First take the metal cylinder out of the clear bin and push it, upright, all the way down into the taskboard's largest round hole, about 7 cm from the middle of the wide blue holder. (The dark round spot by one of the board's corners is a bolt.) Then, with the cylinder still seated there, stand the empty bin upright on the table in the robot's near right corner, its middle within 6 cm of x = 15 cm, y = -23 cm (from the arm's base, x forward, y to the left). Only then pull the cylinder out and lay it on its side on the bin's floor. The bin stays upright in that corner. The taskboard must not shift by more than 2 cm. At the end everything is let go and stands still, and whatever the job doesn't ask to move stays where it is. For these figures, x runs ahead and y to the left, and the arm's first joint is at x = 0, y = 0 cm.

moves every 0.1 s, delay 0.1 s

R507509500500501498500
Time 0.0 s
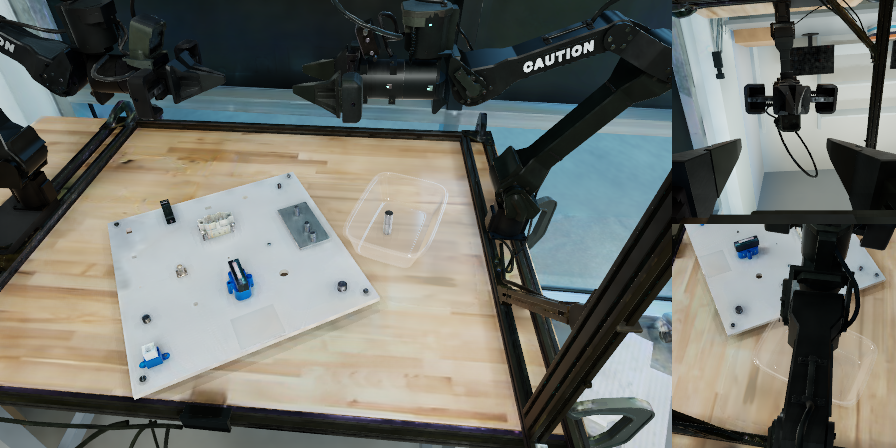C542 R485574409401504510490494401080

R514518499499502495500
R523532498498504490492
R529538498497506487492
R536547498496509482486
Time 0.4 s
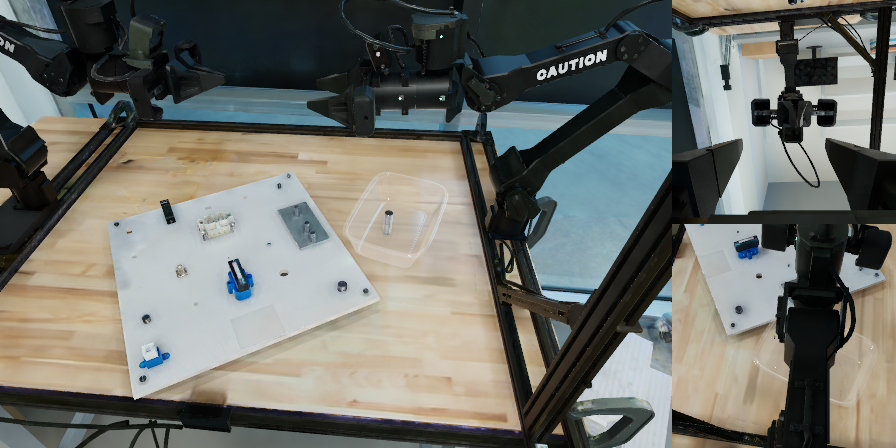C542 R492581408402512513486494401075

R540551498496510479490
R541553498496511477485
R542552498495511476490
R540551497495510478485
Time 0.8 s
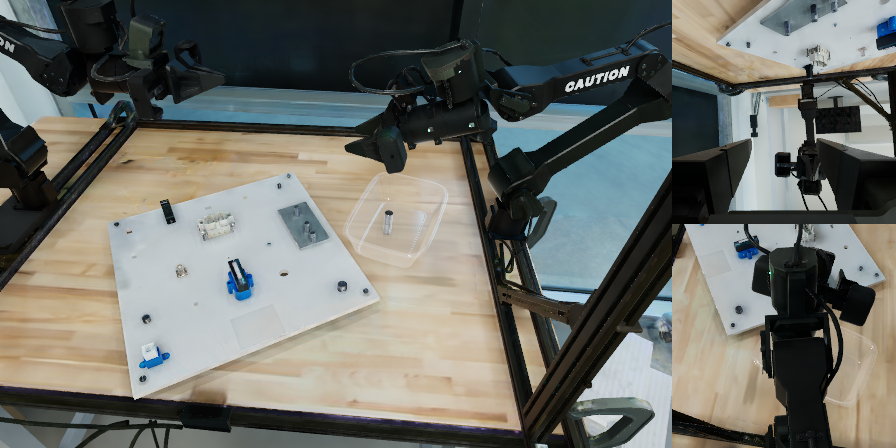C542 R508601407412541525471494405058

R537550498496510480489
R530546498497507483484
R525542499498506486490
R518537500499504491494
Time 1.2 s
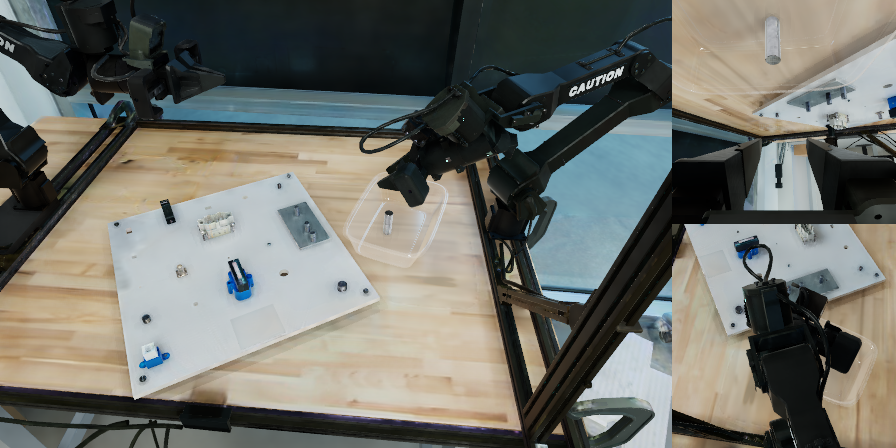C542 R521619406428563531458497409039

R513533499499502495500
R509525500
R506519500
R503510500
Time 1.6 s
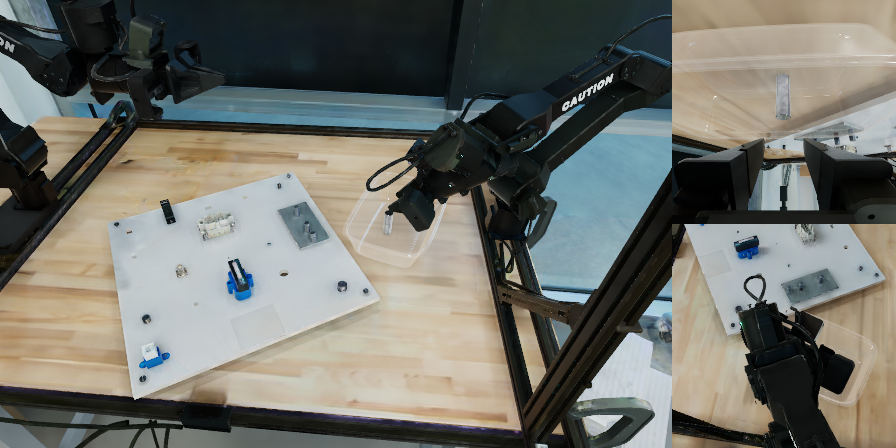C542 R526631405434568532456500410036

R501504500
hold
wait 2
R495510502
R488519505
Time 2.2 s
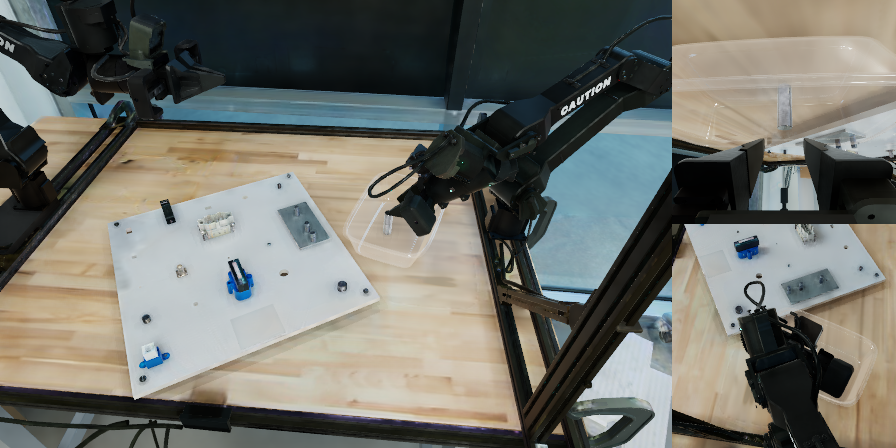C542 R526633405434568532455499410036

R488519505
R491514504
R497508501500500500463
R499503500500500500463
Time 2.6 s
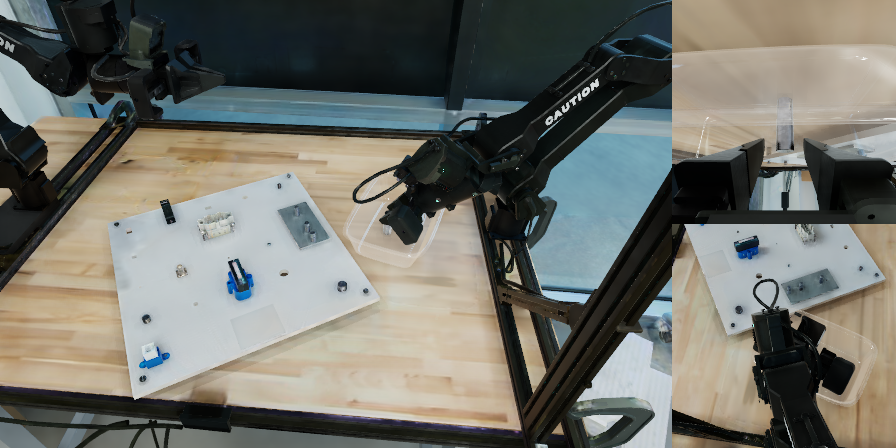C542 R523640407434568532455500411030

R500501500500500499476
R500501500500500499485
R501501500500500500485
R501501500500500500485
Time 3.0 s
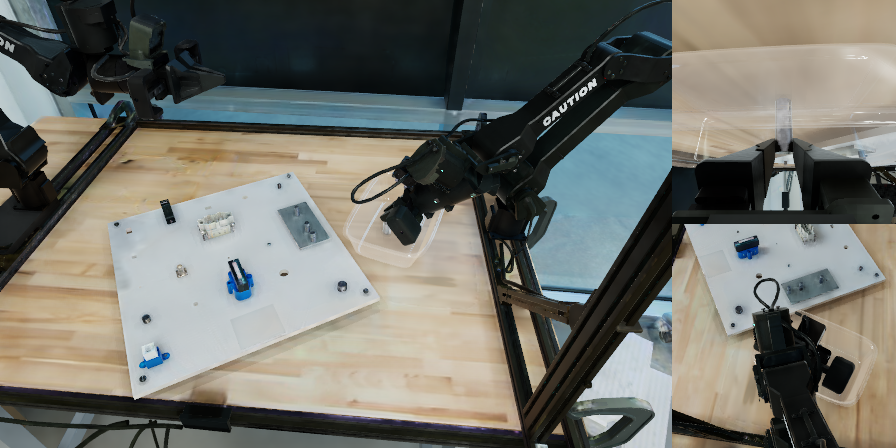C542 R522640407434568533455500411016

hold
hold
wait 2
R499488499
R498475499
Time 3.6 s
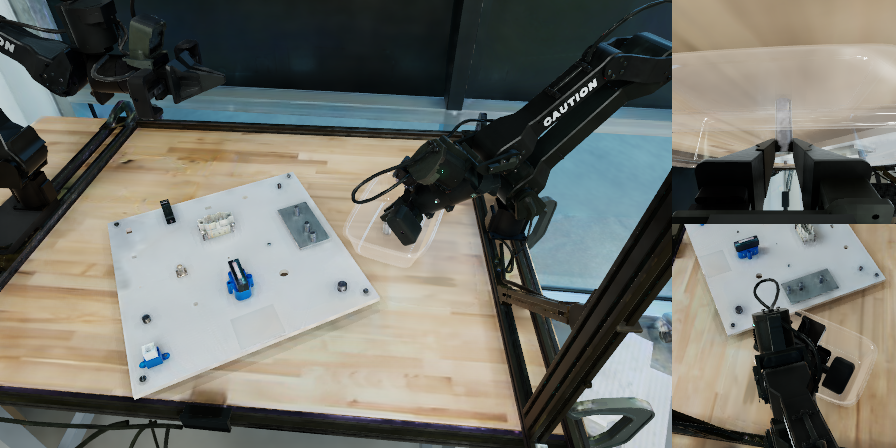C542 R522640407434568533455500411016

R494457496500496499490
R492447494499494498490
R473455481499488496490
R456469470499485495490
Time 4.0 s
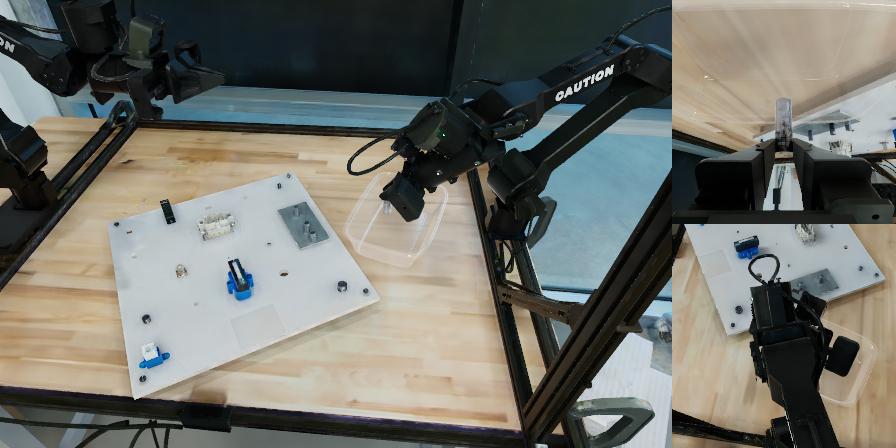C542 R520624405435570528461501408016

R445487462498482494490
R443496460498481493490
R443501460498481493490
R444500461499482494490
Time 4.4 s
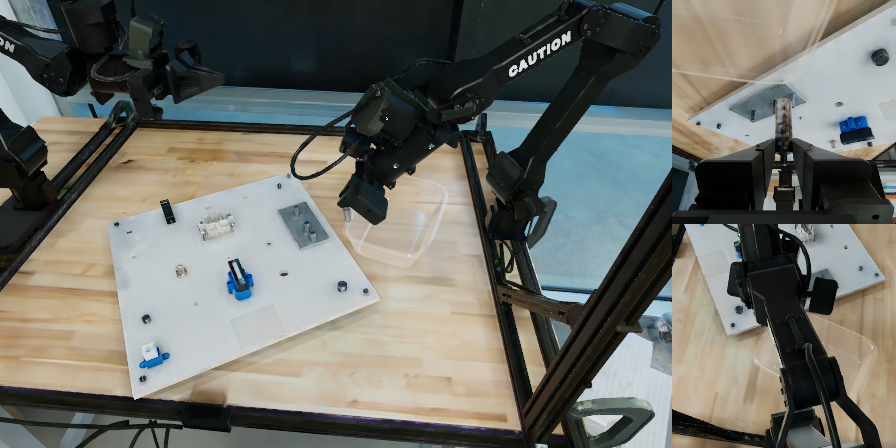C542 R498620391438577511485501401016

R452508466499485495490
R458514472499488496490
R470521480499492497490
R477523485499494498490
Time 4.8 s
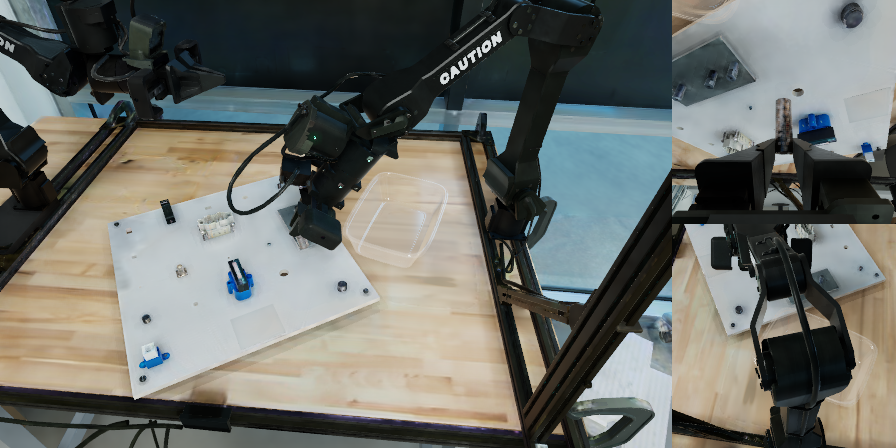C542 R480625378443582498504500400016

R486520491
R491516494
R495507497
R498502498
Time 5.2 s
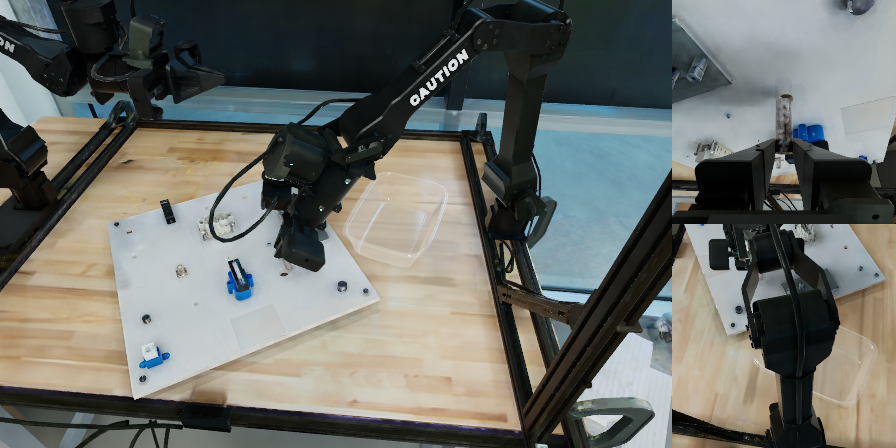C542 R475632375445583495508499400016

hold
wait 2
R499501500
R498504500
R499505500
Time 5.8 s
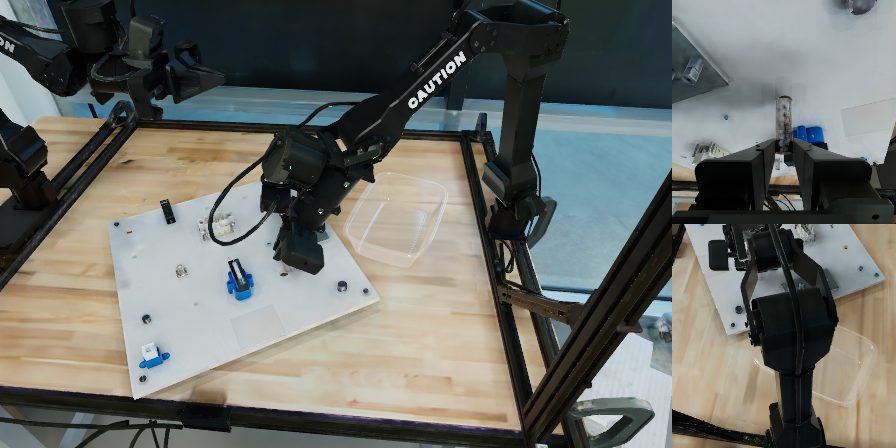C542 R475633375445583495508499400016

R500506500
R499504499
R497503500
R496502500
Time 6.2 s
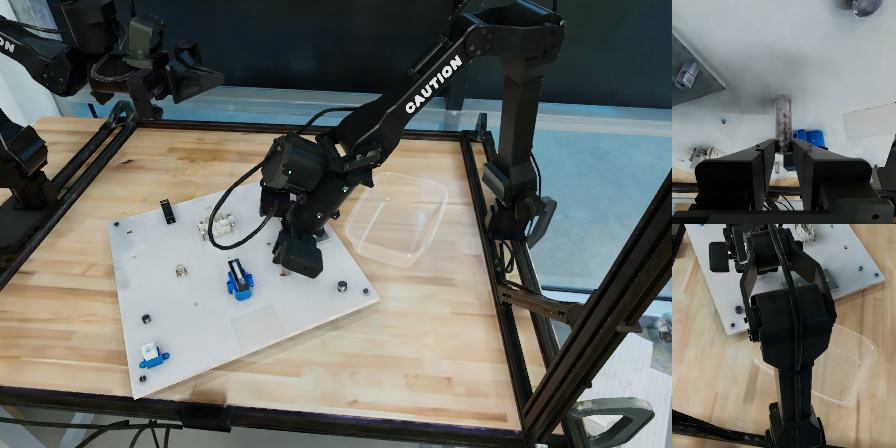C542 R474635374444583495509499400016

R499501500500500506490
R503501500499500512490
R504501501499500510490
R504502501500500509490
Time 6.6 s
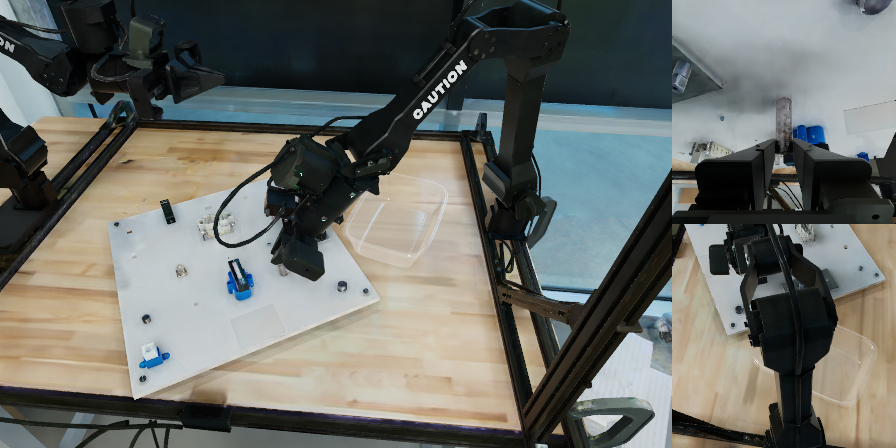C542 R474635374436577494508499400016

R504501500500500511490
R505503500500500510490
R502504500499500505490
R501505500
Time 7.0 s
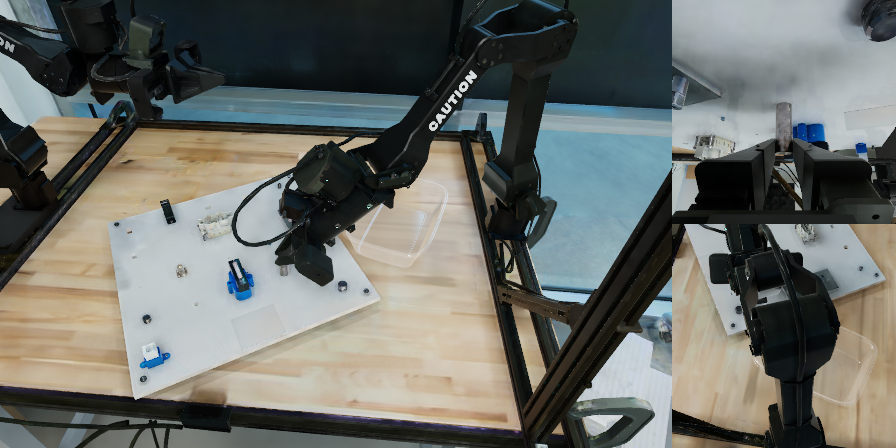C542 R475636375427568494508500400016

R501506500
R501506501
R501506500
R501506500
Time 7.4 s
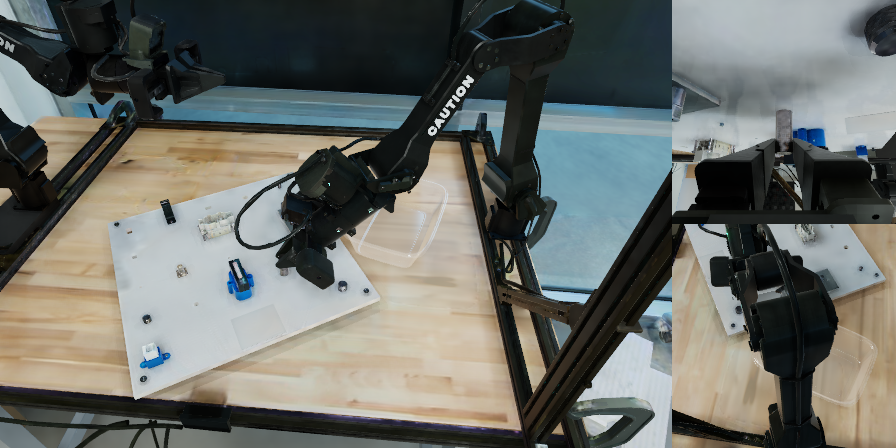C542 R475637375427568494508499400016

R501506500
R500506500
R501506500
R501507500
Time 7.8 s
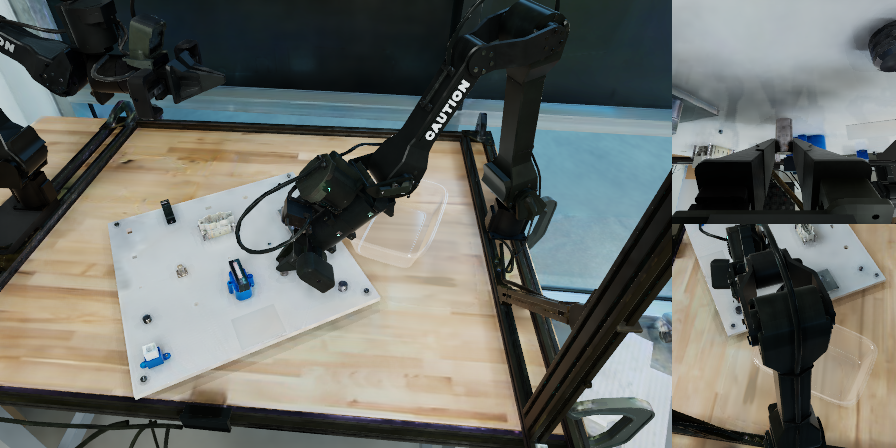C542 R475639375427568494508499400016

R501507500
R501506500
R501503500
hold
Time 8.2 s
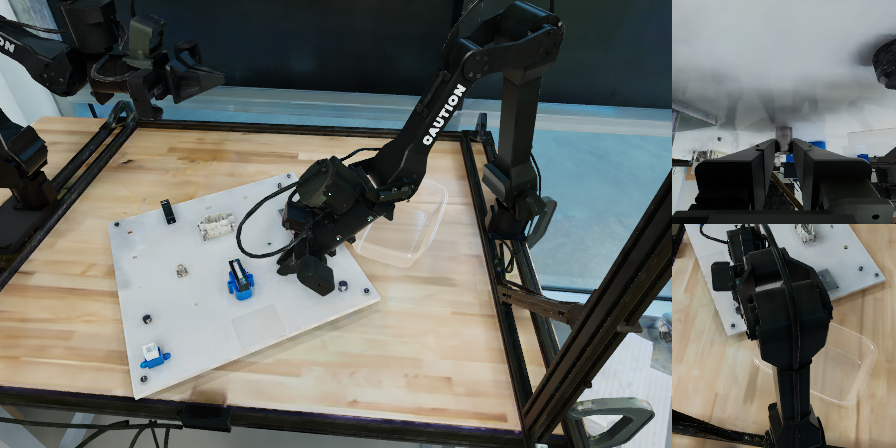C542 R475641375427568494508499400016

hold
hold
R501501500501500500523
R501501500501500500523
R500501500500500499519
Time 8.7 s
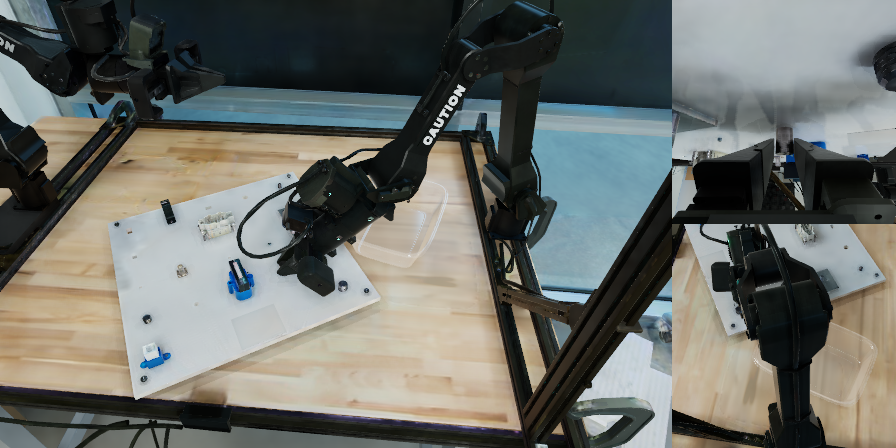C542 R476642375427568494508500400026

hold
hold
hold
hold
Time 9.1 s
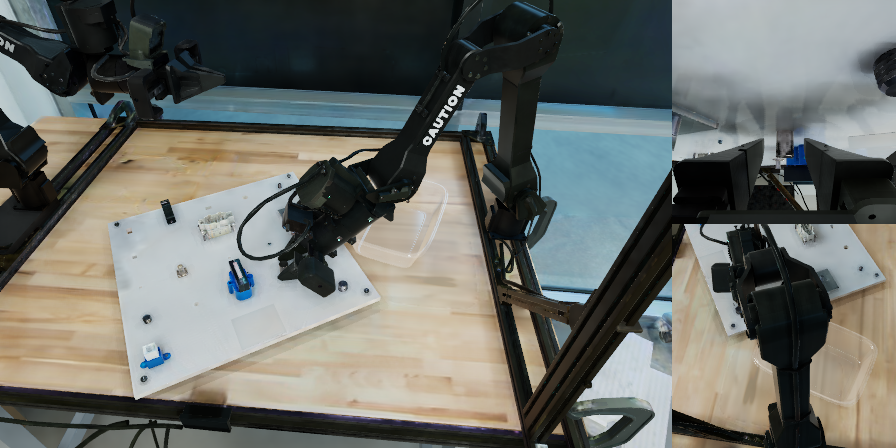C542 R476642375427568494508500400037

R505490500
R509480502
R515470502501495496500
R518464503502490492500
R519467509504484488500
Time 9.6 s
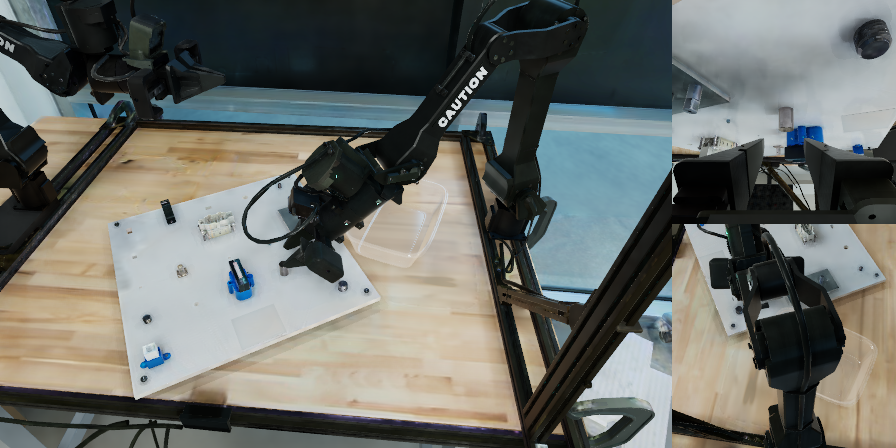C542 R480633375430571492511500401037

R520474515505480485500
R519484521504479484500
R518490523504479484500
R516496525504479484500
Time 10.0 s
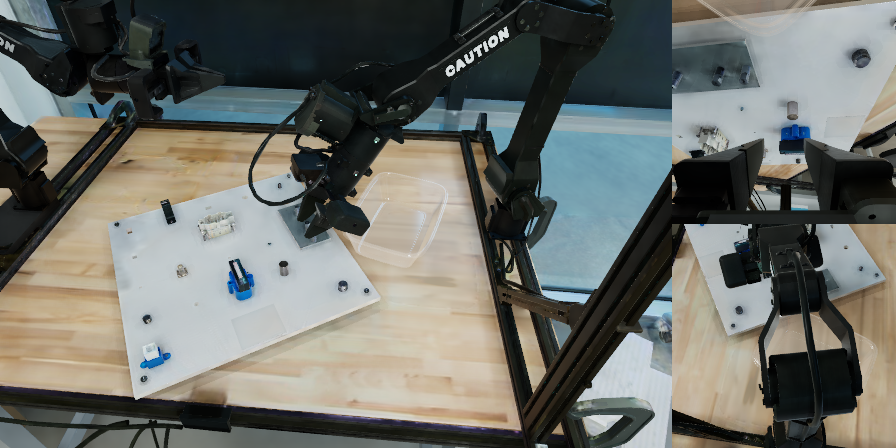C542 R487624382449584480537501407037

R515498525504479484500
R514500525504479484500
R514499525505479484500
R514499525505478484500
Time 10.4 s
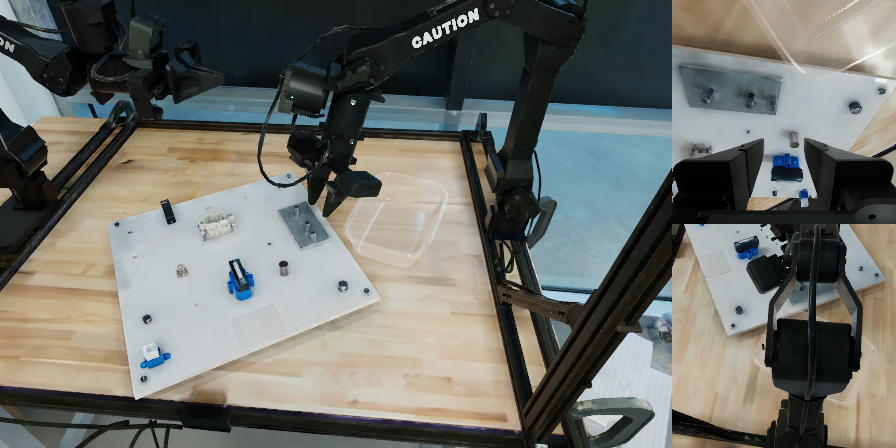C542 R492623392476594474562494422037

R514498525504479484500
R514498528504479484500
R515498529504479484500
R518502530505479484500
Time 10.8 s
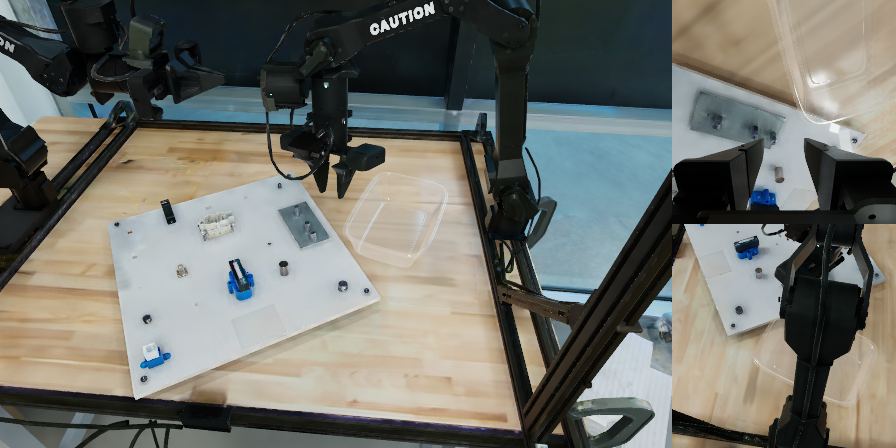C542 R498622403506597477579482442037

R520507531505480484500
R519514525503485488500
R518518519502490492500
R515518511501495496500
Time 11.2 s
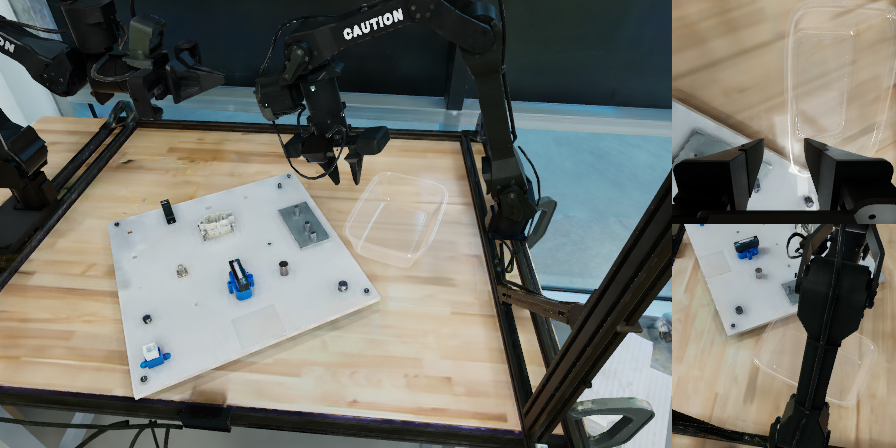C542 R505626414528595486587468461037

R509517506
R504509502
R501502500
hold
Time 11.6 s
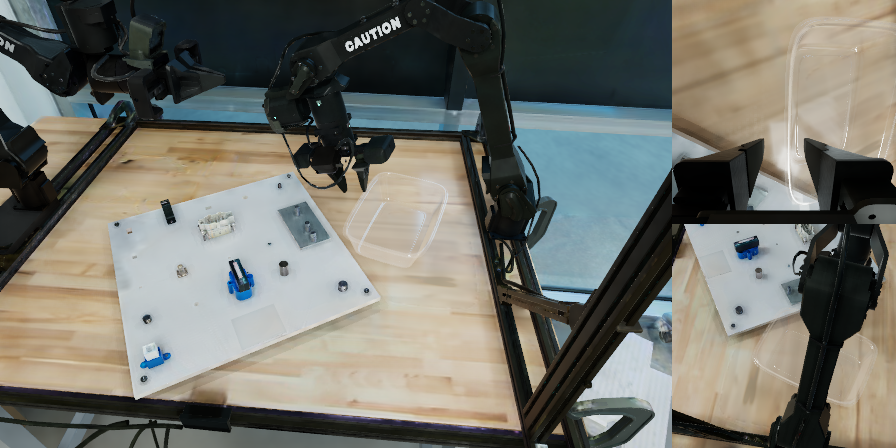C542 R508632416530595488587467463037

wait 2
R504509499
R507518498
R508521497
R505519497
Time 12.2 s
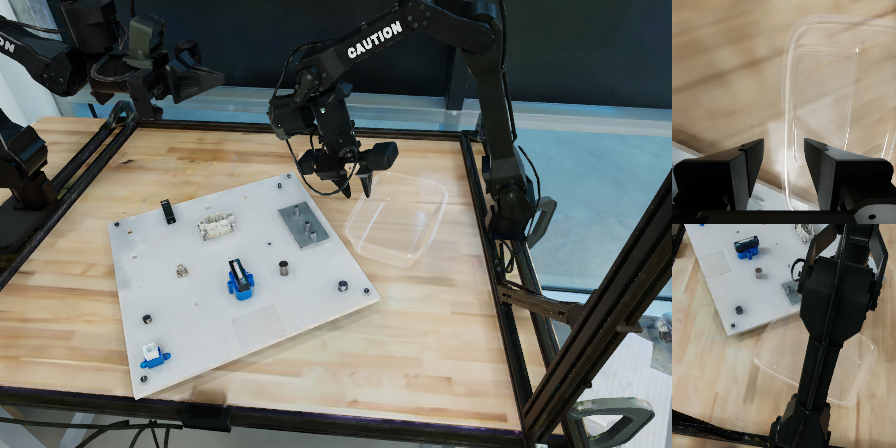C542 R510636415530594488587467463037

R505515498
R504511499
R502506499499500500463
R501502499499501500463
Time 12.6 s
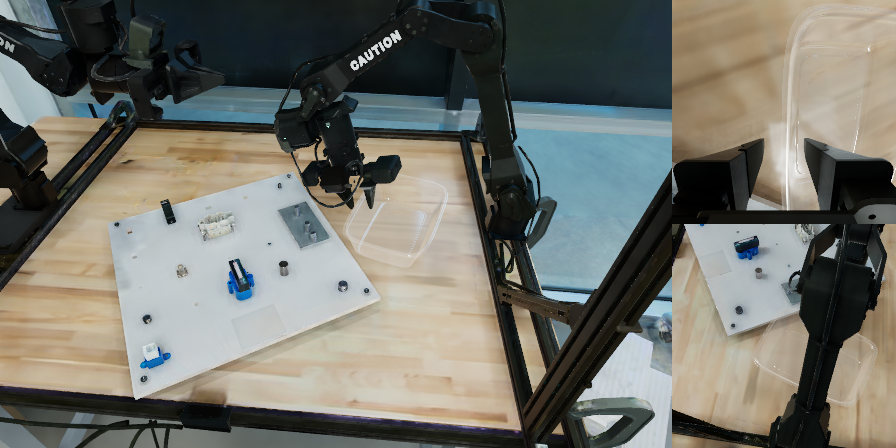C542 R512641415530595487587467464031

R500500500500501500475
R499500500500500500495
R499500500500500500495
R499500500500500500495
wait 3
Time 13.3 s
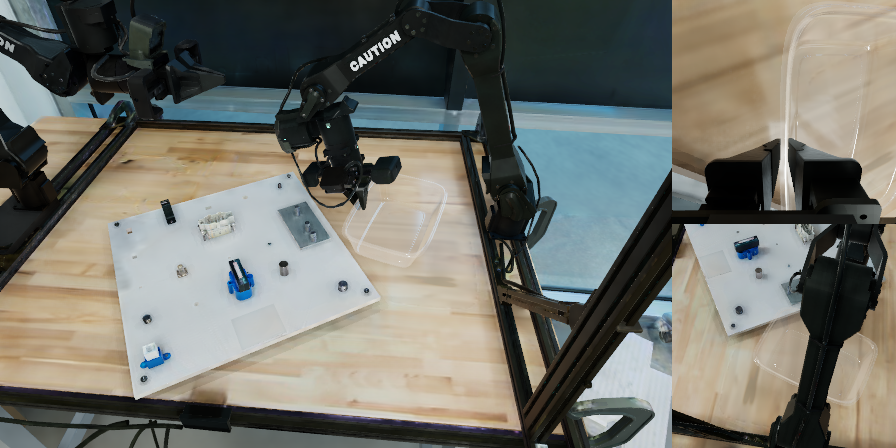C542 R512641414530594487587467463006

hold
R500491501
R500481503
R499468512500498500495
R499461521501496500495
R497470542500491500495
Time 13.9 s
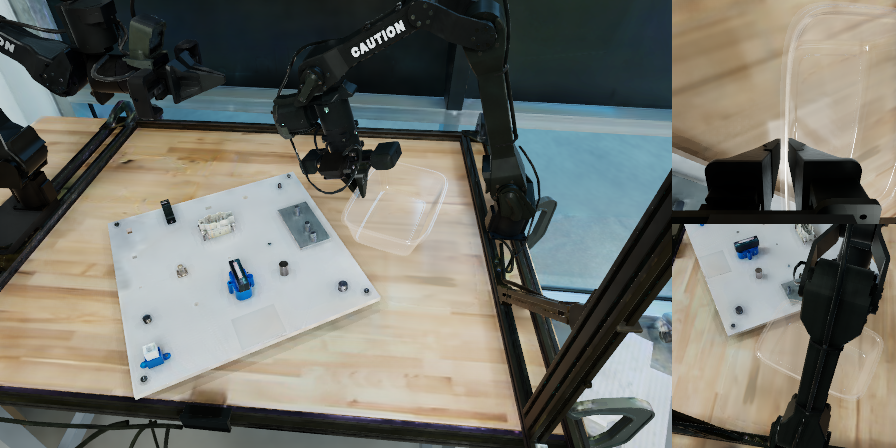C542 R511633417530594486587467464006

R496484559500486500495
R503493568500484500495
R510497567501482500495
R525501557501483500495
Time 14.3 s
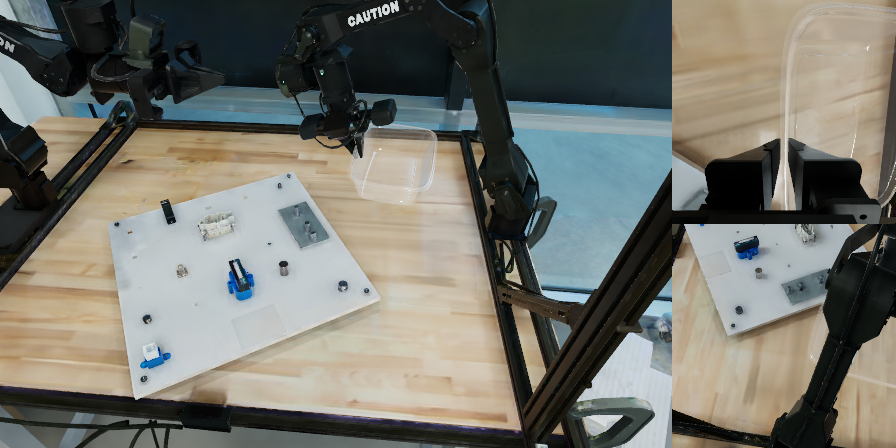C542 R511626440532594493593467481006

R536503548500485500495
R535515534500489500495
R529524525500492500495
R517529514500496500495
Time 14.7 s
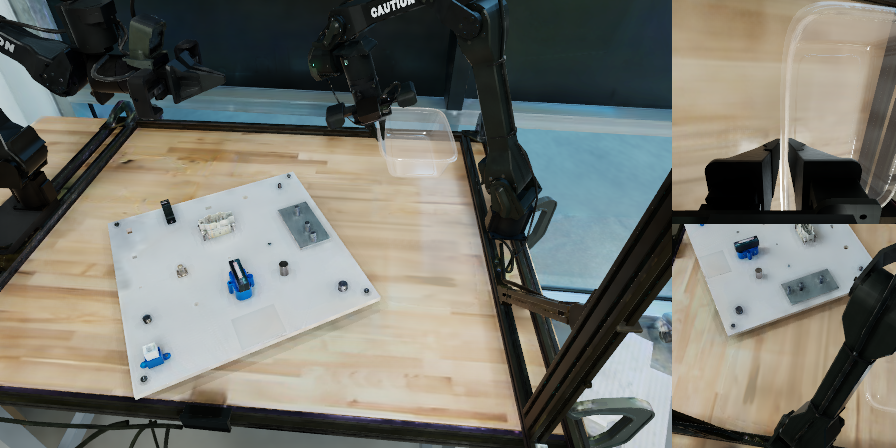C542 R524630457533594498594467499006

R509529507
R504522503
R503517502
R501508502
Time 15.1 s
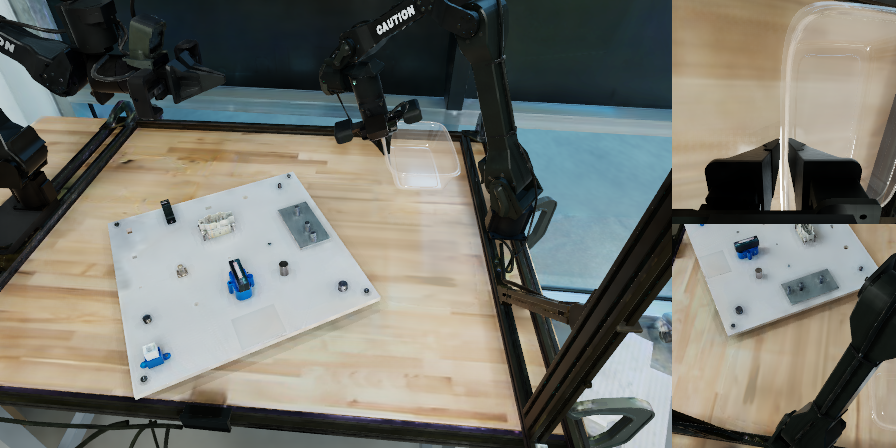C542 R527640460532595500595468500006

R500503501
hold
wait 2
R500500500500500499531
R500500500500500500531
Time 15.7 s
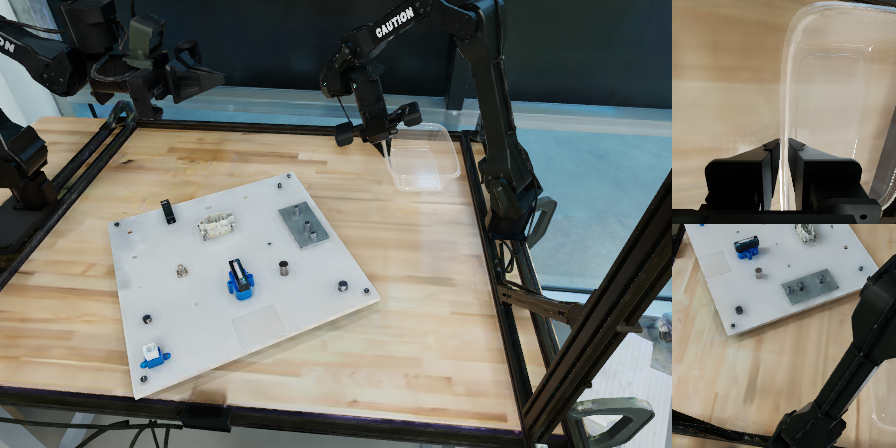C542 R528641461533595500595467500009

R500500500500500500524
R501500500500500500505
hold
hold
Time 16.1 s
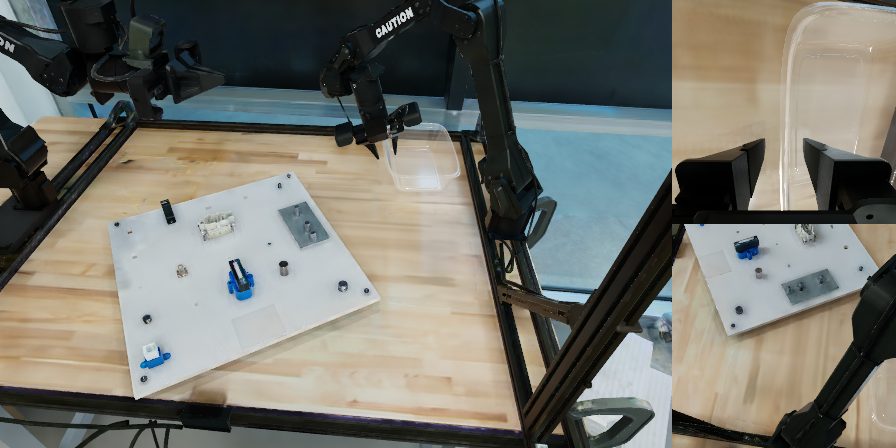C542 R528641461533594500594467500035

hold
R496488500
R492477499
R484463494498506504500
R480456487496511507500
R474468470493517511500
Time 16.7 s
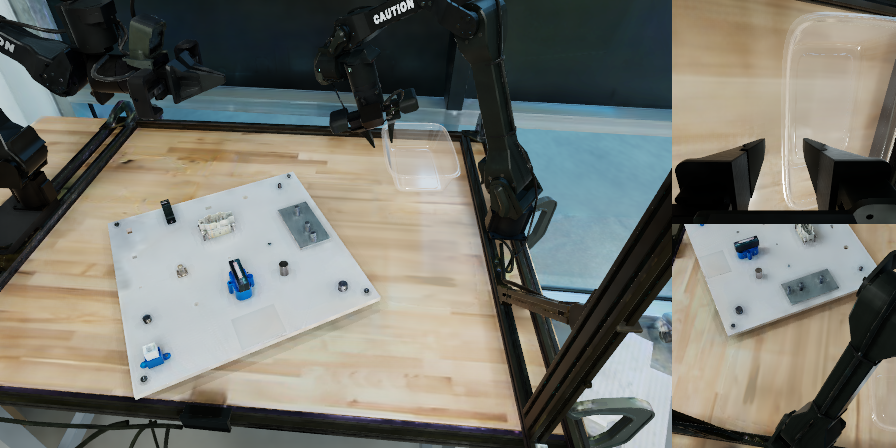C542 R523631460530595497595470497035

R473485455492521514500
R474497450491522515500
R476499453491522515500
R478500457490523515500
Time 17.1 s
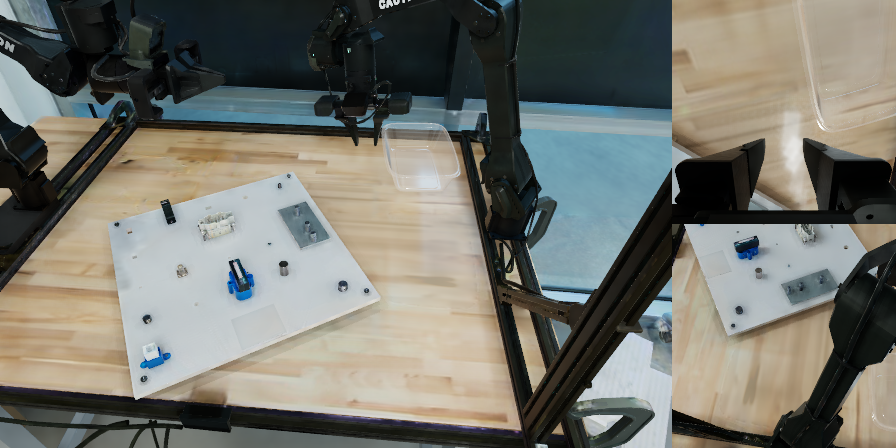C542 R513624443509598481595486472035

R478499458491523515500
R479499459491523515500
R479499459491522515500
R479500460490522515500
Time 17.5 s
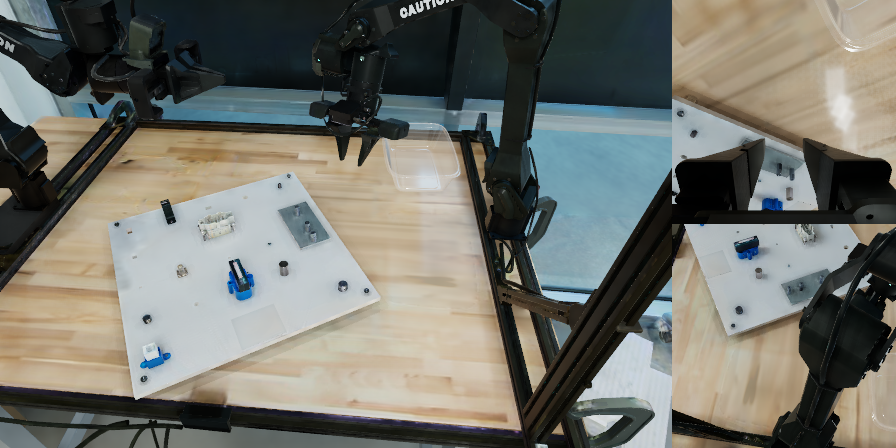C542 R505624426481594471583500445035

R479499461491522515500
R480499460491523515500
R479498460491522515500
R479498459490522515500
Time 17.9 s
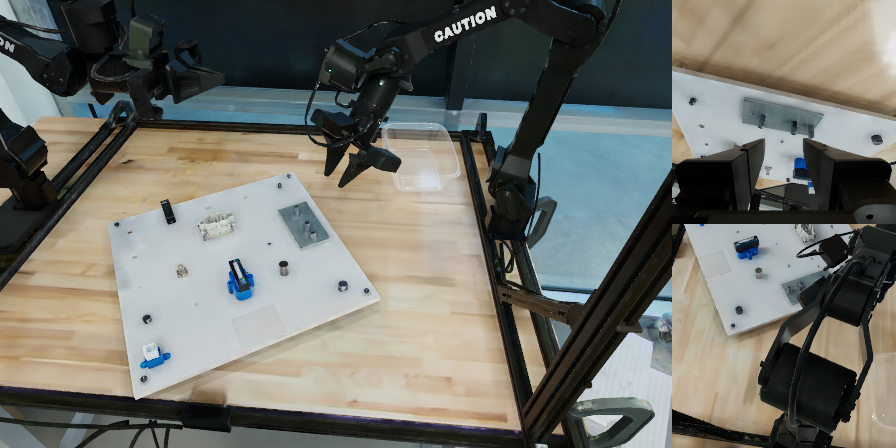C542 R497623411453583471561507421035

R479498458490523515500
R478498456490523515500
R477497454490523515500
R477504456491520514500
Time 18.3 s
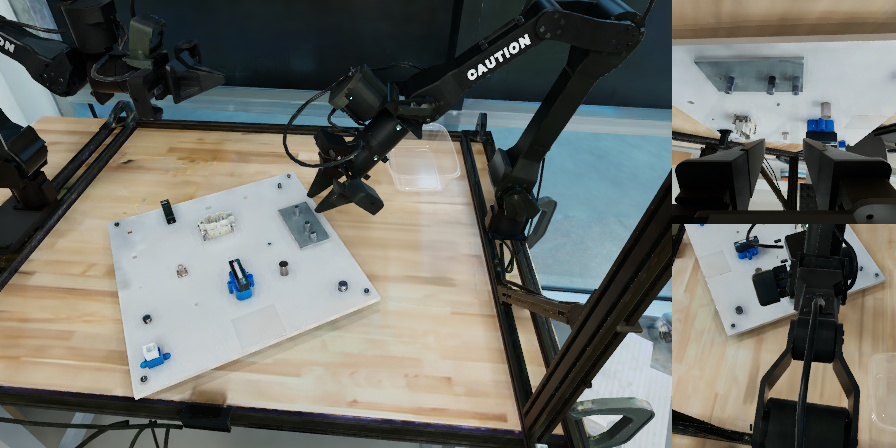C542 R488623393429567480533506406035

R479512459492519512500
R484520469494514509500
R489524476497508506500
R494524488499504502500
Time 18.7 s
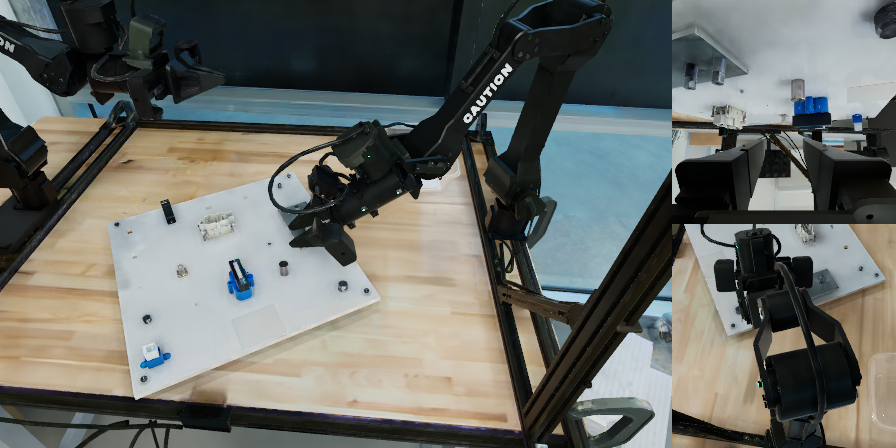C542 R480628378416554492510501400035

R497520492
R499511497
R500503499
hold
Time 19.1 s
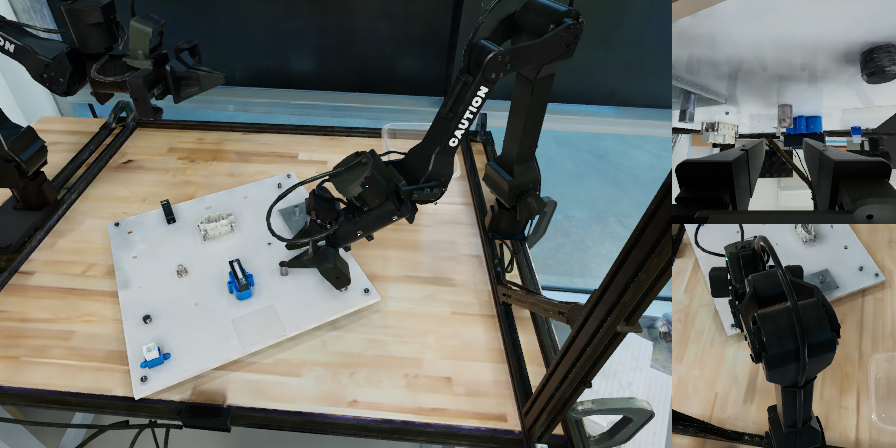C542 R479635375415553493509501400035

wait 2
R495508500
R490517500
R490516499
R492512499
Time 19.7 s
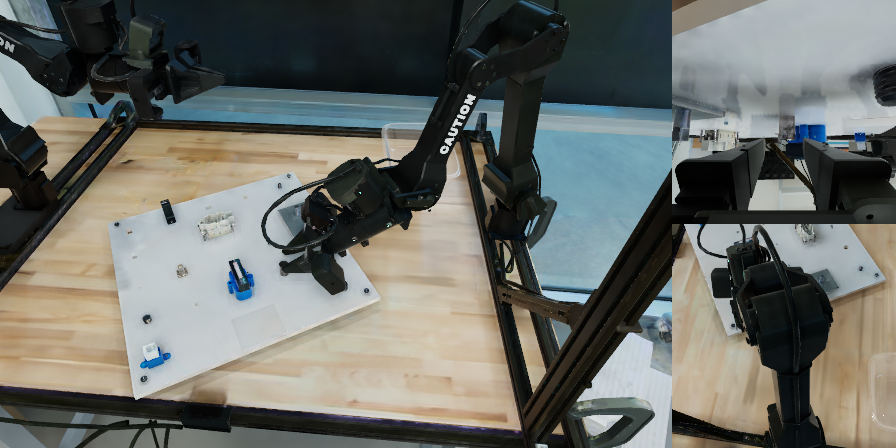C542 R477639375415553494508501400035

R496507500500500500464
R499502500500500500464
R499500500500500500477
R500500500500500500485
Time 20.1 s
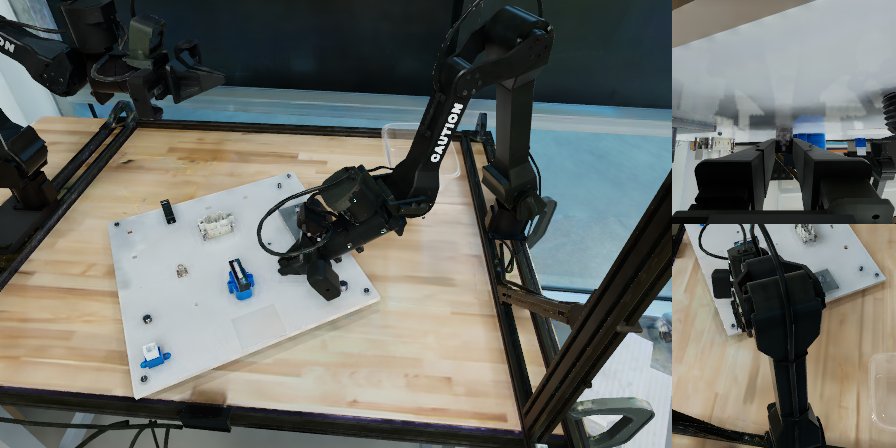C542 R476641375415553493508500400016

R500500501500500500485
R500501501500500500485
hold
hold
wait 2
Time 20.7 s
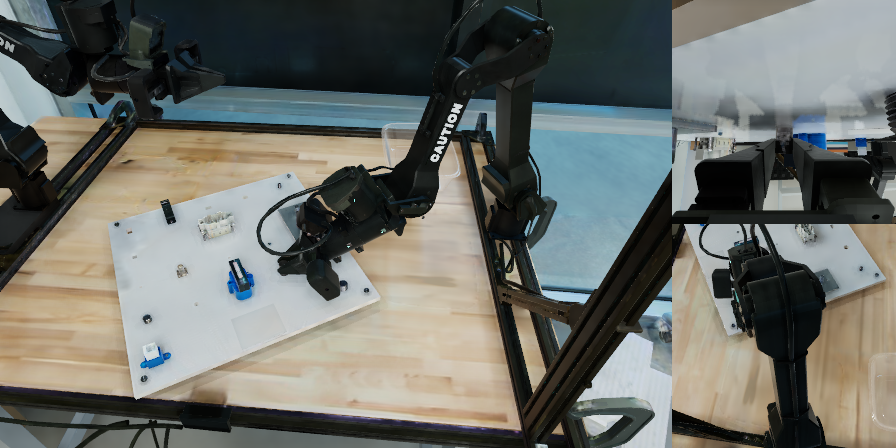C542 R475641375415553493508500400016

R500493500
R501487500
R500480500
R500478500
R501469502499502499490
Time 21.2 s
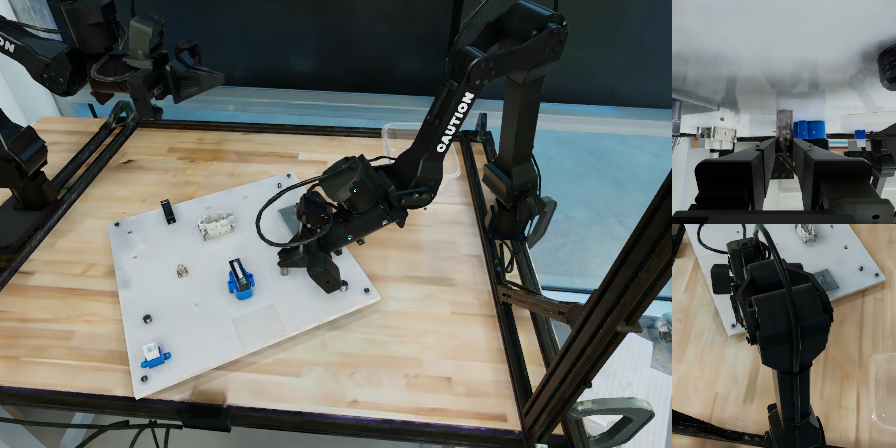C542 R476636375416553493508500400016

R503461504497503497490
R518469522493509492490
R532480538488514488490
R538493546486518485490
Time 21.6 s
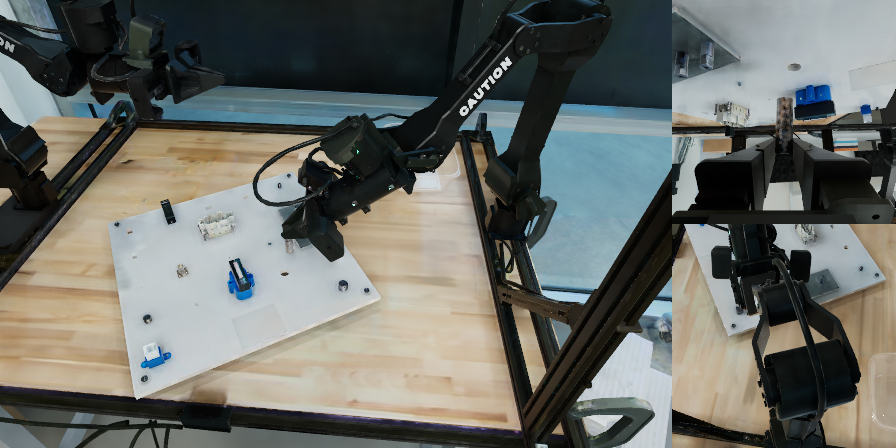C542 R480623381419559497499494400016

R538498545485518485490
R537501542486518484490
R535501540485518484490
R533500537485518485490
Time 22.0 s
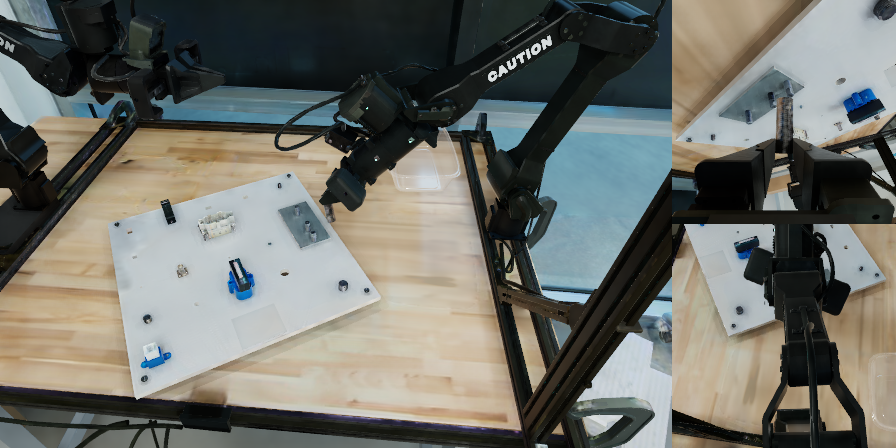C542 R496622399434575503471478407016

R533500537485519485490
R532500535486519485490
R531499535486519485490
R531500535485518485490
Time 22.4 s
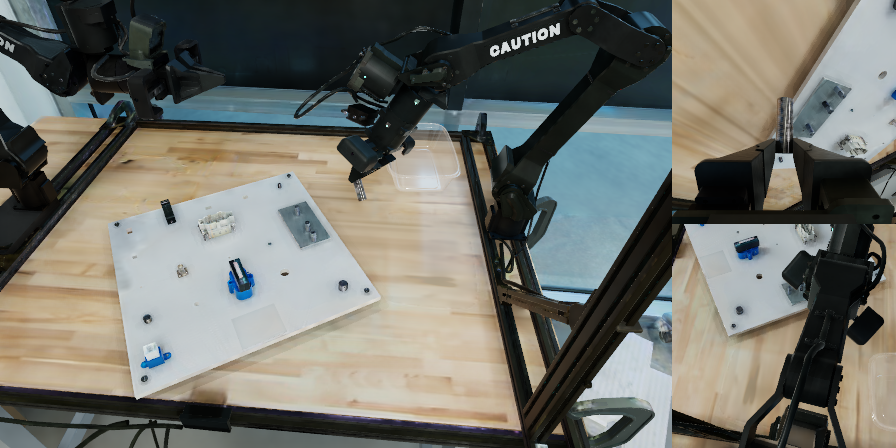C542 R509622413452588502442470424016

R531500535485518485490
R532500535486518485490
R532499535486518485490
R533499536485518484490
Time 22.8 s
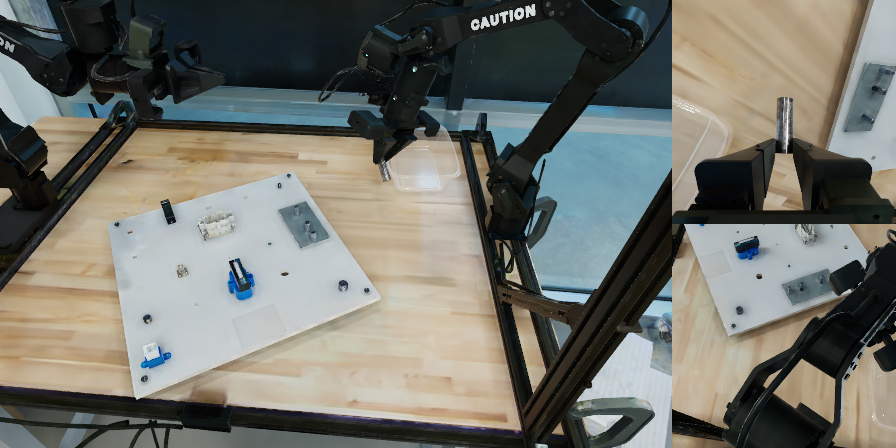C542 R522623428471596493419472449016

R534499538485519484490
R535501540485519485490
R536501542486519485490
R533517537487517486490
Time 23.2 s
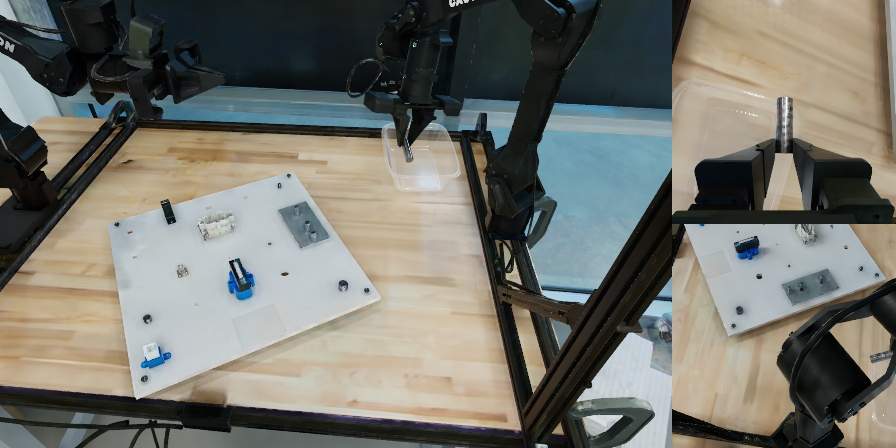C542 R536623443488597478404483477016

R528532531488516486490
R517542518491512490490
R508542510494508493490
R503537505497504497490
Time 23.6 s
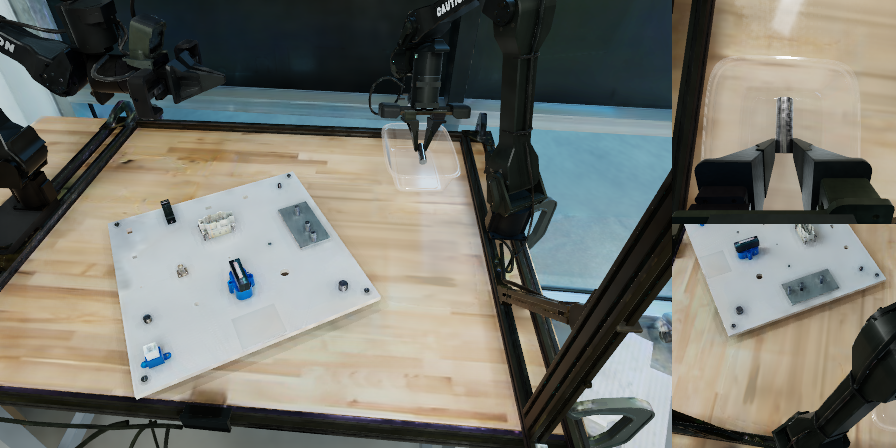C542 R545636453499593464400498497016

R503531504
R502521503
R501515502
R500506501
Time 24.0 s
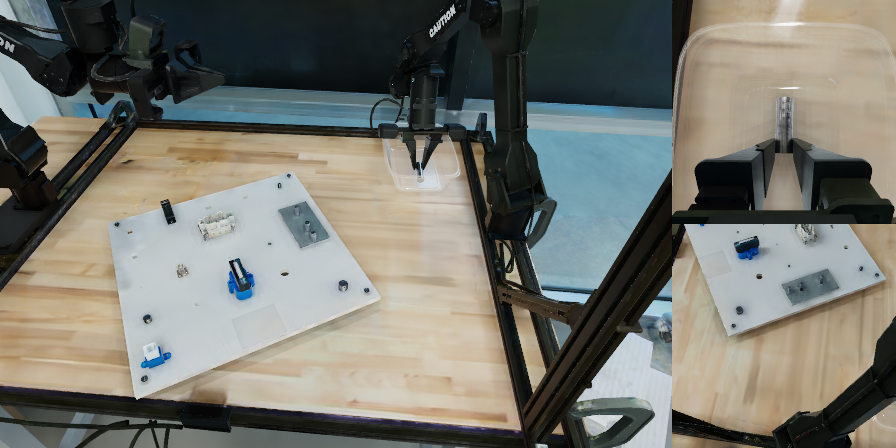C542 R546647455499593463400500500016

R500503500
hold
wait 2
R500500500500500500515
R500500500500500500515
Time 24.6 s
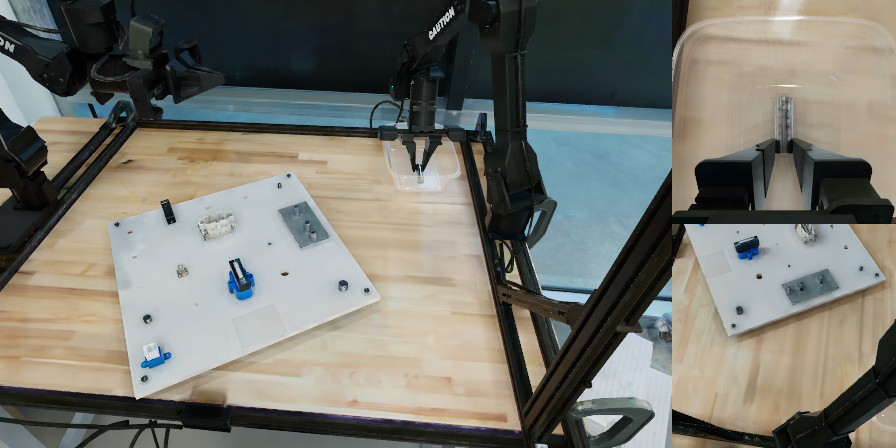C542 R546648455499593463400499500016

R500500499500500500513
hold
hold
hold
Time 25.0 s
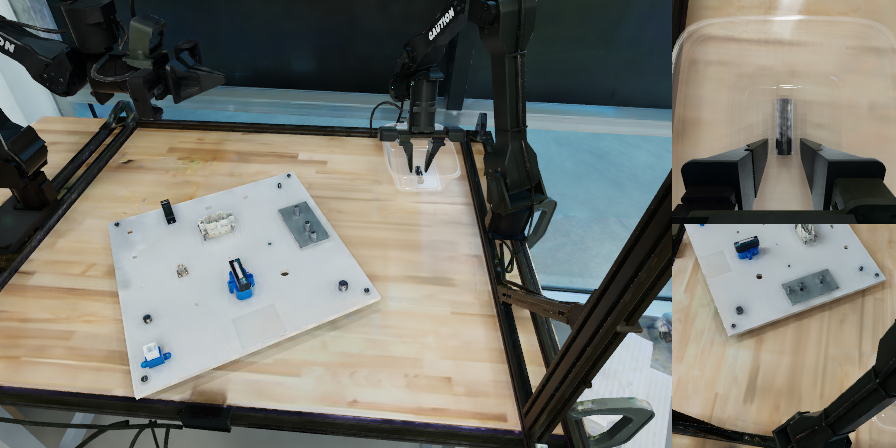C542 R546648454499593463400499500029

hold
R500490500
R501481500501500500500
R500467501508500500500
R500460502514500500500
R500459502517500500500
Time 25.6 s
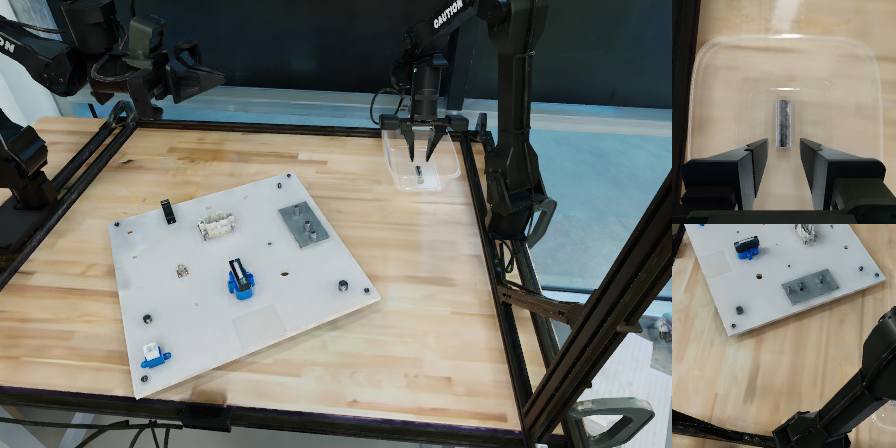C542 R546639455499595469400499499029

R500462501517500500500
R501469500513500500500
R500474500509500500500
R500486501504501500500
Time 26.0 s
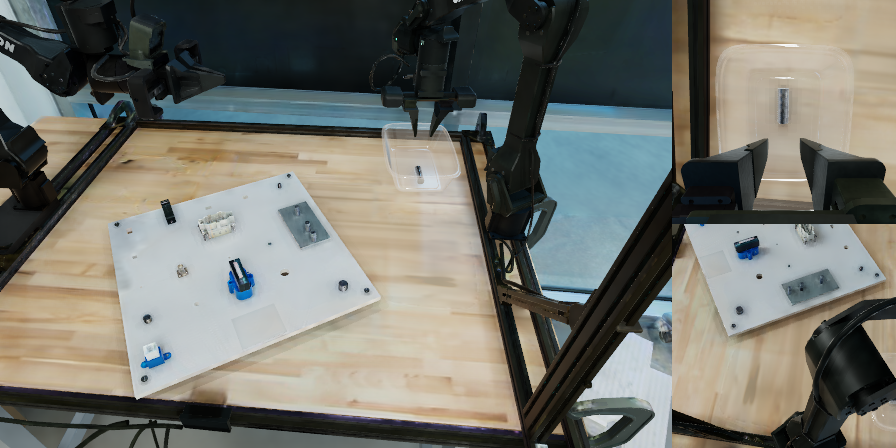C542 R546624455499599489400499499029

R500495501
hold
hold
hold
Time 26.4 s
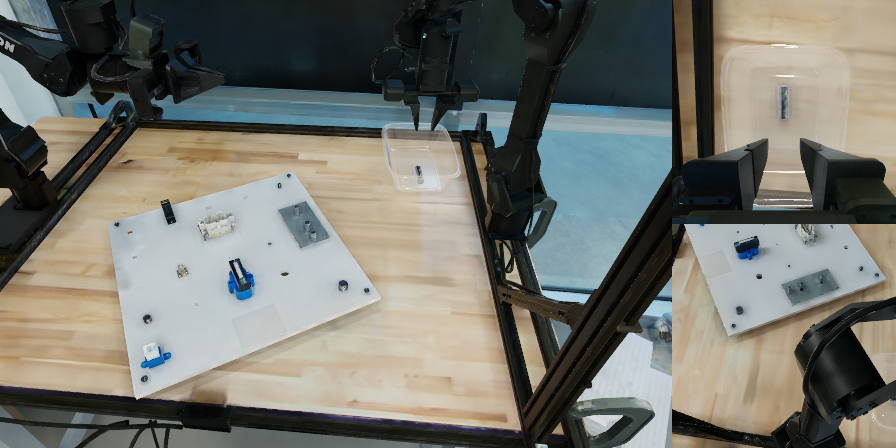C542 R546622455499600491400499500029

hold
hold
hold
hold
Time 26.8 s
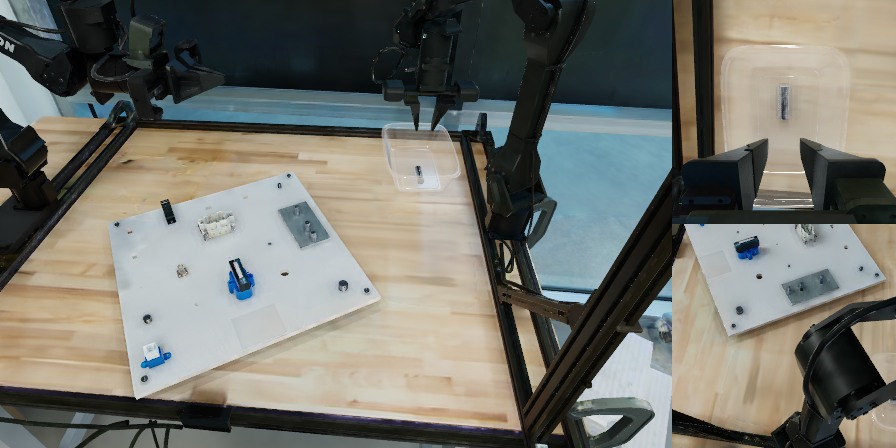C542 R546622455499600491400499500029

hold
hold
hold
hold
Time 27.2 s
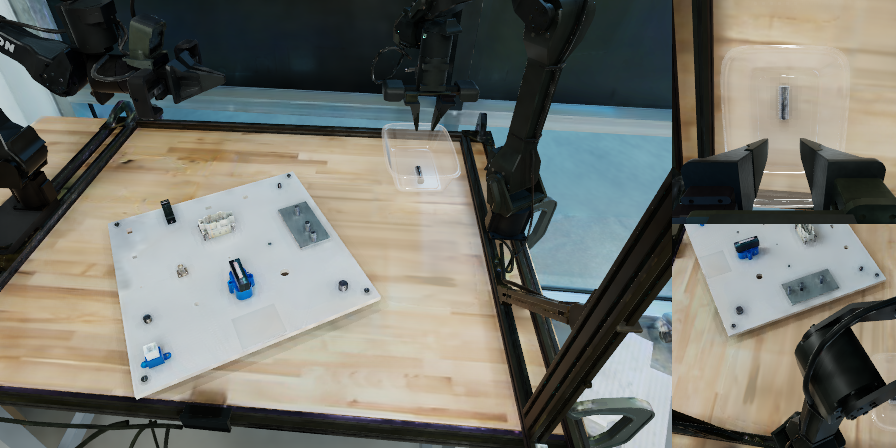C542 R546622455499600491400499500029

hold
hold
hold
hold
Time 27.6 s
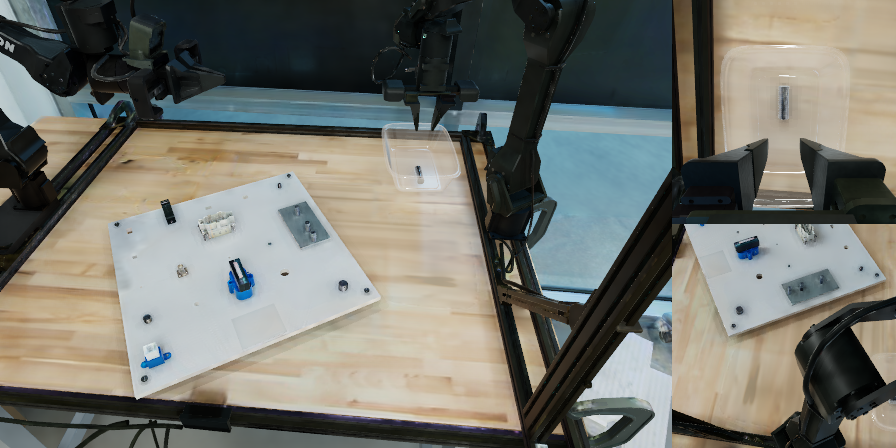C542 R546622455499600491400499500029

done
